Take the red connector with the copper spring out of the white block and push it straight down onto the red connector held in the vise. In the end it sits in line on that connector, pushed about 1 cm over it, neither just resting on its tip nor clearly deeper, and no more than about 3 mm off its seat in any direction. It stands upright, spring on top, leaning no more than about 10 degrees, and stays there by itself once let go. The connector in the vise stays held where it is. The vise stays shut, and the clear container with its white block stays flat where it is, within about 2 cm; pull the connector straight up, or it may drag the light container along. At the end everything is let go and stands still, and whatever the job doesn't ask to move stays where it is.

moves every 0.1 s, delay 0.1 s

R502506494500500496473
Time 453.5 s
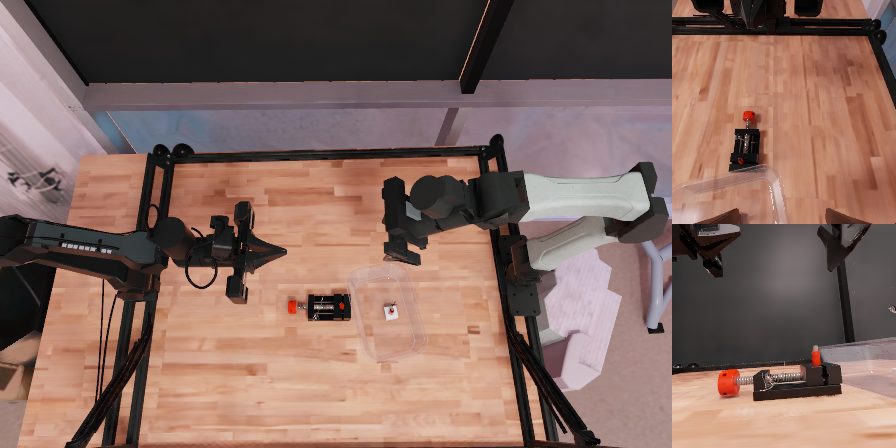C568 R525716329428569501501499600068

R504513487500500492473
R508526476500500483486
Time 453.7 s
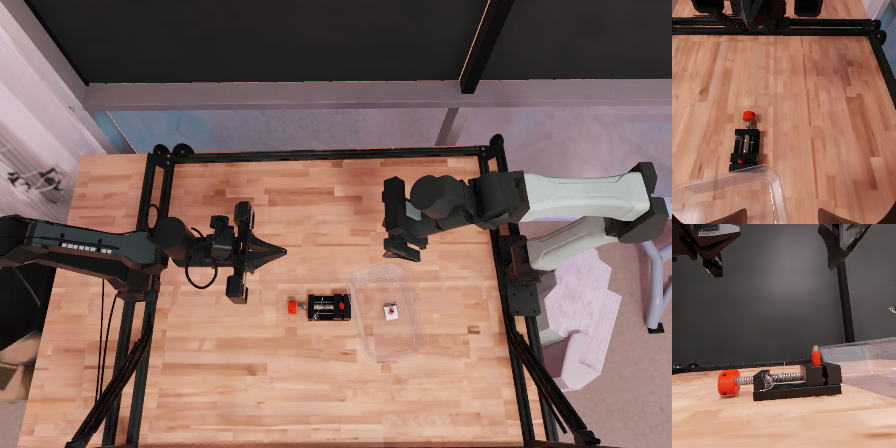C568 R524715327428569500500500600045

R513543466500500474507
R519557463500502467500
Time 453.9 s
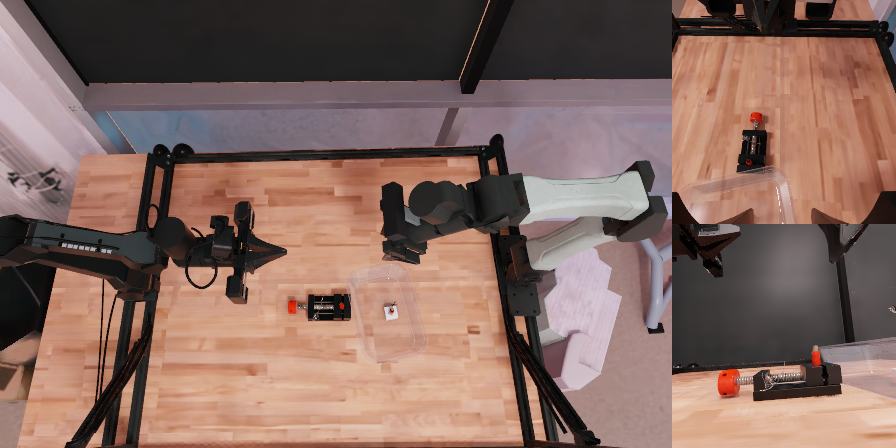C568 R523717322431573498497501600047

R525563466501503463500
R526557473502504466500
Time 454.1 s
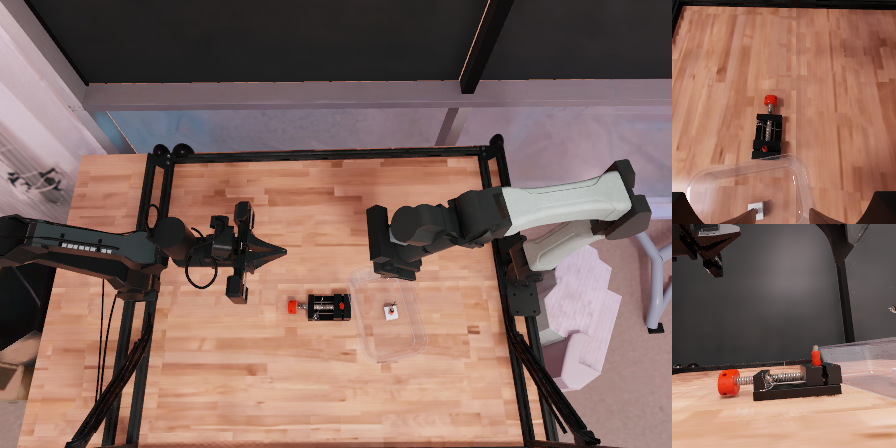C568 R525728313447585496496503600046

R525549478503504469500
R523541484503504474500
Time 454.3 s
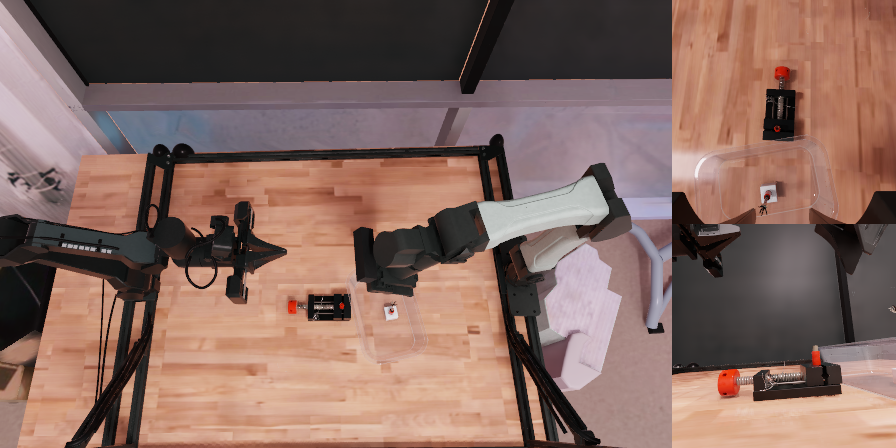C568 R527733310456590496497503600046

R520536487503504477500
R518529492503503482500
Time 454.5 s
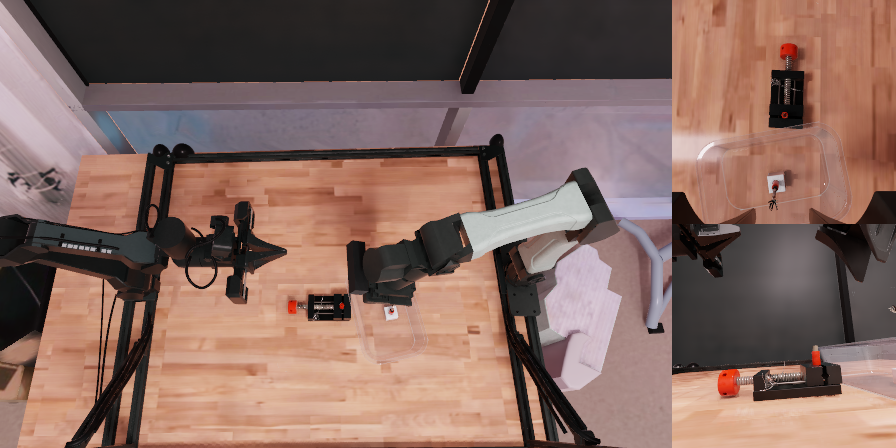C568 R528738308464593496498503600046

R516524494503502485500
R515517496502502488500
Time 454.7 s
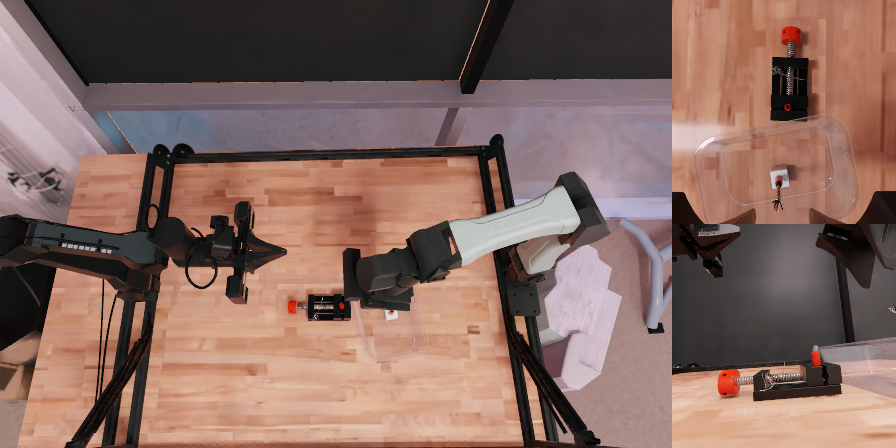C568 R529741307470595497500503600046

R512513498502501490500
R511511499502501492500
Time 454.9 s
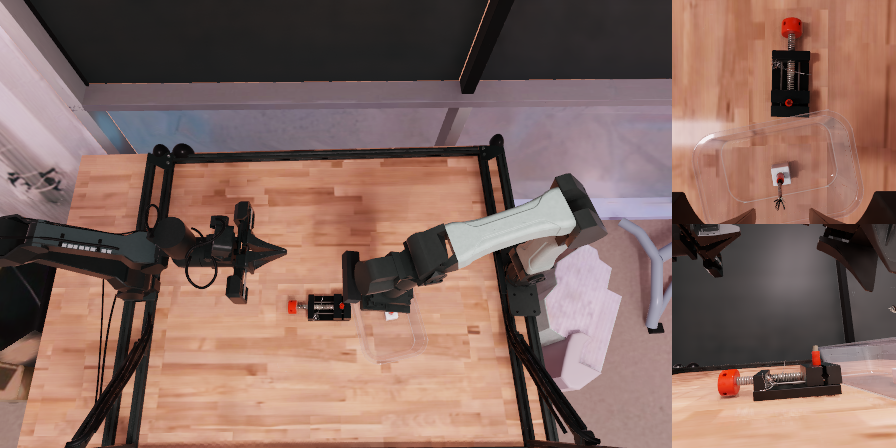C568 R529741306471596498500503600046

R511510499502500492500
R511511499502500492500
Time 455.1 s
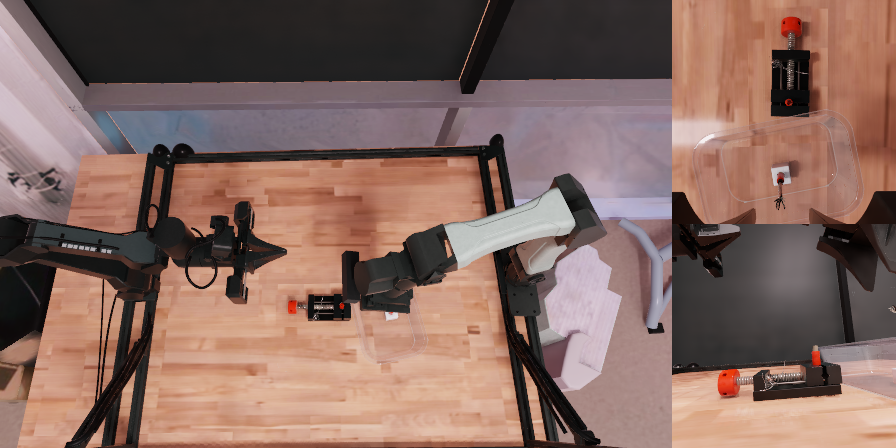C568 R529741306471596498500503600046

R511511499502500492500
R510509499502500493500
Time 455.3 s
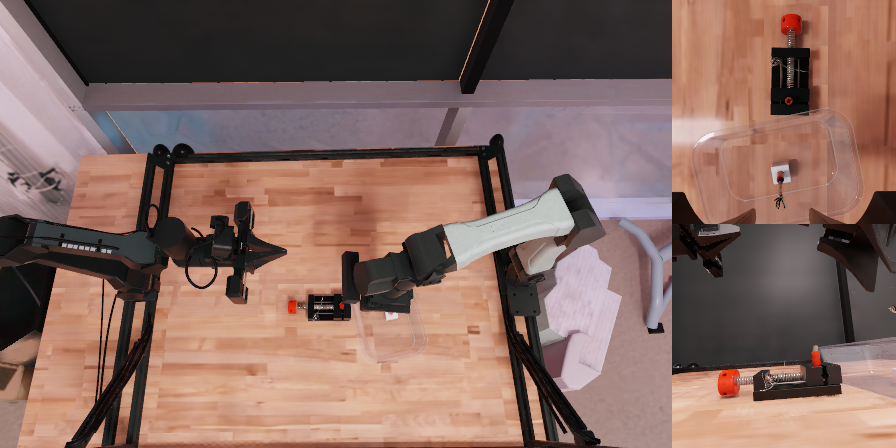C568 R531743306475597498500502600046

R508506499501500496500
R504502500
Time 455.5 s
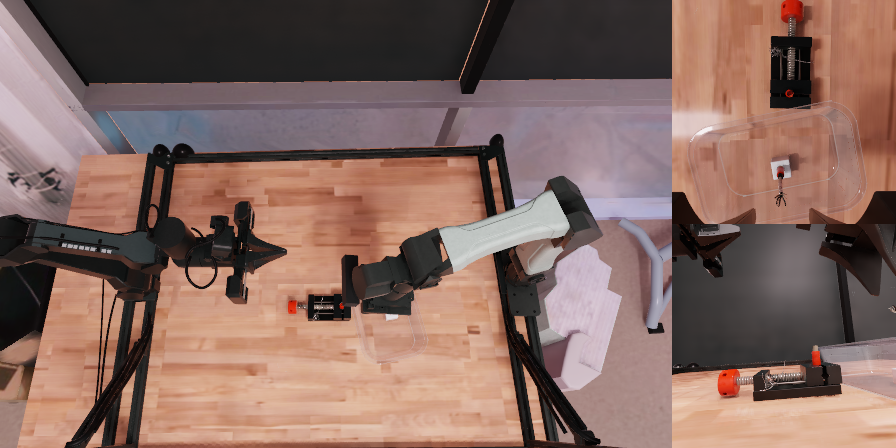C568 R532744306477597499500501600046

hold
hold
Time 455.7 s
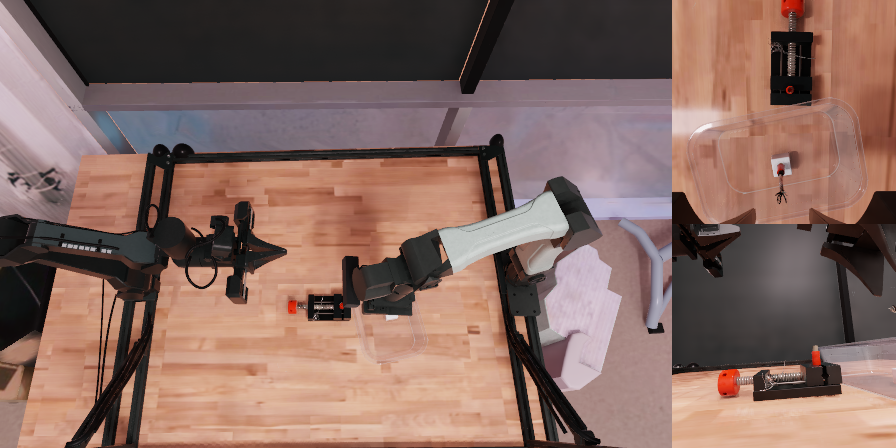C568 R532744306477597499500501600046

hold
R501511500500500500488
R502521499500500500488
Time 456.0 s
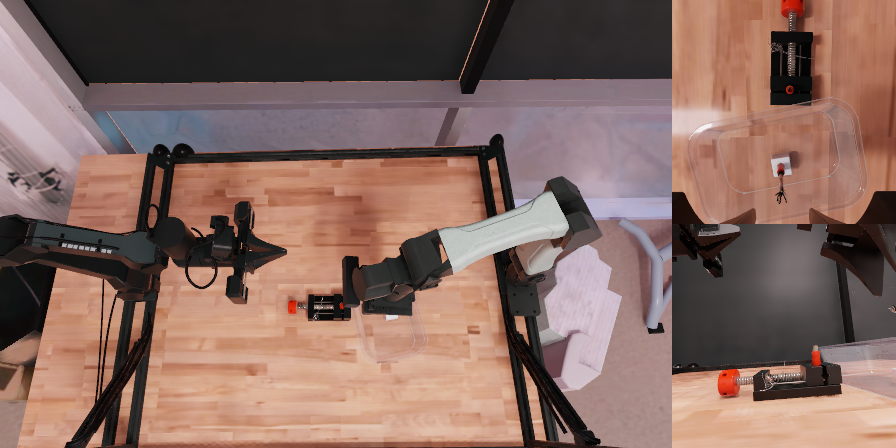C568 R532744306478597499500501600034

R503535499500500500495
R501543498500500501504
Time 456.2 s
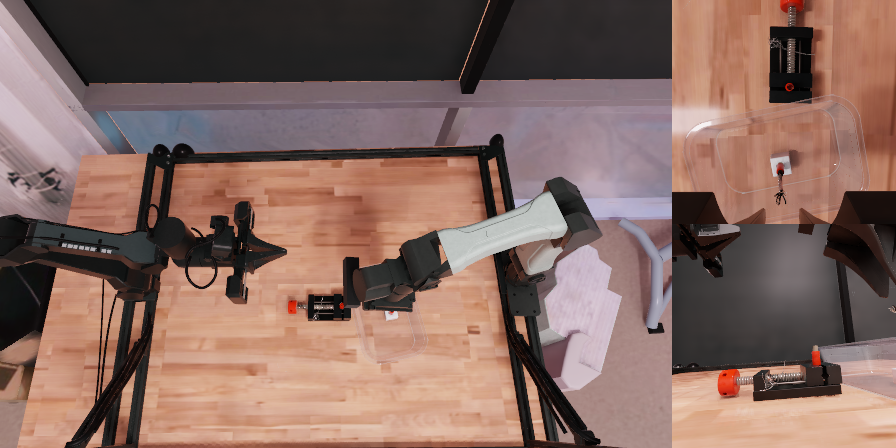C568 R534748306480598499500501600035

R495540497
R490535496499500504500
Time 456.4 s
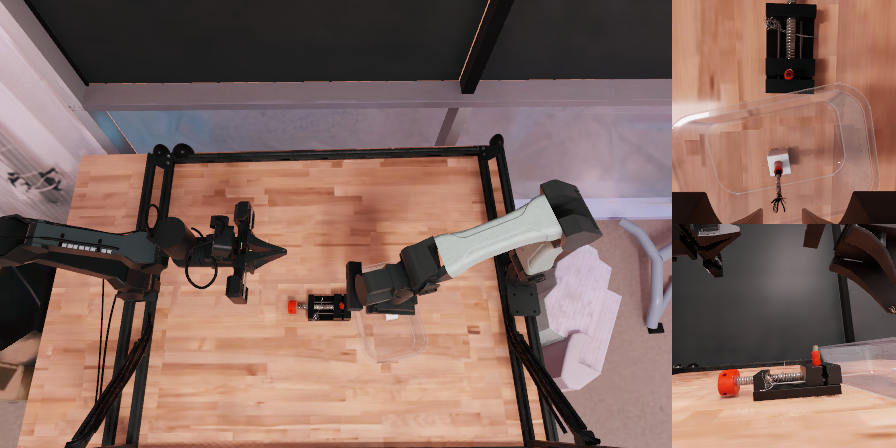C568 R536754306482598500500500600033

R488527496499500505500
R489522497499500505500
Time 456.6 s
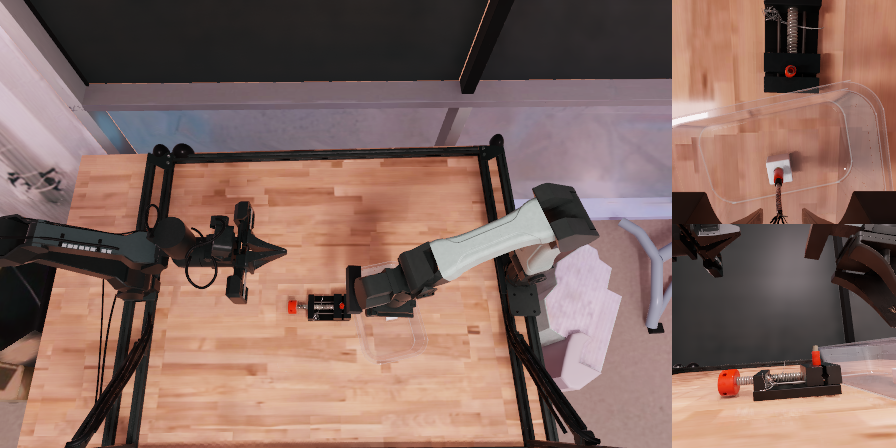C568 R535759306481598500501500600033

R491515498499500505500
R493511498499500504500
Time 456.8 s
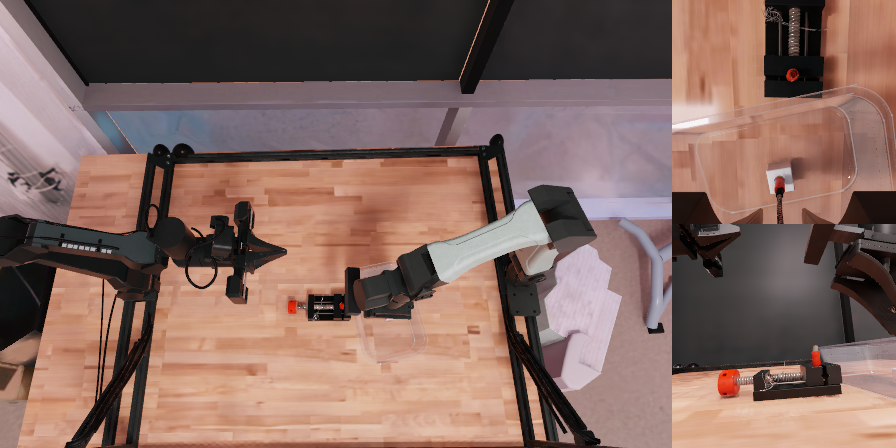C568 R534760306479598499500501600033

R495508499
R496507499
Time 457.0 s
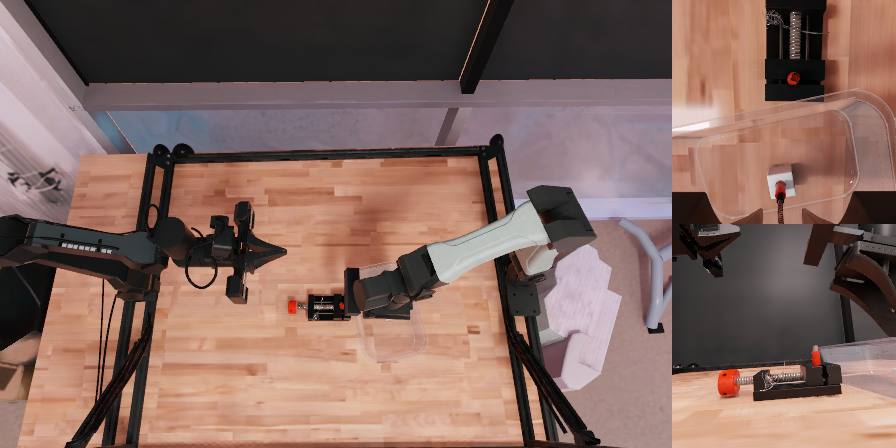C568 R533760306478598499501501600033

R497507500
R498507500
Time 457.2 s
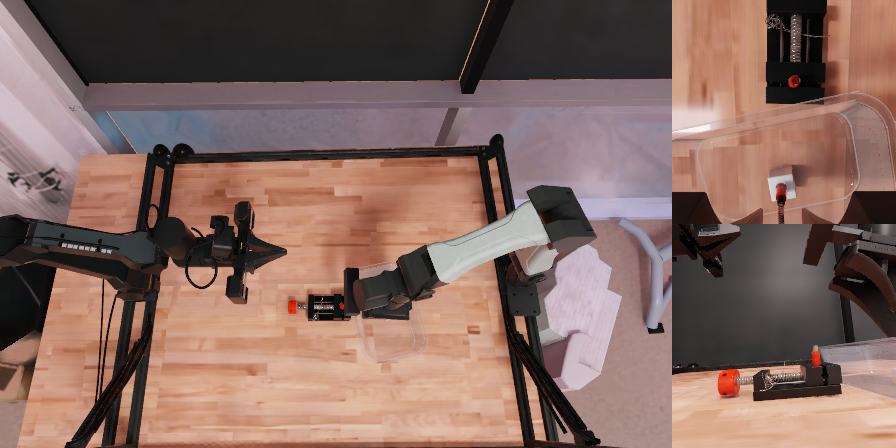C568 R533761305477597499501501600033

R499506500
R499504500
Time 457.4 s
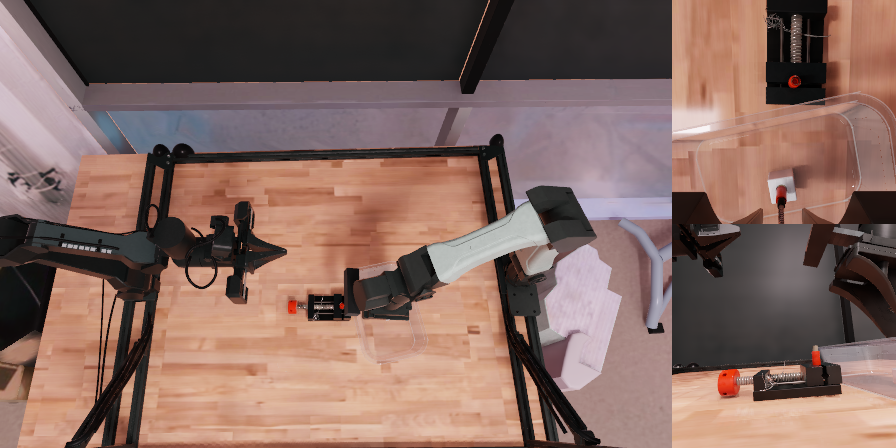C568 R533762305477597499501501600033

R499502500
hold
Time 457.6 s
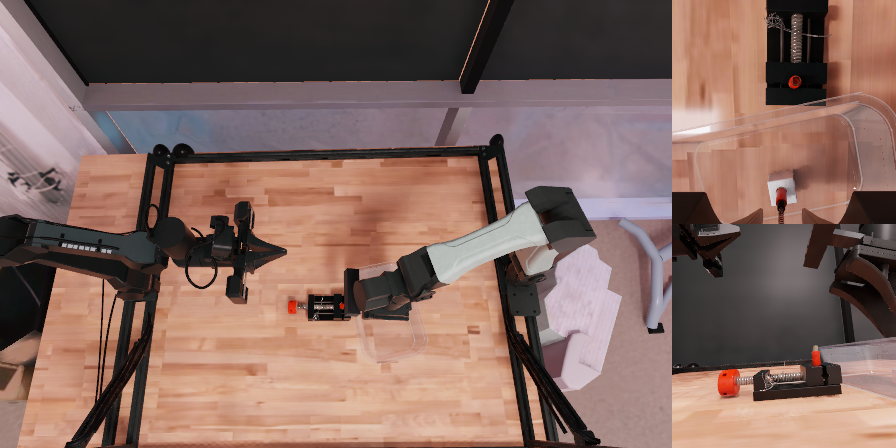C568 R533762305477597499500502600033

hold
hold
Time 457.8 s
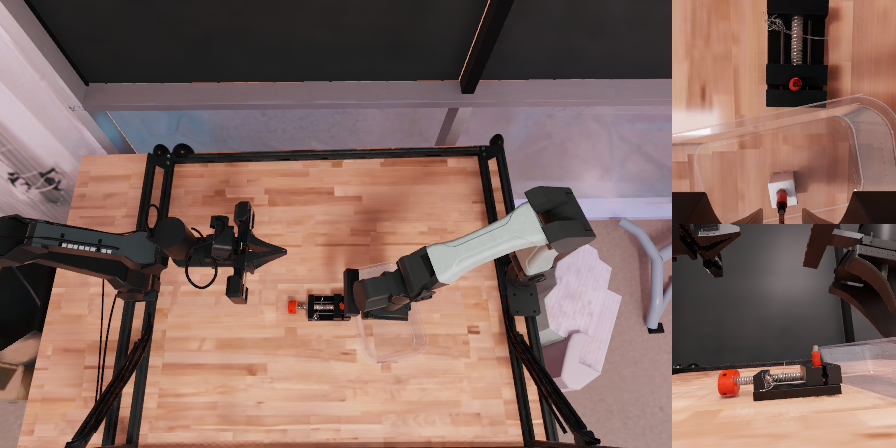C568 R533762305476597498500502600033

hold
R501505500
R501511500
R500514500
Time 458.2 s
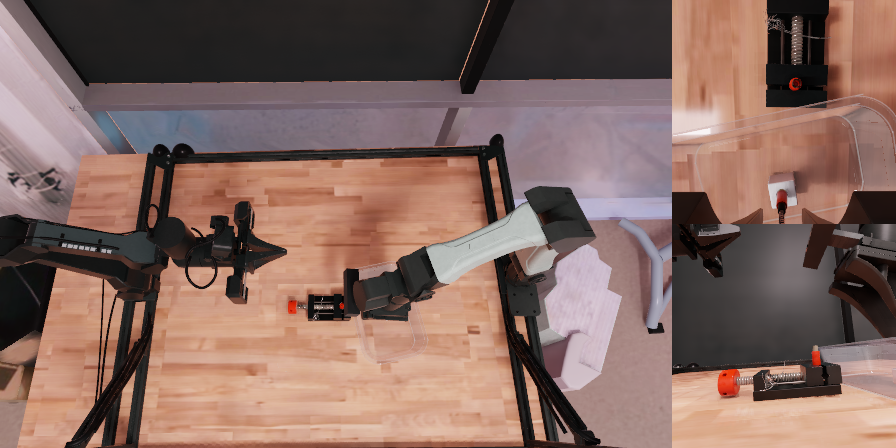C568 R533764306477597499501501600033

R499514499
R497510499
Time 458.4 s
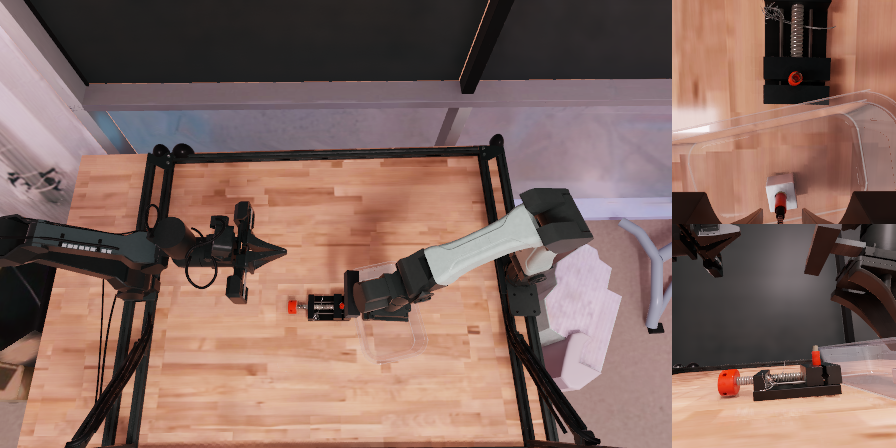C568 R534767306478598499501501600033

R496507498
R496504498
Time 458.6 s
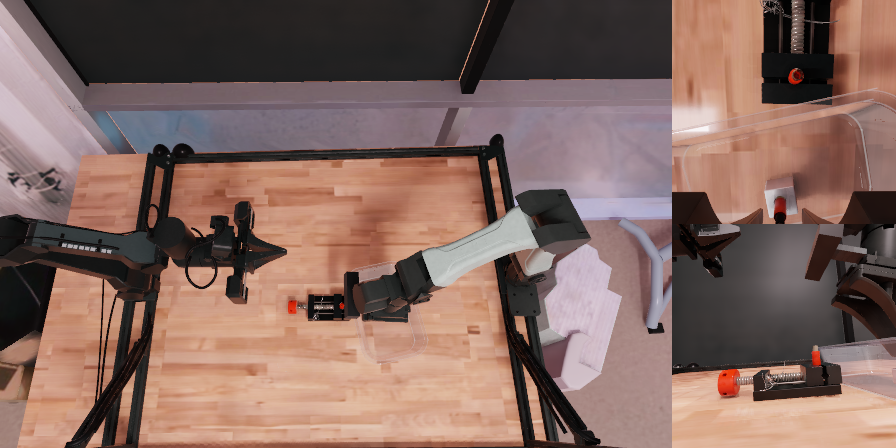C568 R534768306478598499500501600033

R497503499
R498501499
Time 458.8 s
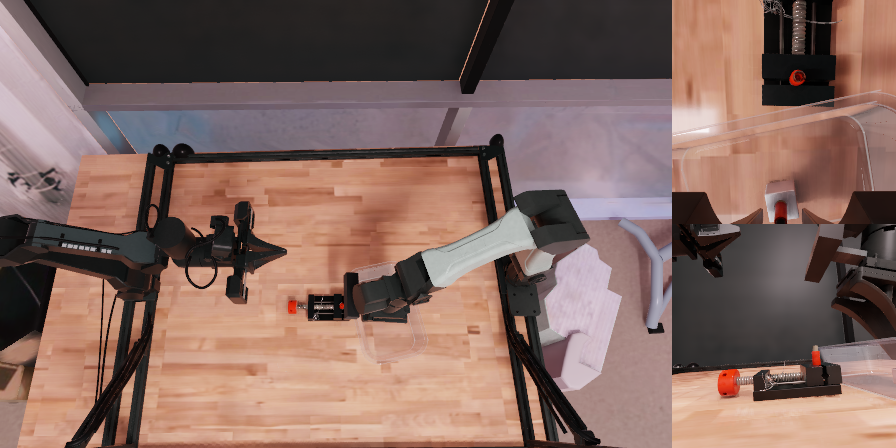C568 R533768305477597499500501600033

hold
hold
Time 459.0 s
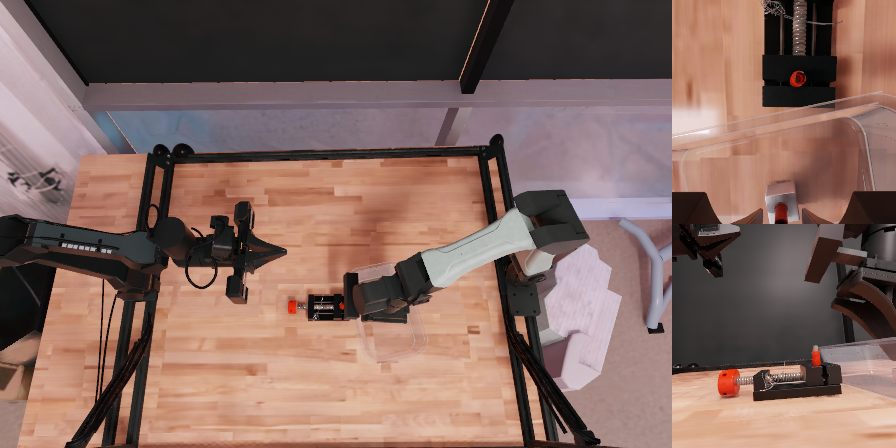C568 R533768305477597499500501600033

hold
R499500500500500500466
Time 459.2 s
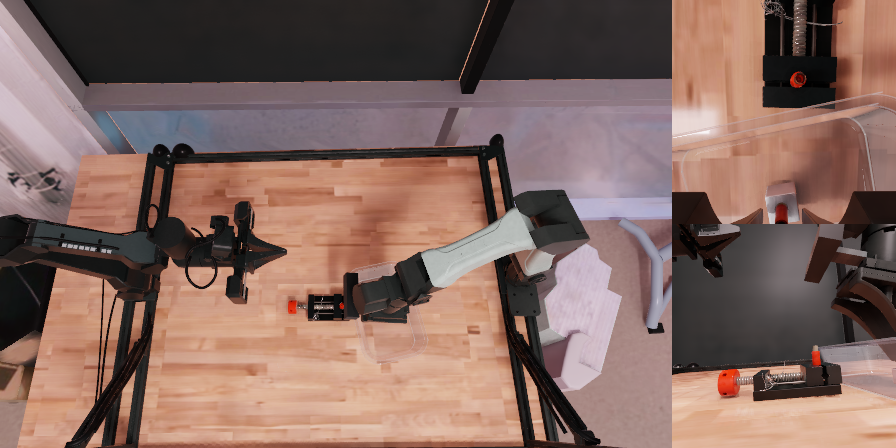C568 R533768305477597499500501600033

R499500500500500500466
R499499500500500500480
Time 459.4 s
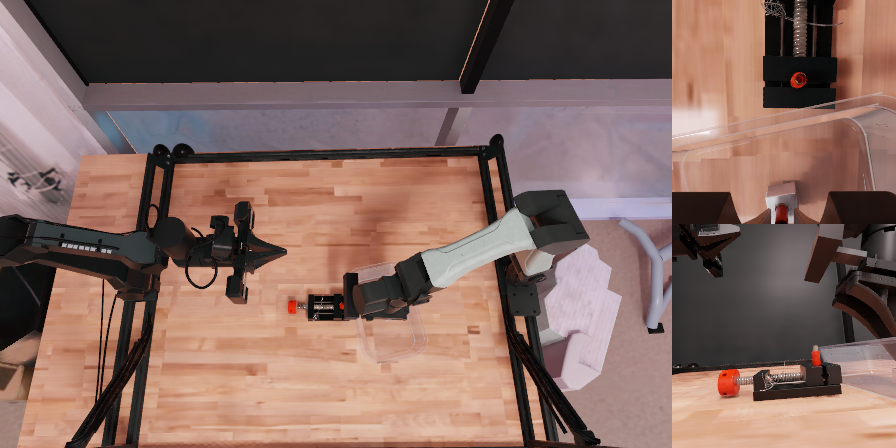C568 R533768305477597499500501600008

R499499500500500500492
R499499500500500500492
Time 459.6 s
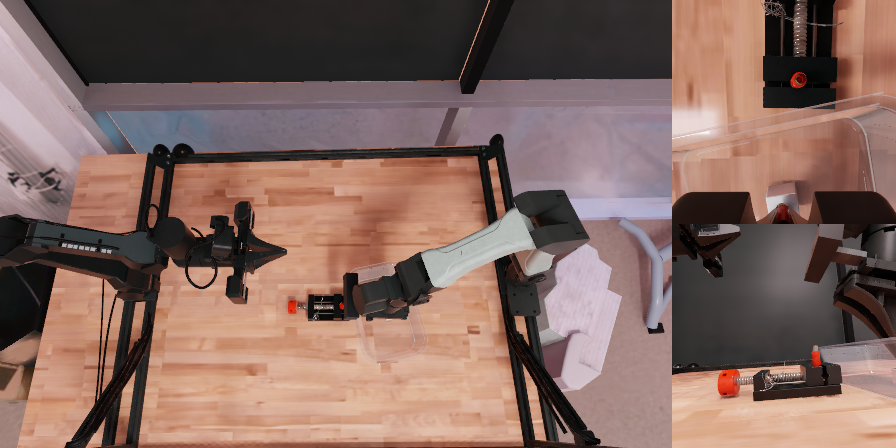C568 R533768305477597499500501600008

R499499500500500500492
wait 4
R500497500
R500496500
R500490500
R500485500
R499472500
R499461500
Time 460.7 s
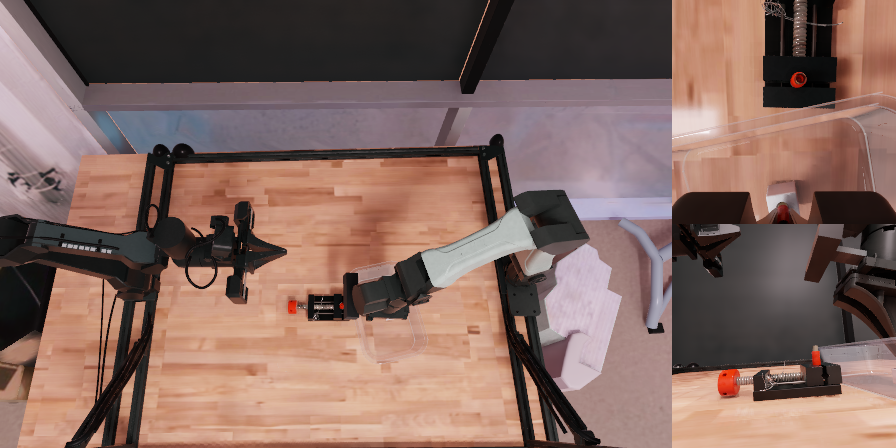C568 R533766305478598499500501600008

R488448502
R479439504
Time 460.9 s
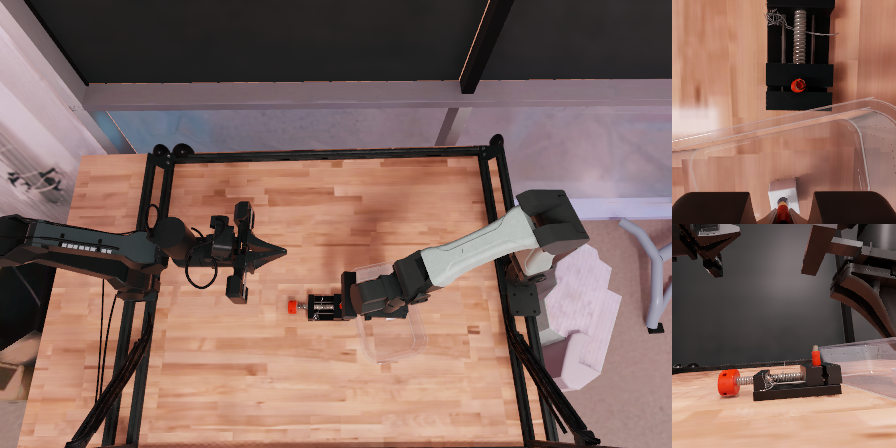C568 R530759304477597499500502600008

R464447507
R457465510
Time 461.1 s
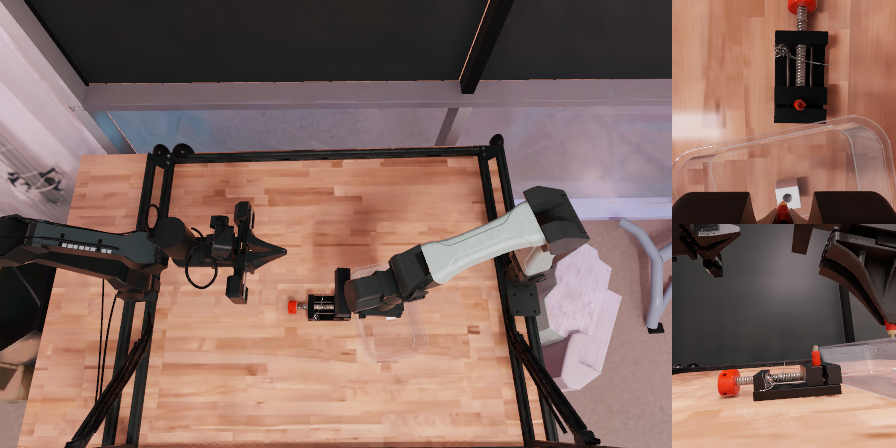C568 R520749303471596497501503600008

R462492515502500494492
R469505515502499491492
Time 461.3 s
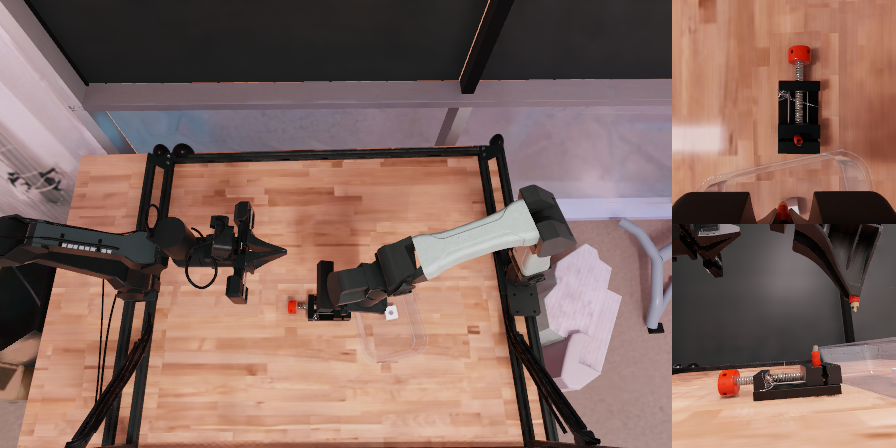C568 R513748304471596498502502600008

R479509512502498492492
R481507508500498495492
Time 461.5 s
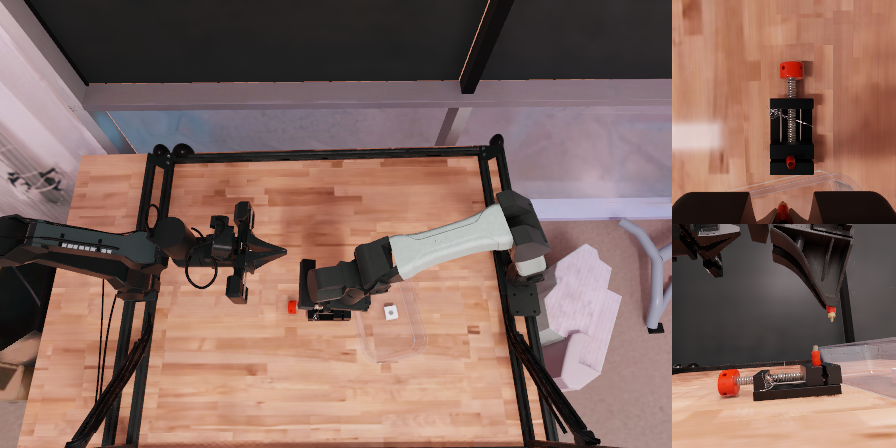C568 R507751306475597500502501600008

R491506507500498497492
R496506506
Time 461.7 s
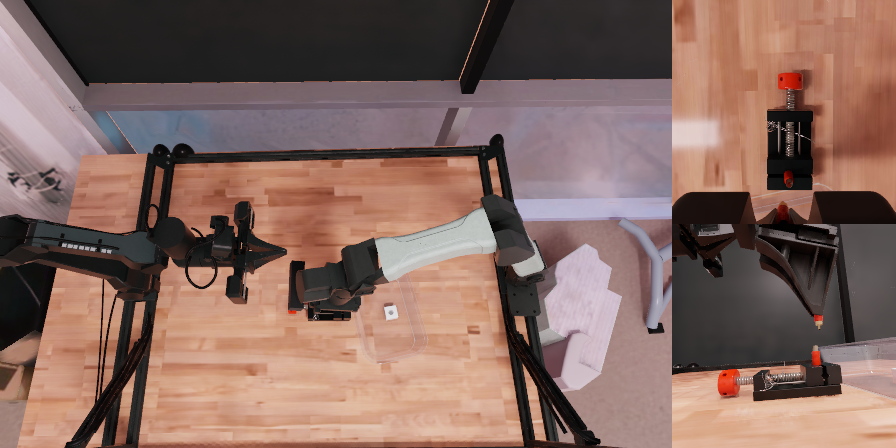C568 R505753306476597500501500600008

R500502506
R500499506
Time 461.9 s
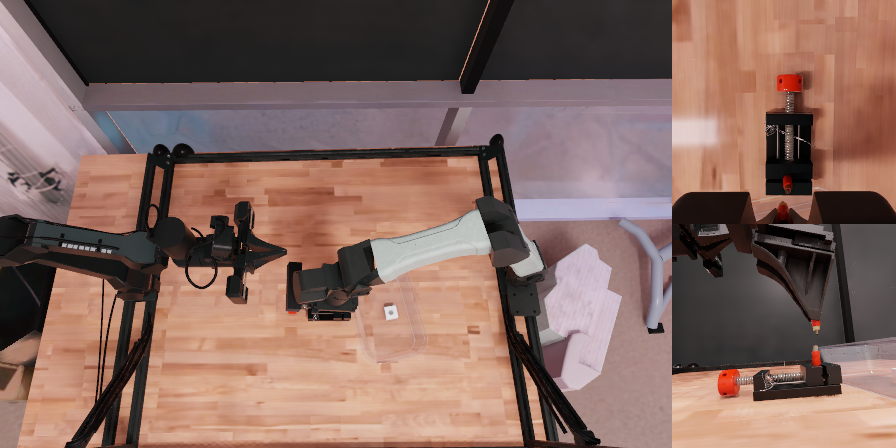C568 R505754306477597500501500600008

R500498505
R500498505
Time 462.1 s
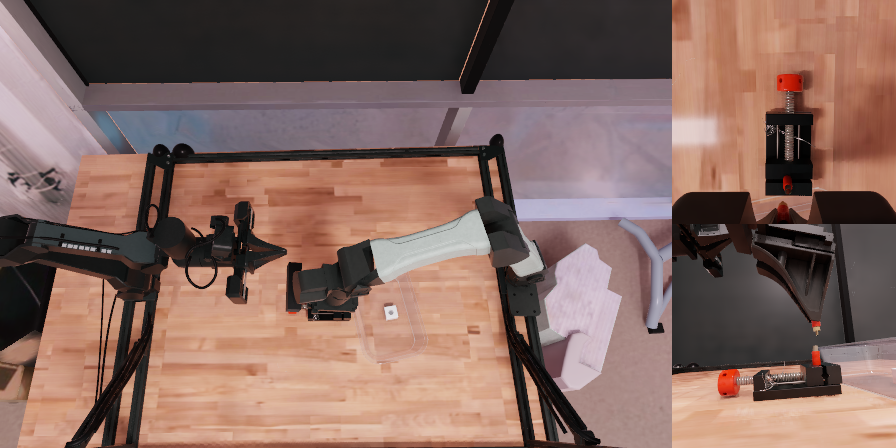C568 R505754307477597500501500600008

R500498505
R500498505
R500498505
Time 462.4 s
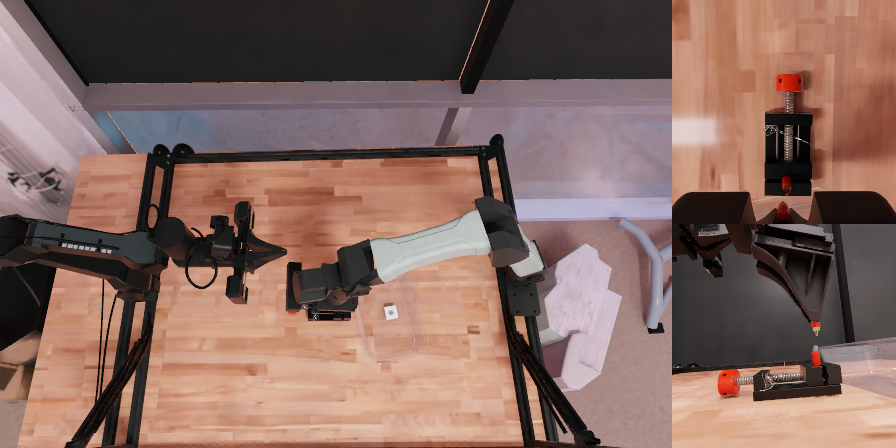C568 R505754308477597501501500600008

R500498502
hold
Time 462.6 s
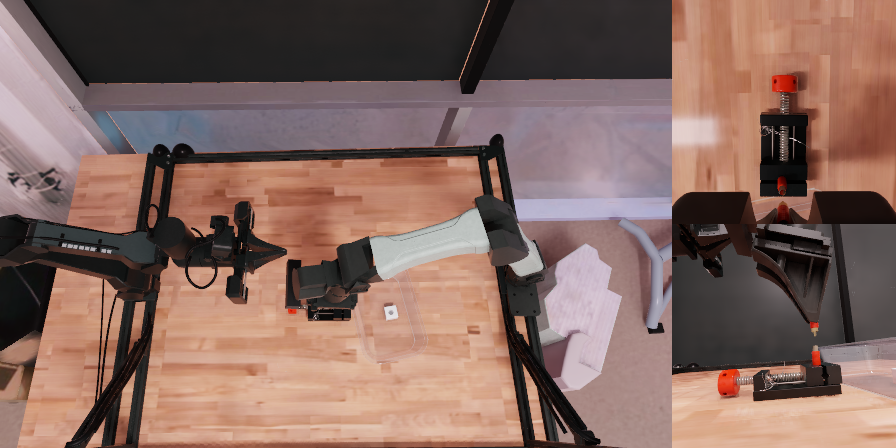C568 R505754308477597501501500600008

R501498498
R501498498
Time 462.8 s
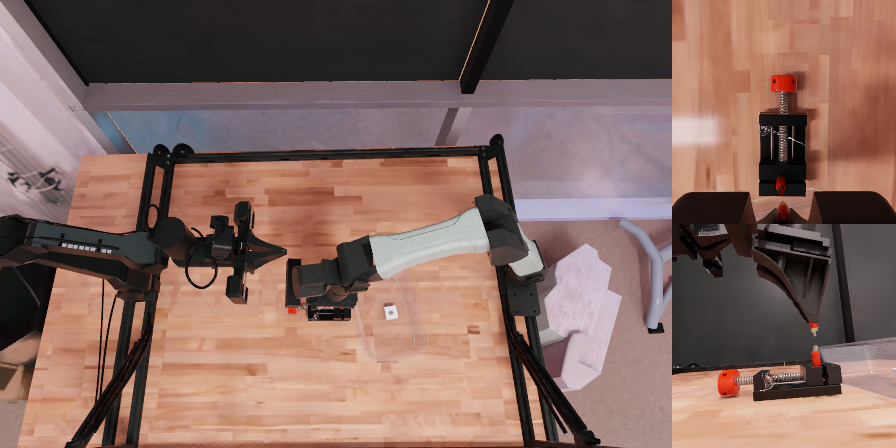C568 R505753308477597500500500600008

hold
hold
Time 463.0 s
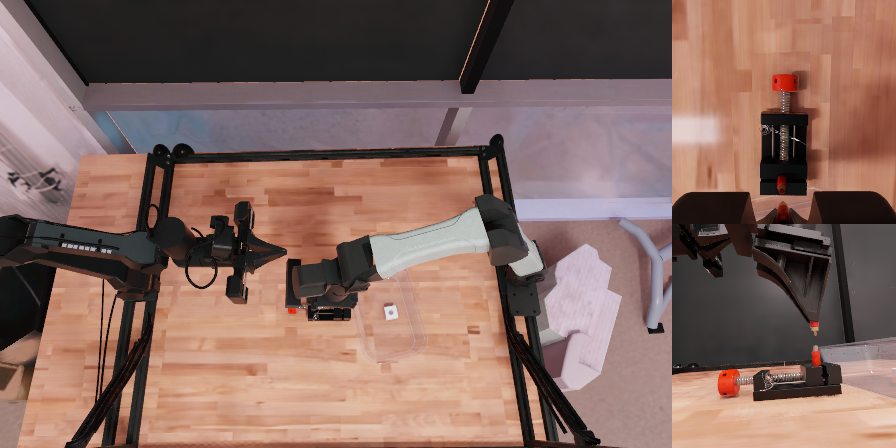C568 R505753308477597499500501600008

hold
R499502500
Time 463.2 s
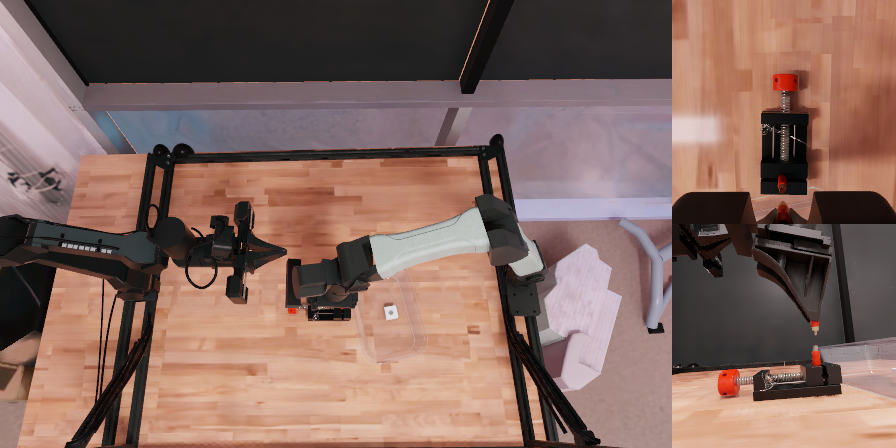C568 R505754308478597499500501600008

R498505499
R498507499
R497509499
R497509499
R497510499
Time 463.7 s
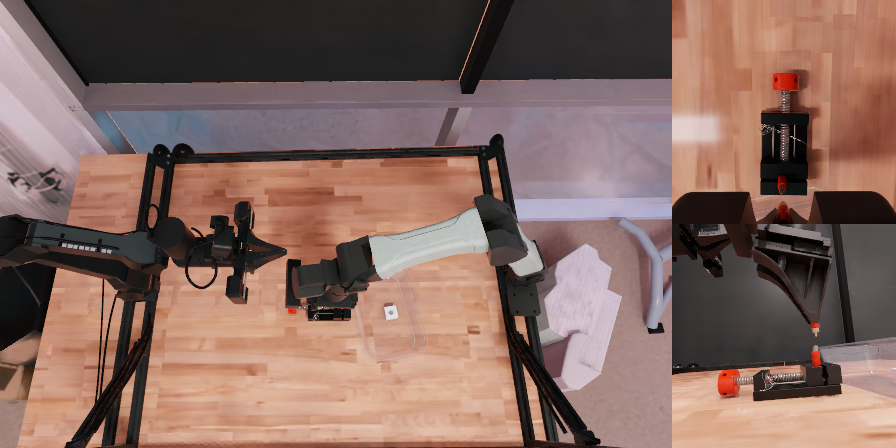C568 R505754308478598500500501600008

R497508499
R497507499
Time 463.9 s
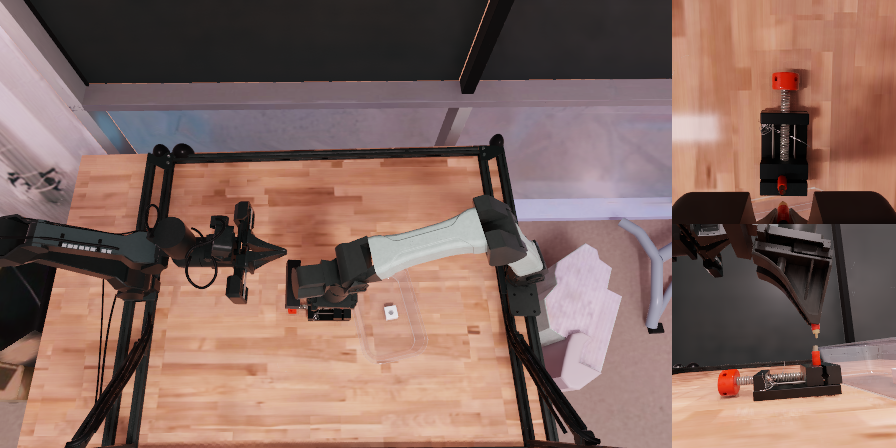C568 R505754308478598500500501600008

R497507499
R497507499
R497507499
R498507500
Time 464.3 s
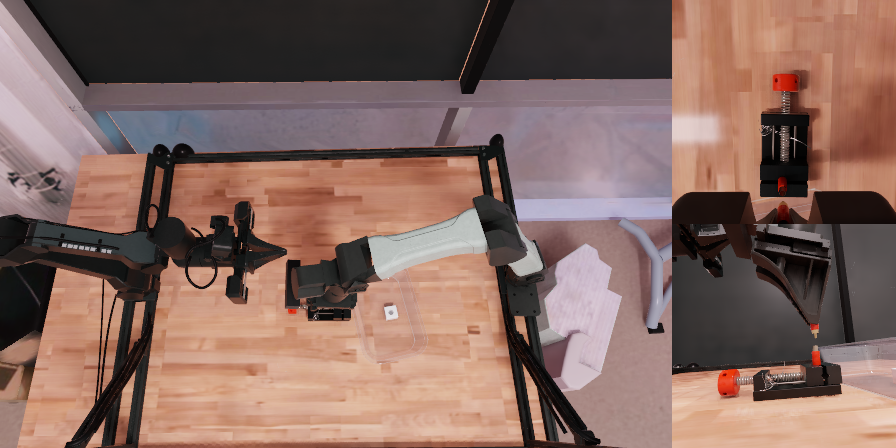C568 R504755308477597499500501600008

R500507500
R502506500
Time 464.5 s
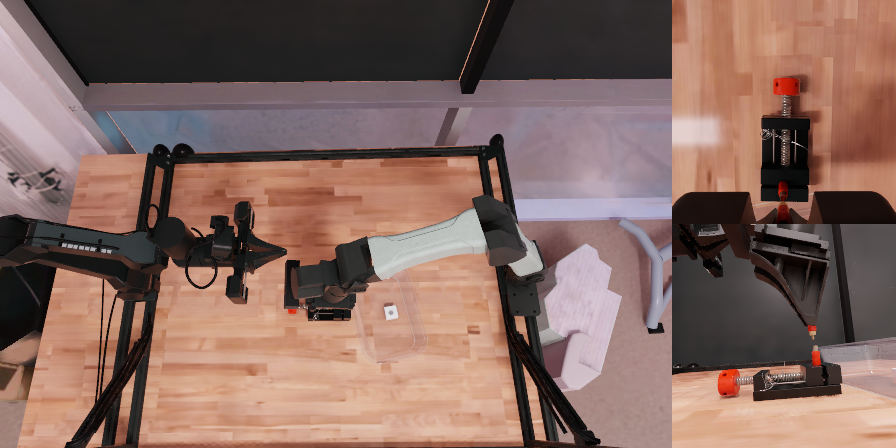C568 R504755308477597499500501600008

R501503500
hold
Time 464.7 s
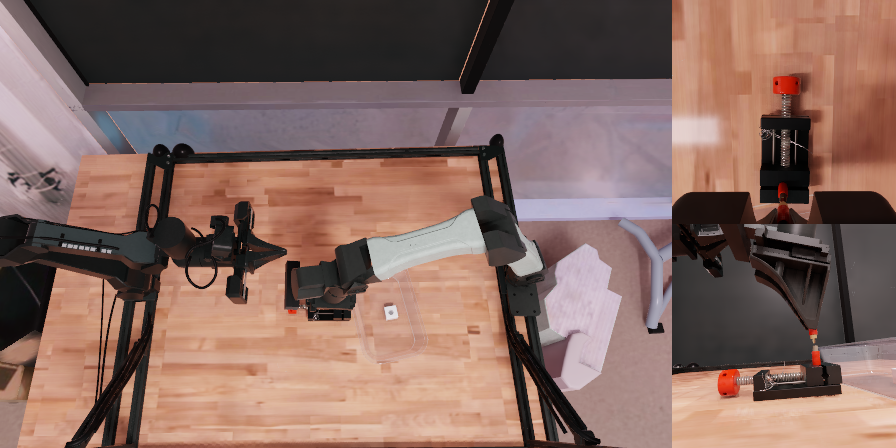C568 R504756308477597499500501600008

hold
hold
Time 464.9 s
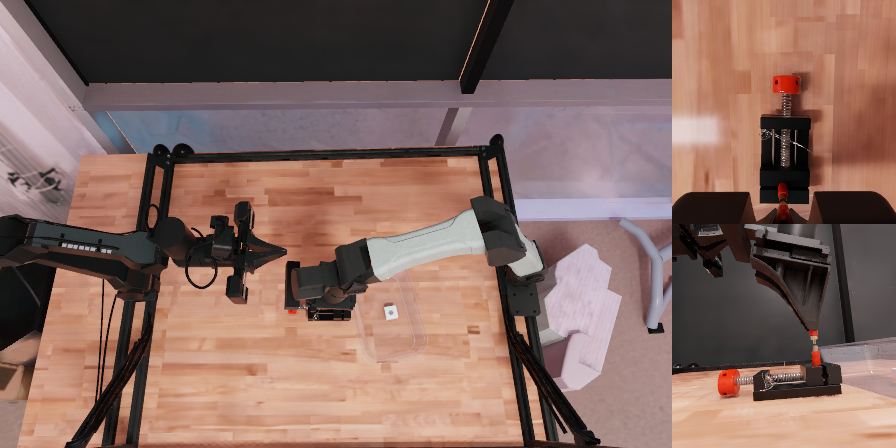C568 R504756308477597499500501600008

R501502500
R501505501500500498492
R502508501
R502509500500500497492
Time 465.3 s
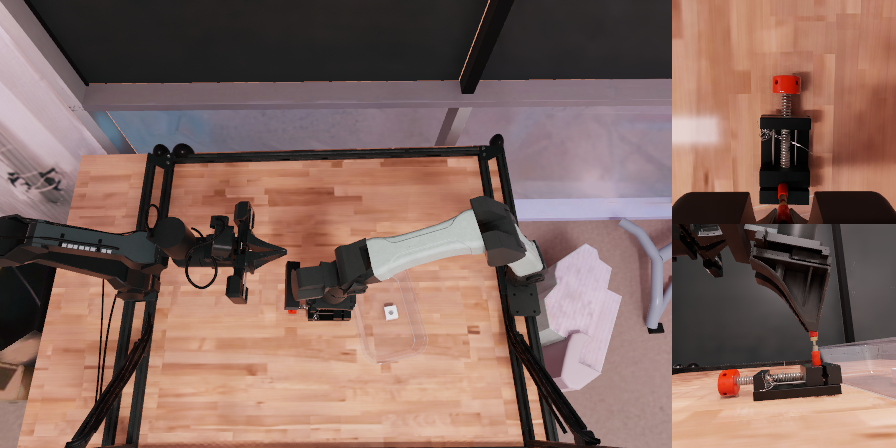C568 R504758308478598499500501600008

R501508501
R501509501500500500492
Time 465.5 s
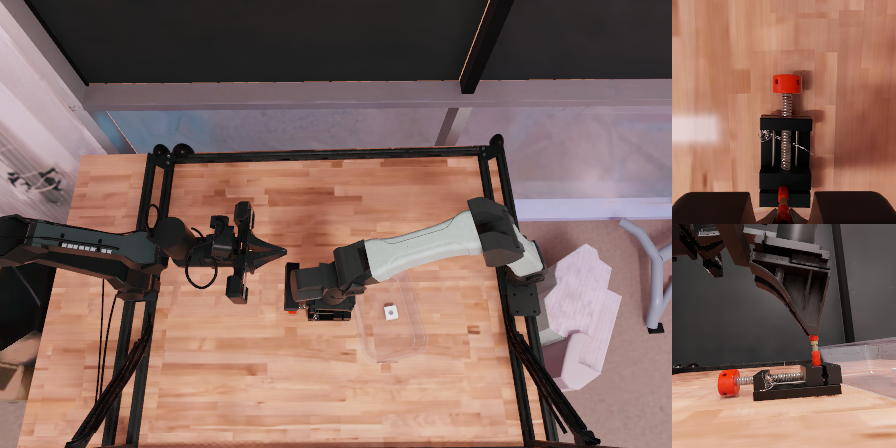C568 R504759308479598499500501600008

R501509500
R500510501500500502492
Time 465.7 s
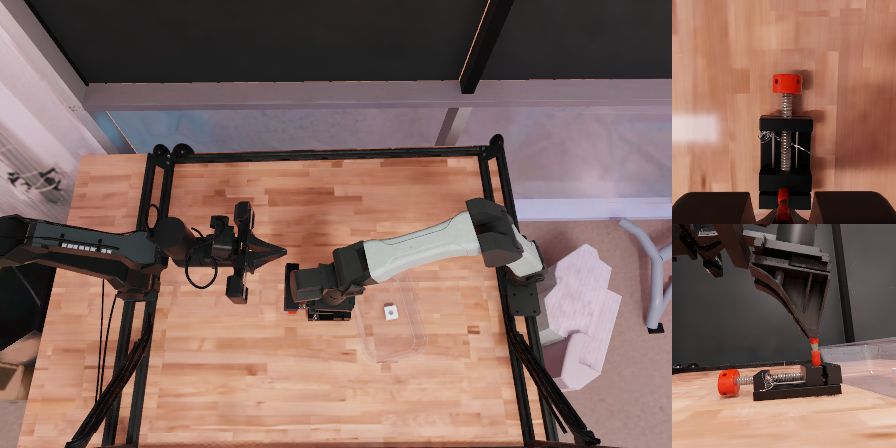C568 R504760308478598499500501600008

R500505501
R500500500500500500492
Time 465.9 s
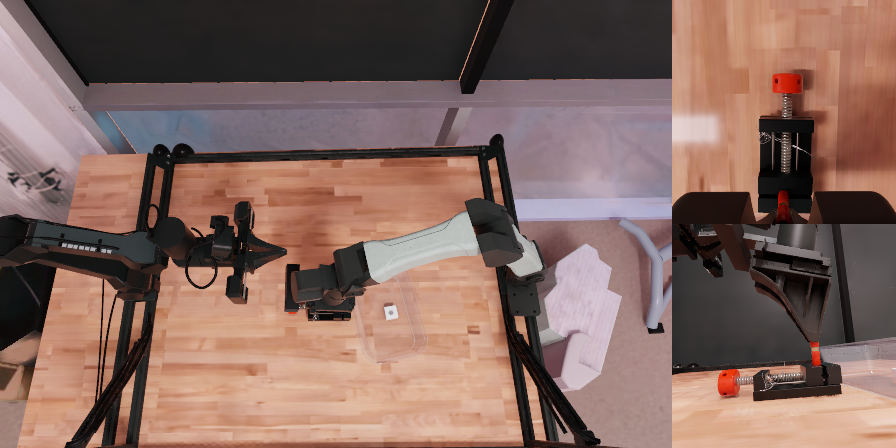C568 R504760308478597499500501600008

hold
hold
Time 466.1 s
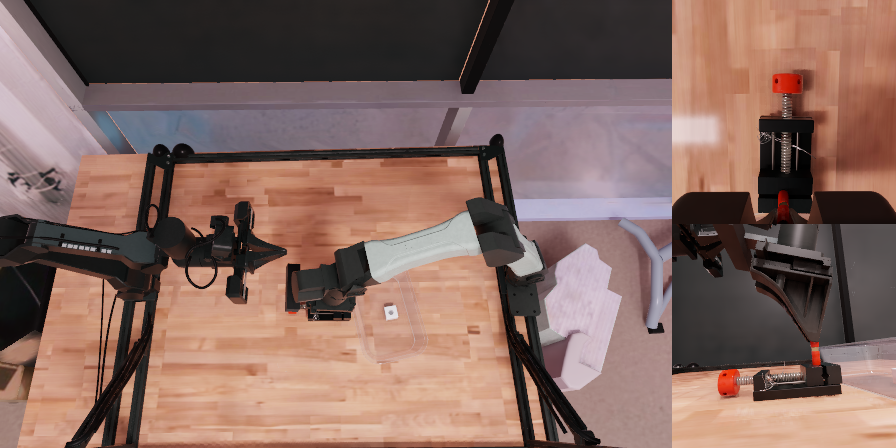C568 R504760308478597499500501600008

hold
R500500500500500500514
R500500500500500500514
R500500500500500500513
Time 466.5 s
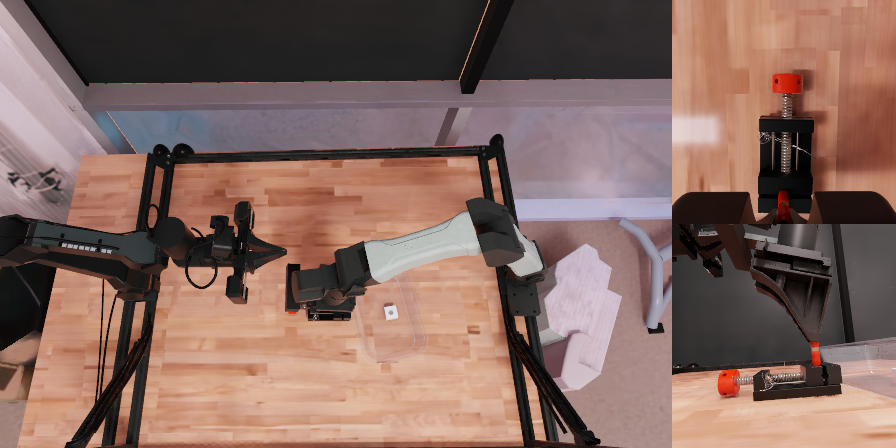C568 R504760308478597499500501600025

hold
hold
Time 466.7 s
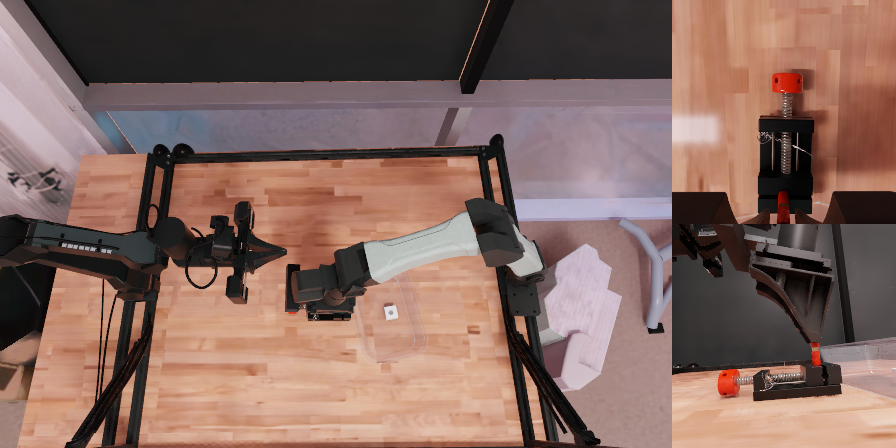C568 R504761308478598499500501600021

hold
hold
R503488500500500503520
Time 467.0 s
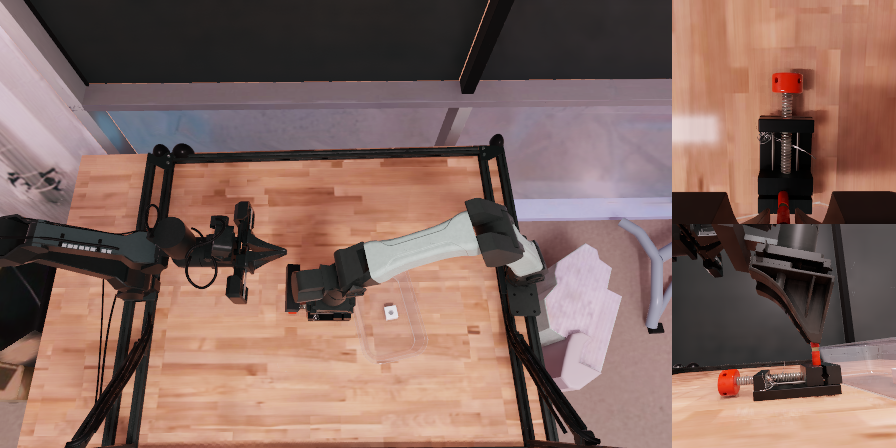C568 R504761308478598499500501600021

R506479500500500506520
R517464501500500511510
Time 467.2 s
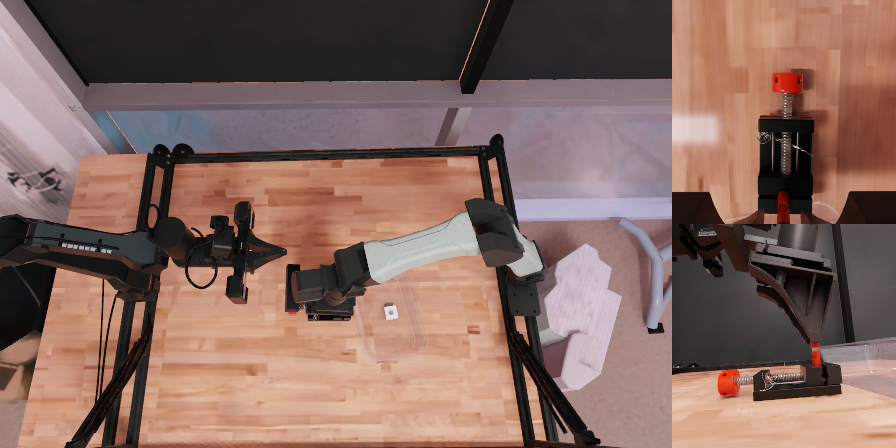C568 R506761308479598499500501600043

R526448502499501517500
R526441501499501521500
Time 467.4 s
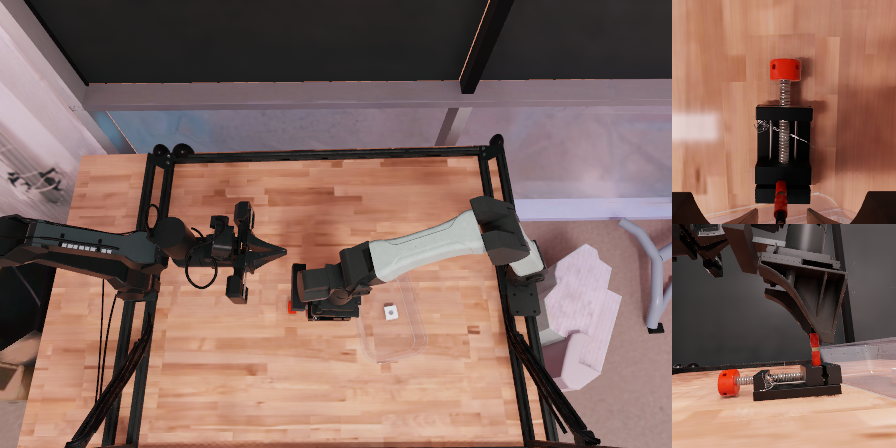C568 R513756309475597499500501600042

R521443498499500522500
R514460498500501519500
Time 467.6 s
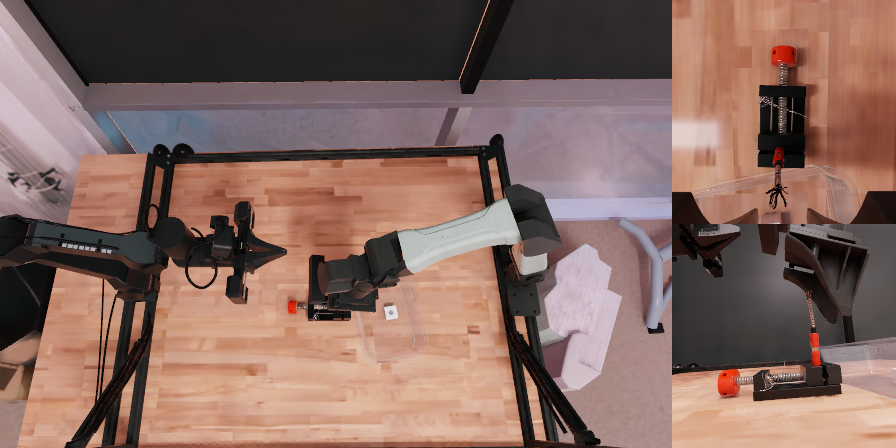C568 R516748309467594497499503600042

R511475500501502513500
R506487501502503508500
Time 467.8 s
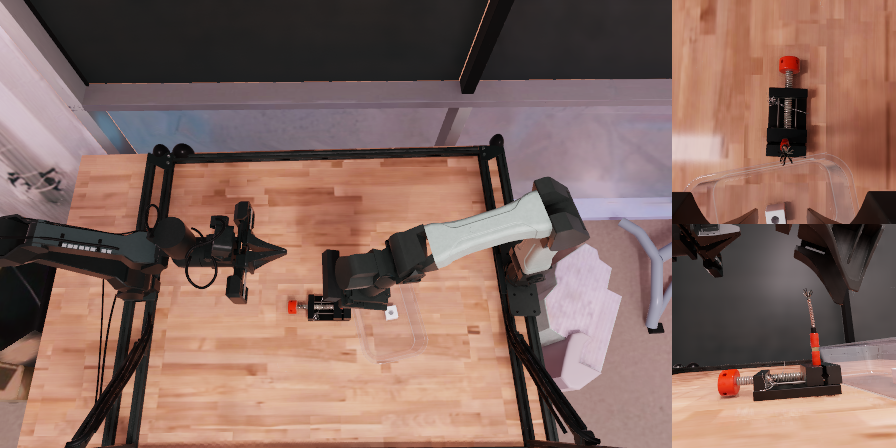C568 R518745308461592496498503600042

R501490502502503506500
R499490501502503506500
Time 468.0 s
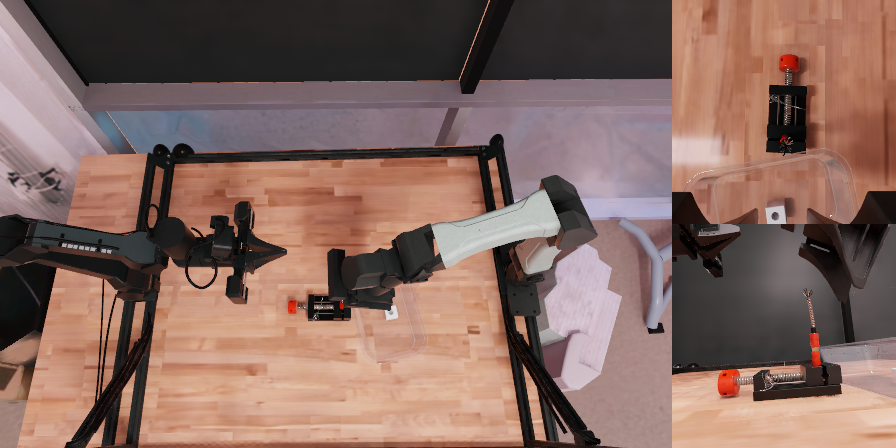C568 R518745308460592497498503600042

R500489502501502506500
R500489502501502505500
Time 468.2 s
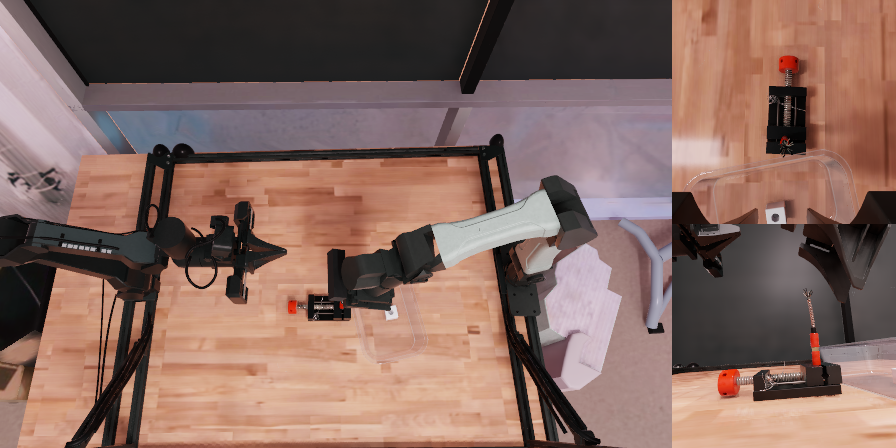C568 R518745308460592497498503600042

R501489502501502505500
R500489501501502505500
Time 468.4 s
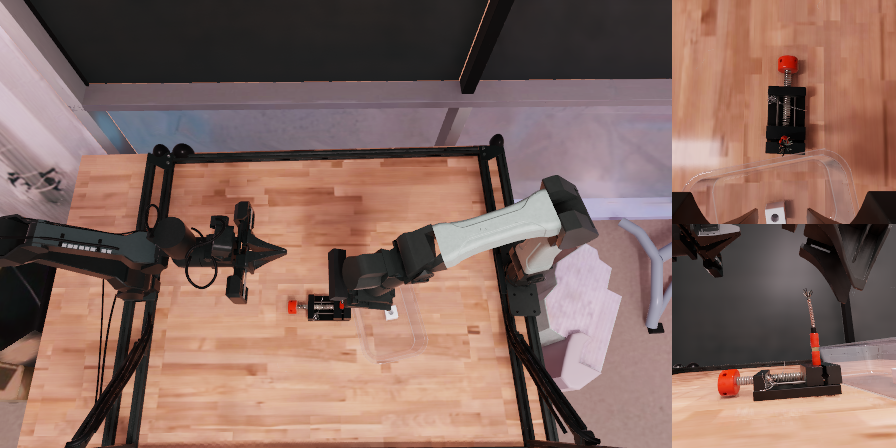C568 R518744308459591497499502600042

R500493500501501503500
hold
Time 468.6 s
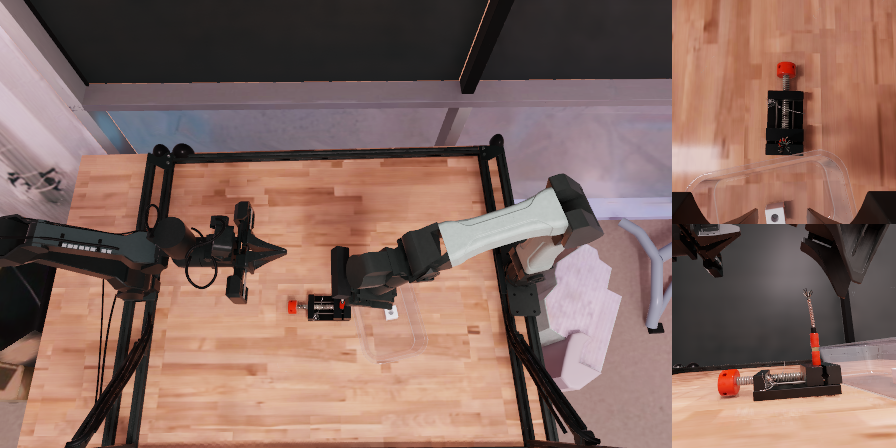C568 R518742308456590498500502600042

R500502501
R500502501
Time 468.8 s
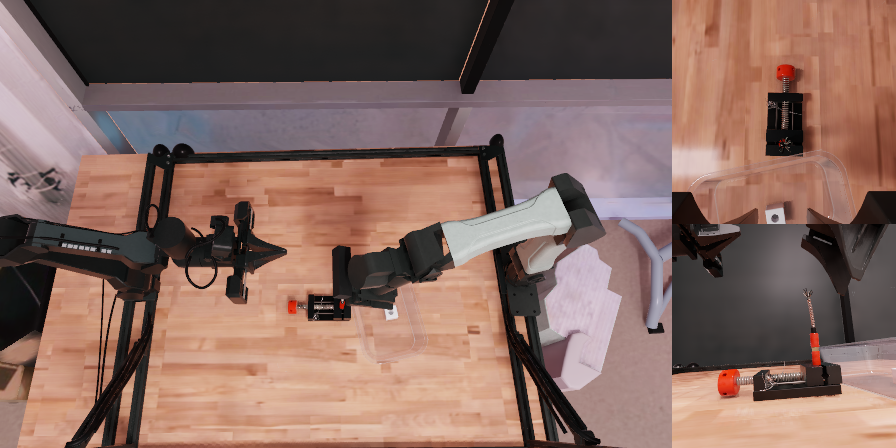C568 R518742308455589498500502600042

R500502500
R500502500
R500502500
R500502500
R500502500
hold
R500502500
R500502500
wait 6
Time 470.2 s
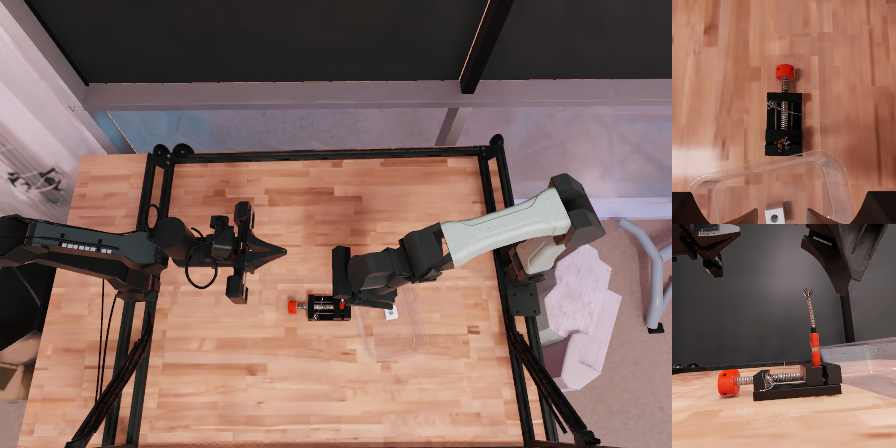C568 R518742308456590499500501600042

hold
hold
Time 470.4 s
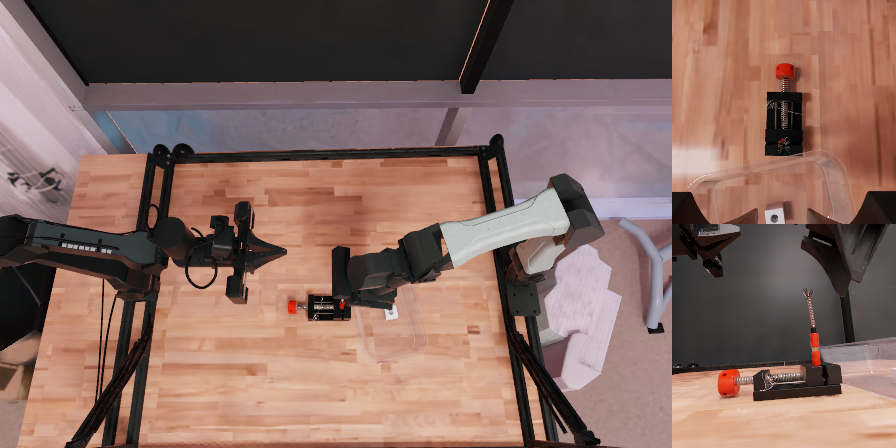C568 R518742308456590499500501600042

hold
hold
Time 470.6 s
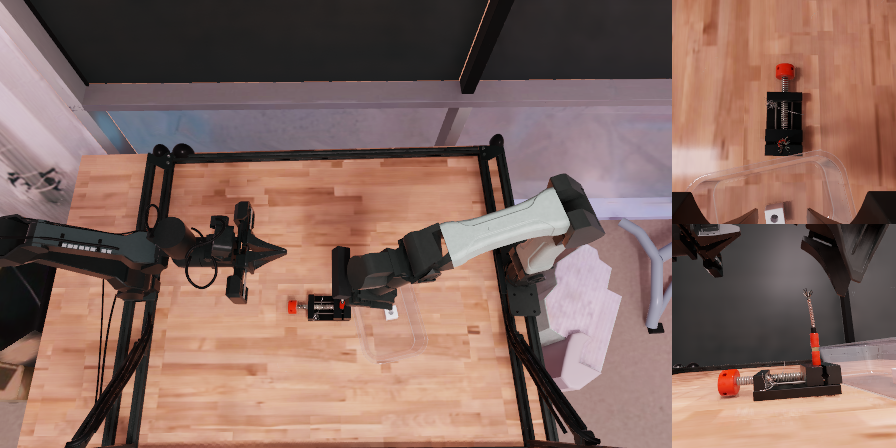C568 R518742308456590499500501600042

hold
hold
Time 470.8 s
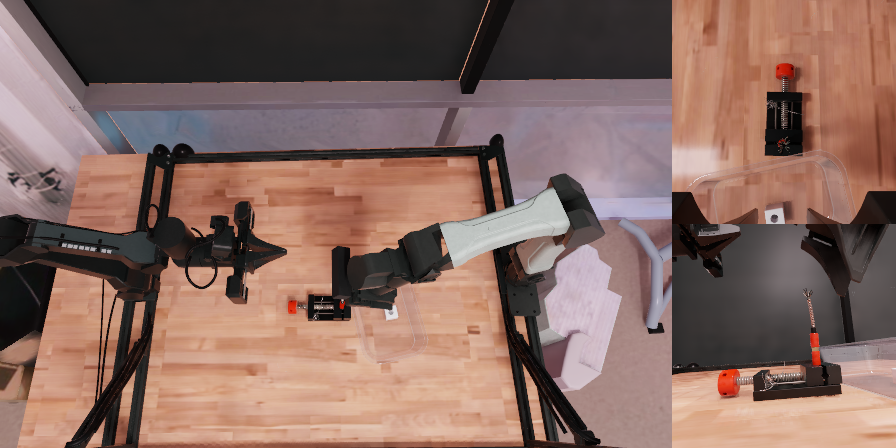C568 R518742308456590499500501600042

hold
hold
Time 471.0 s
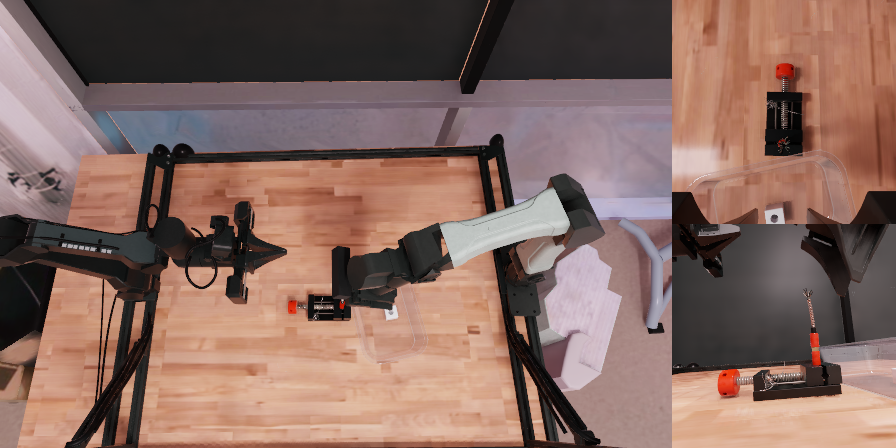C568 R518742308456590499500501600042

done
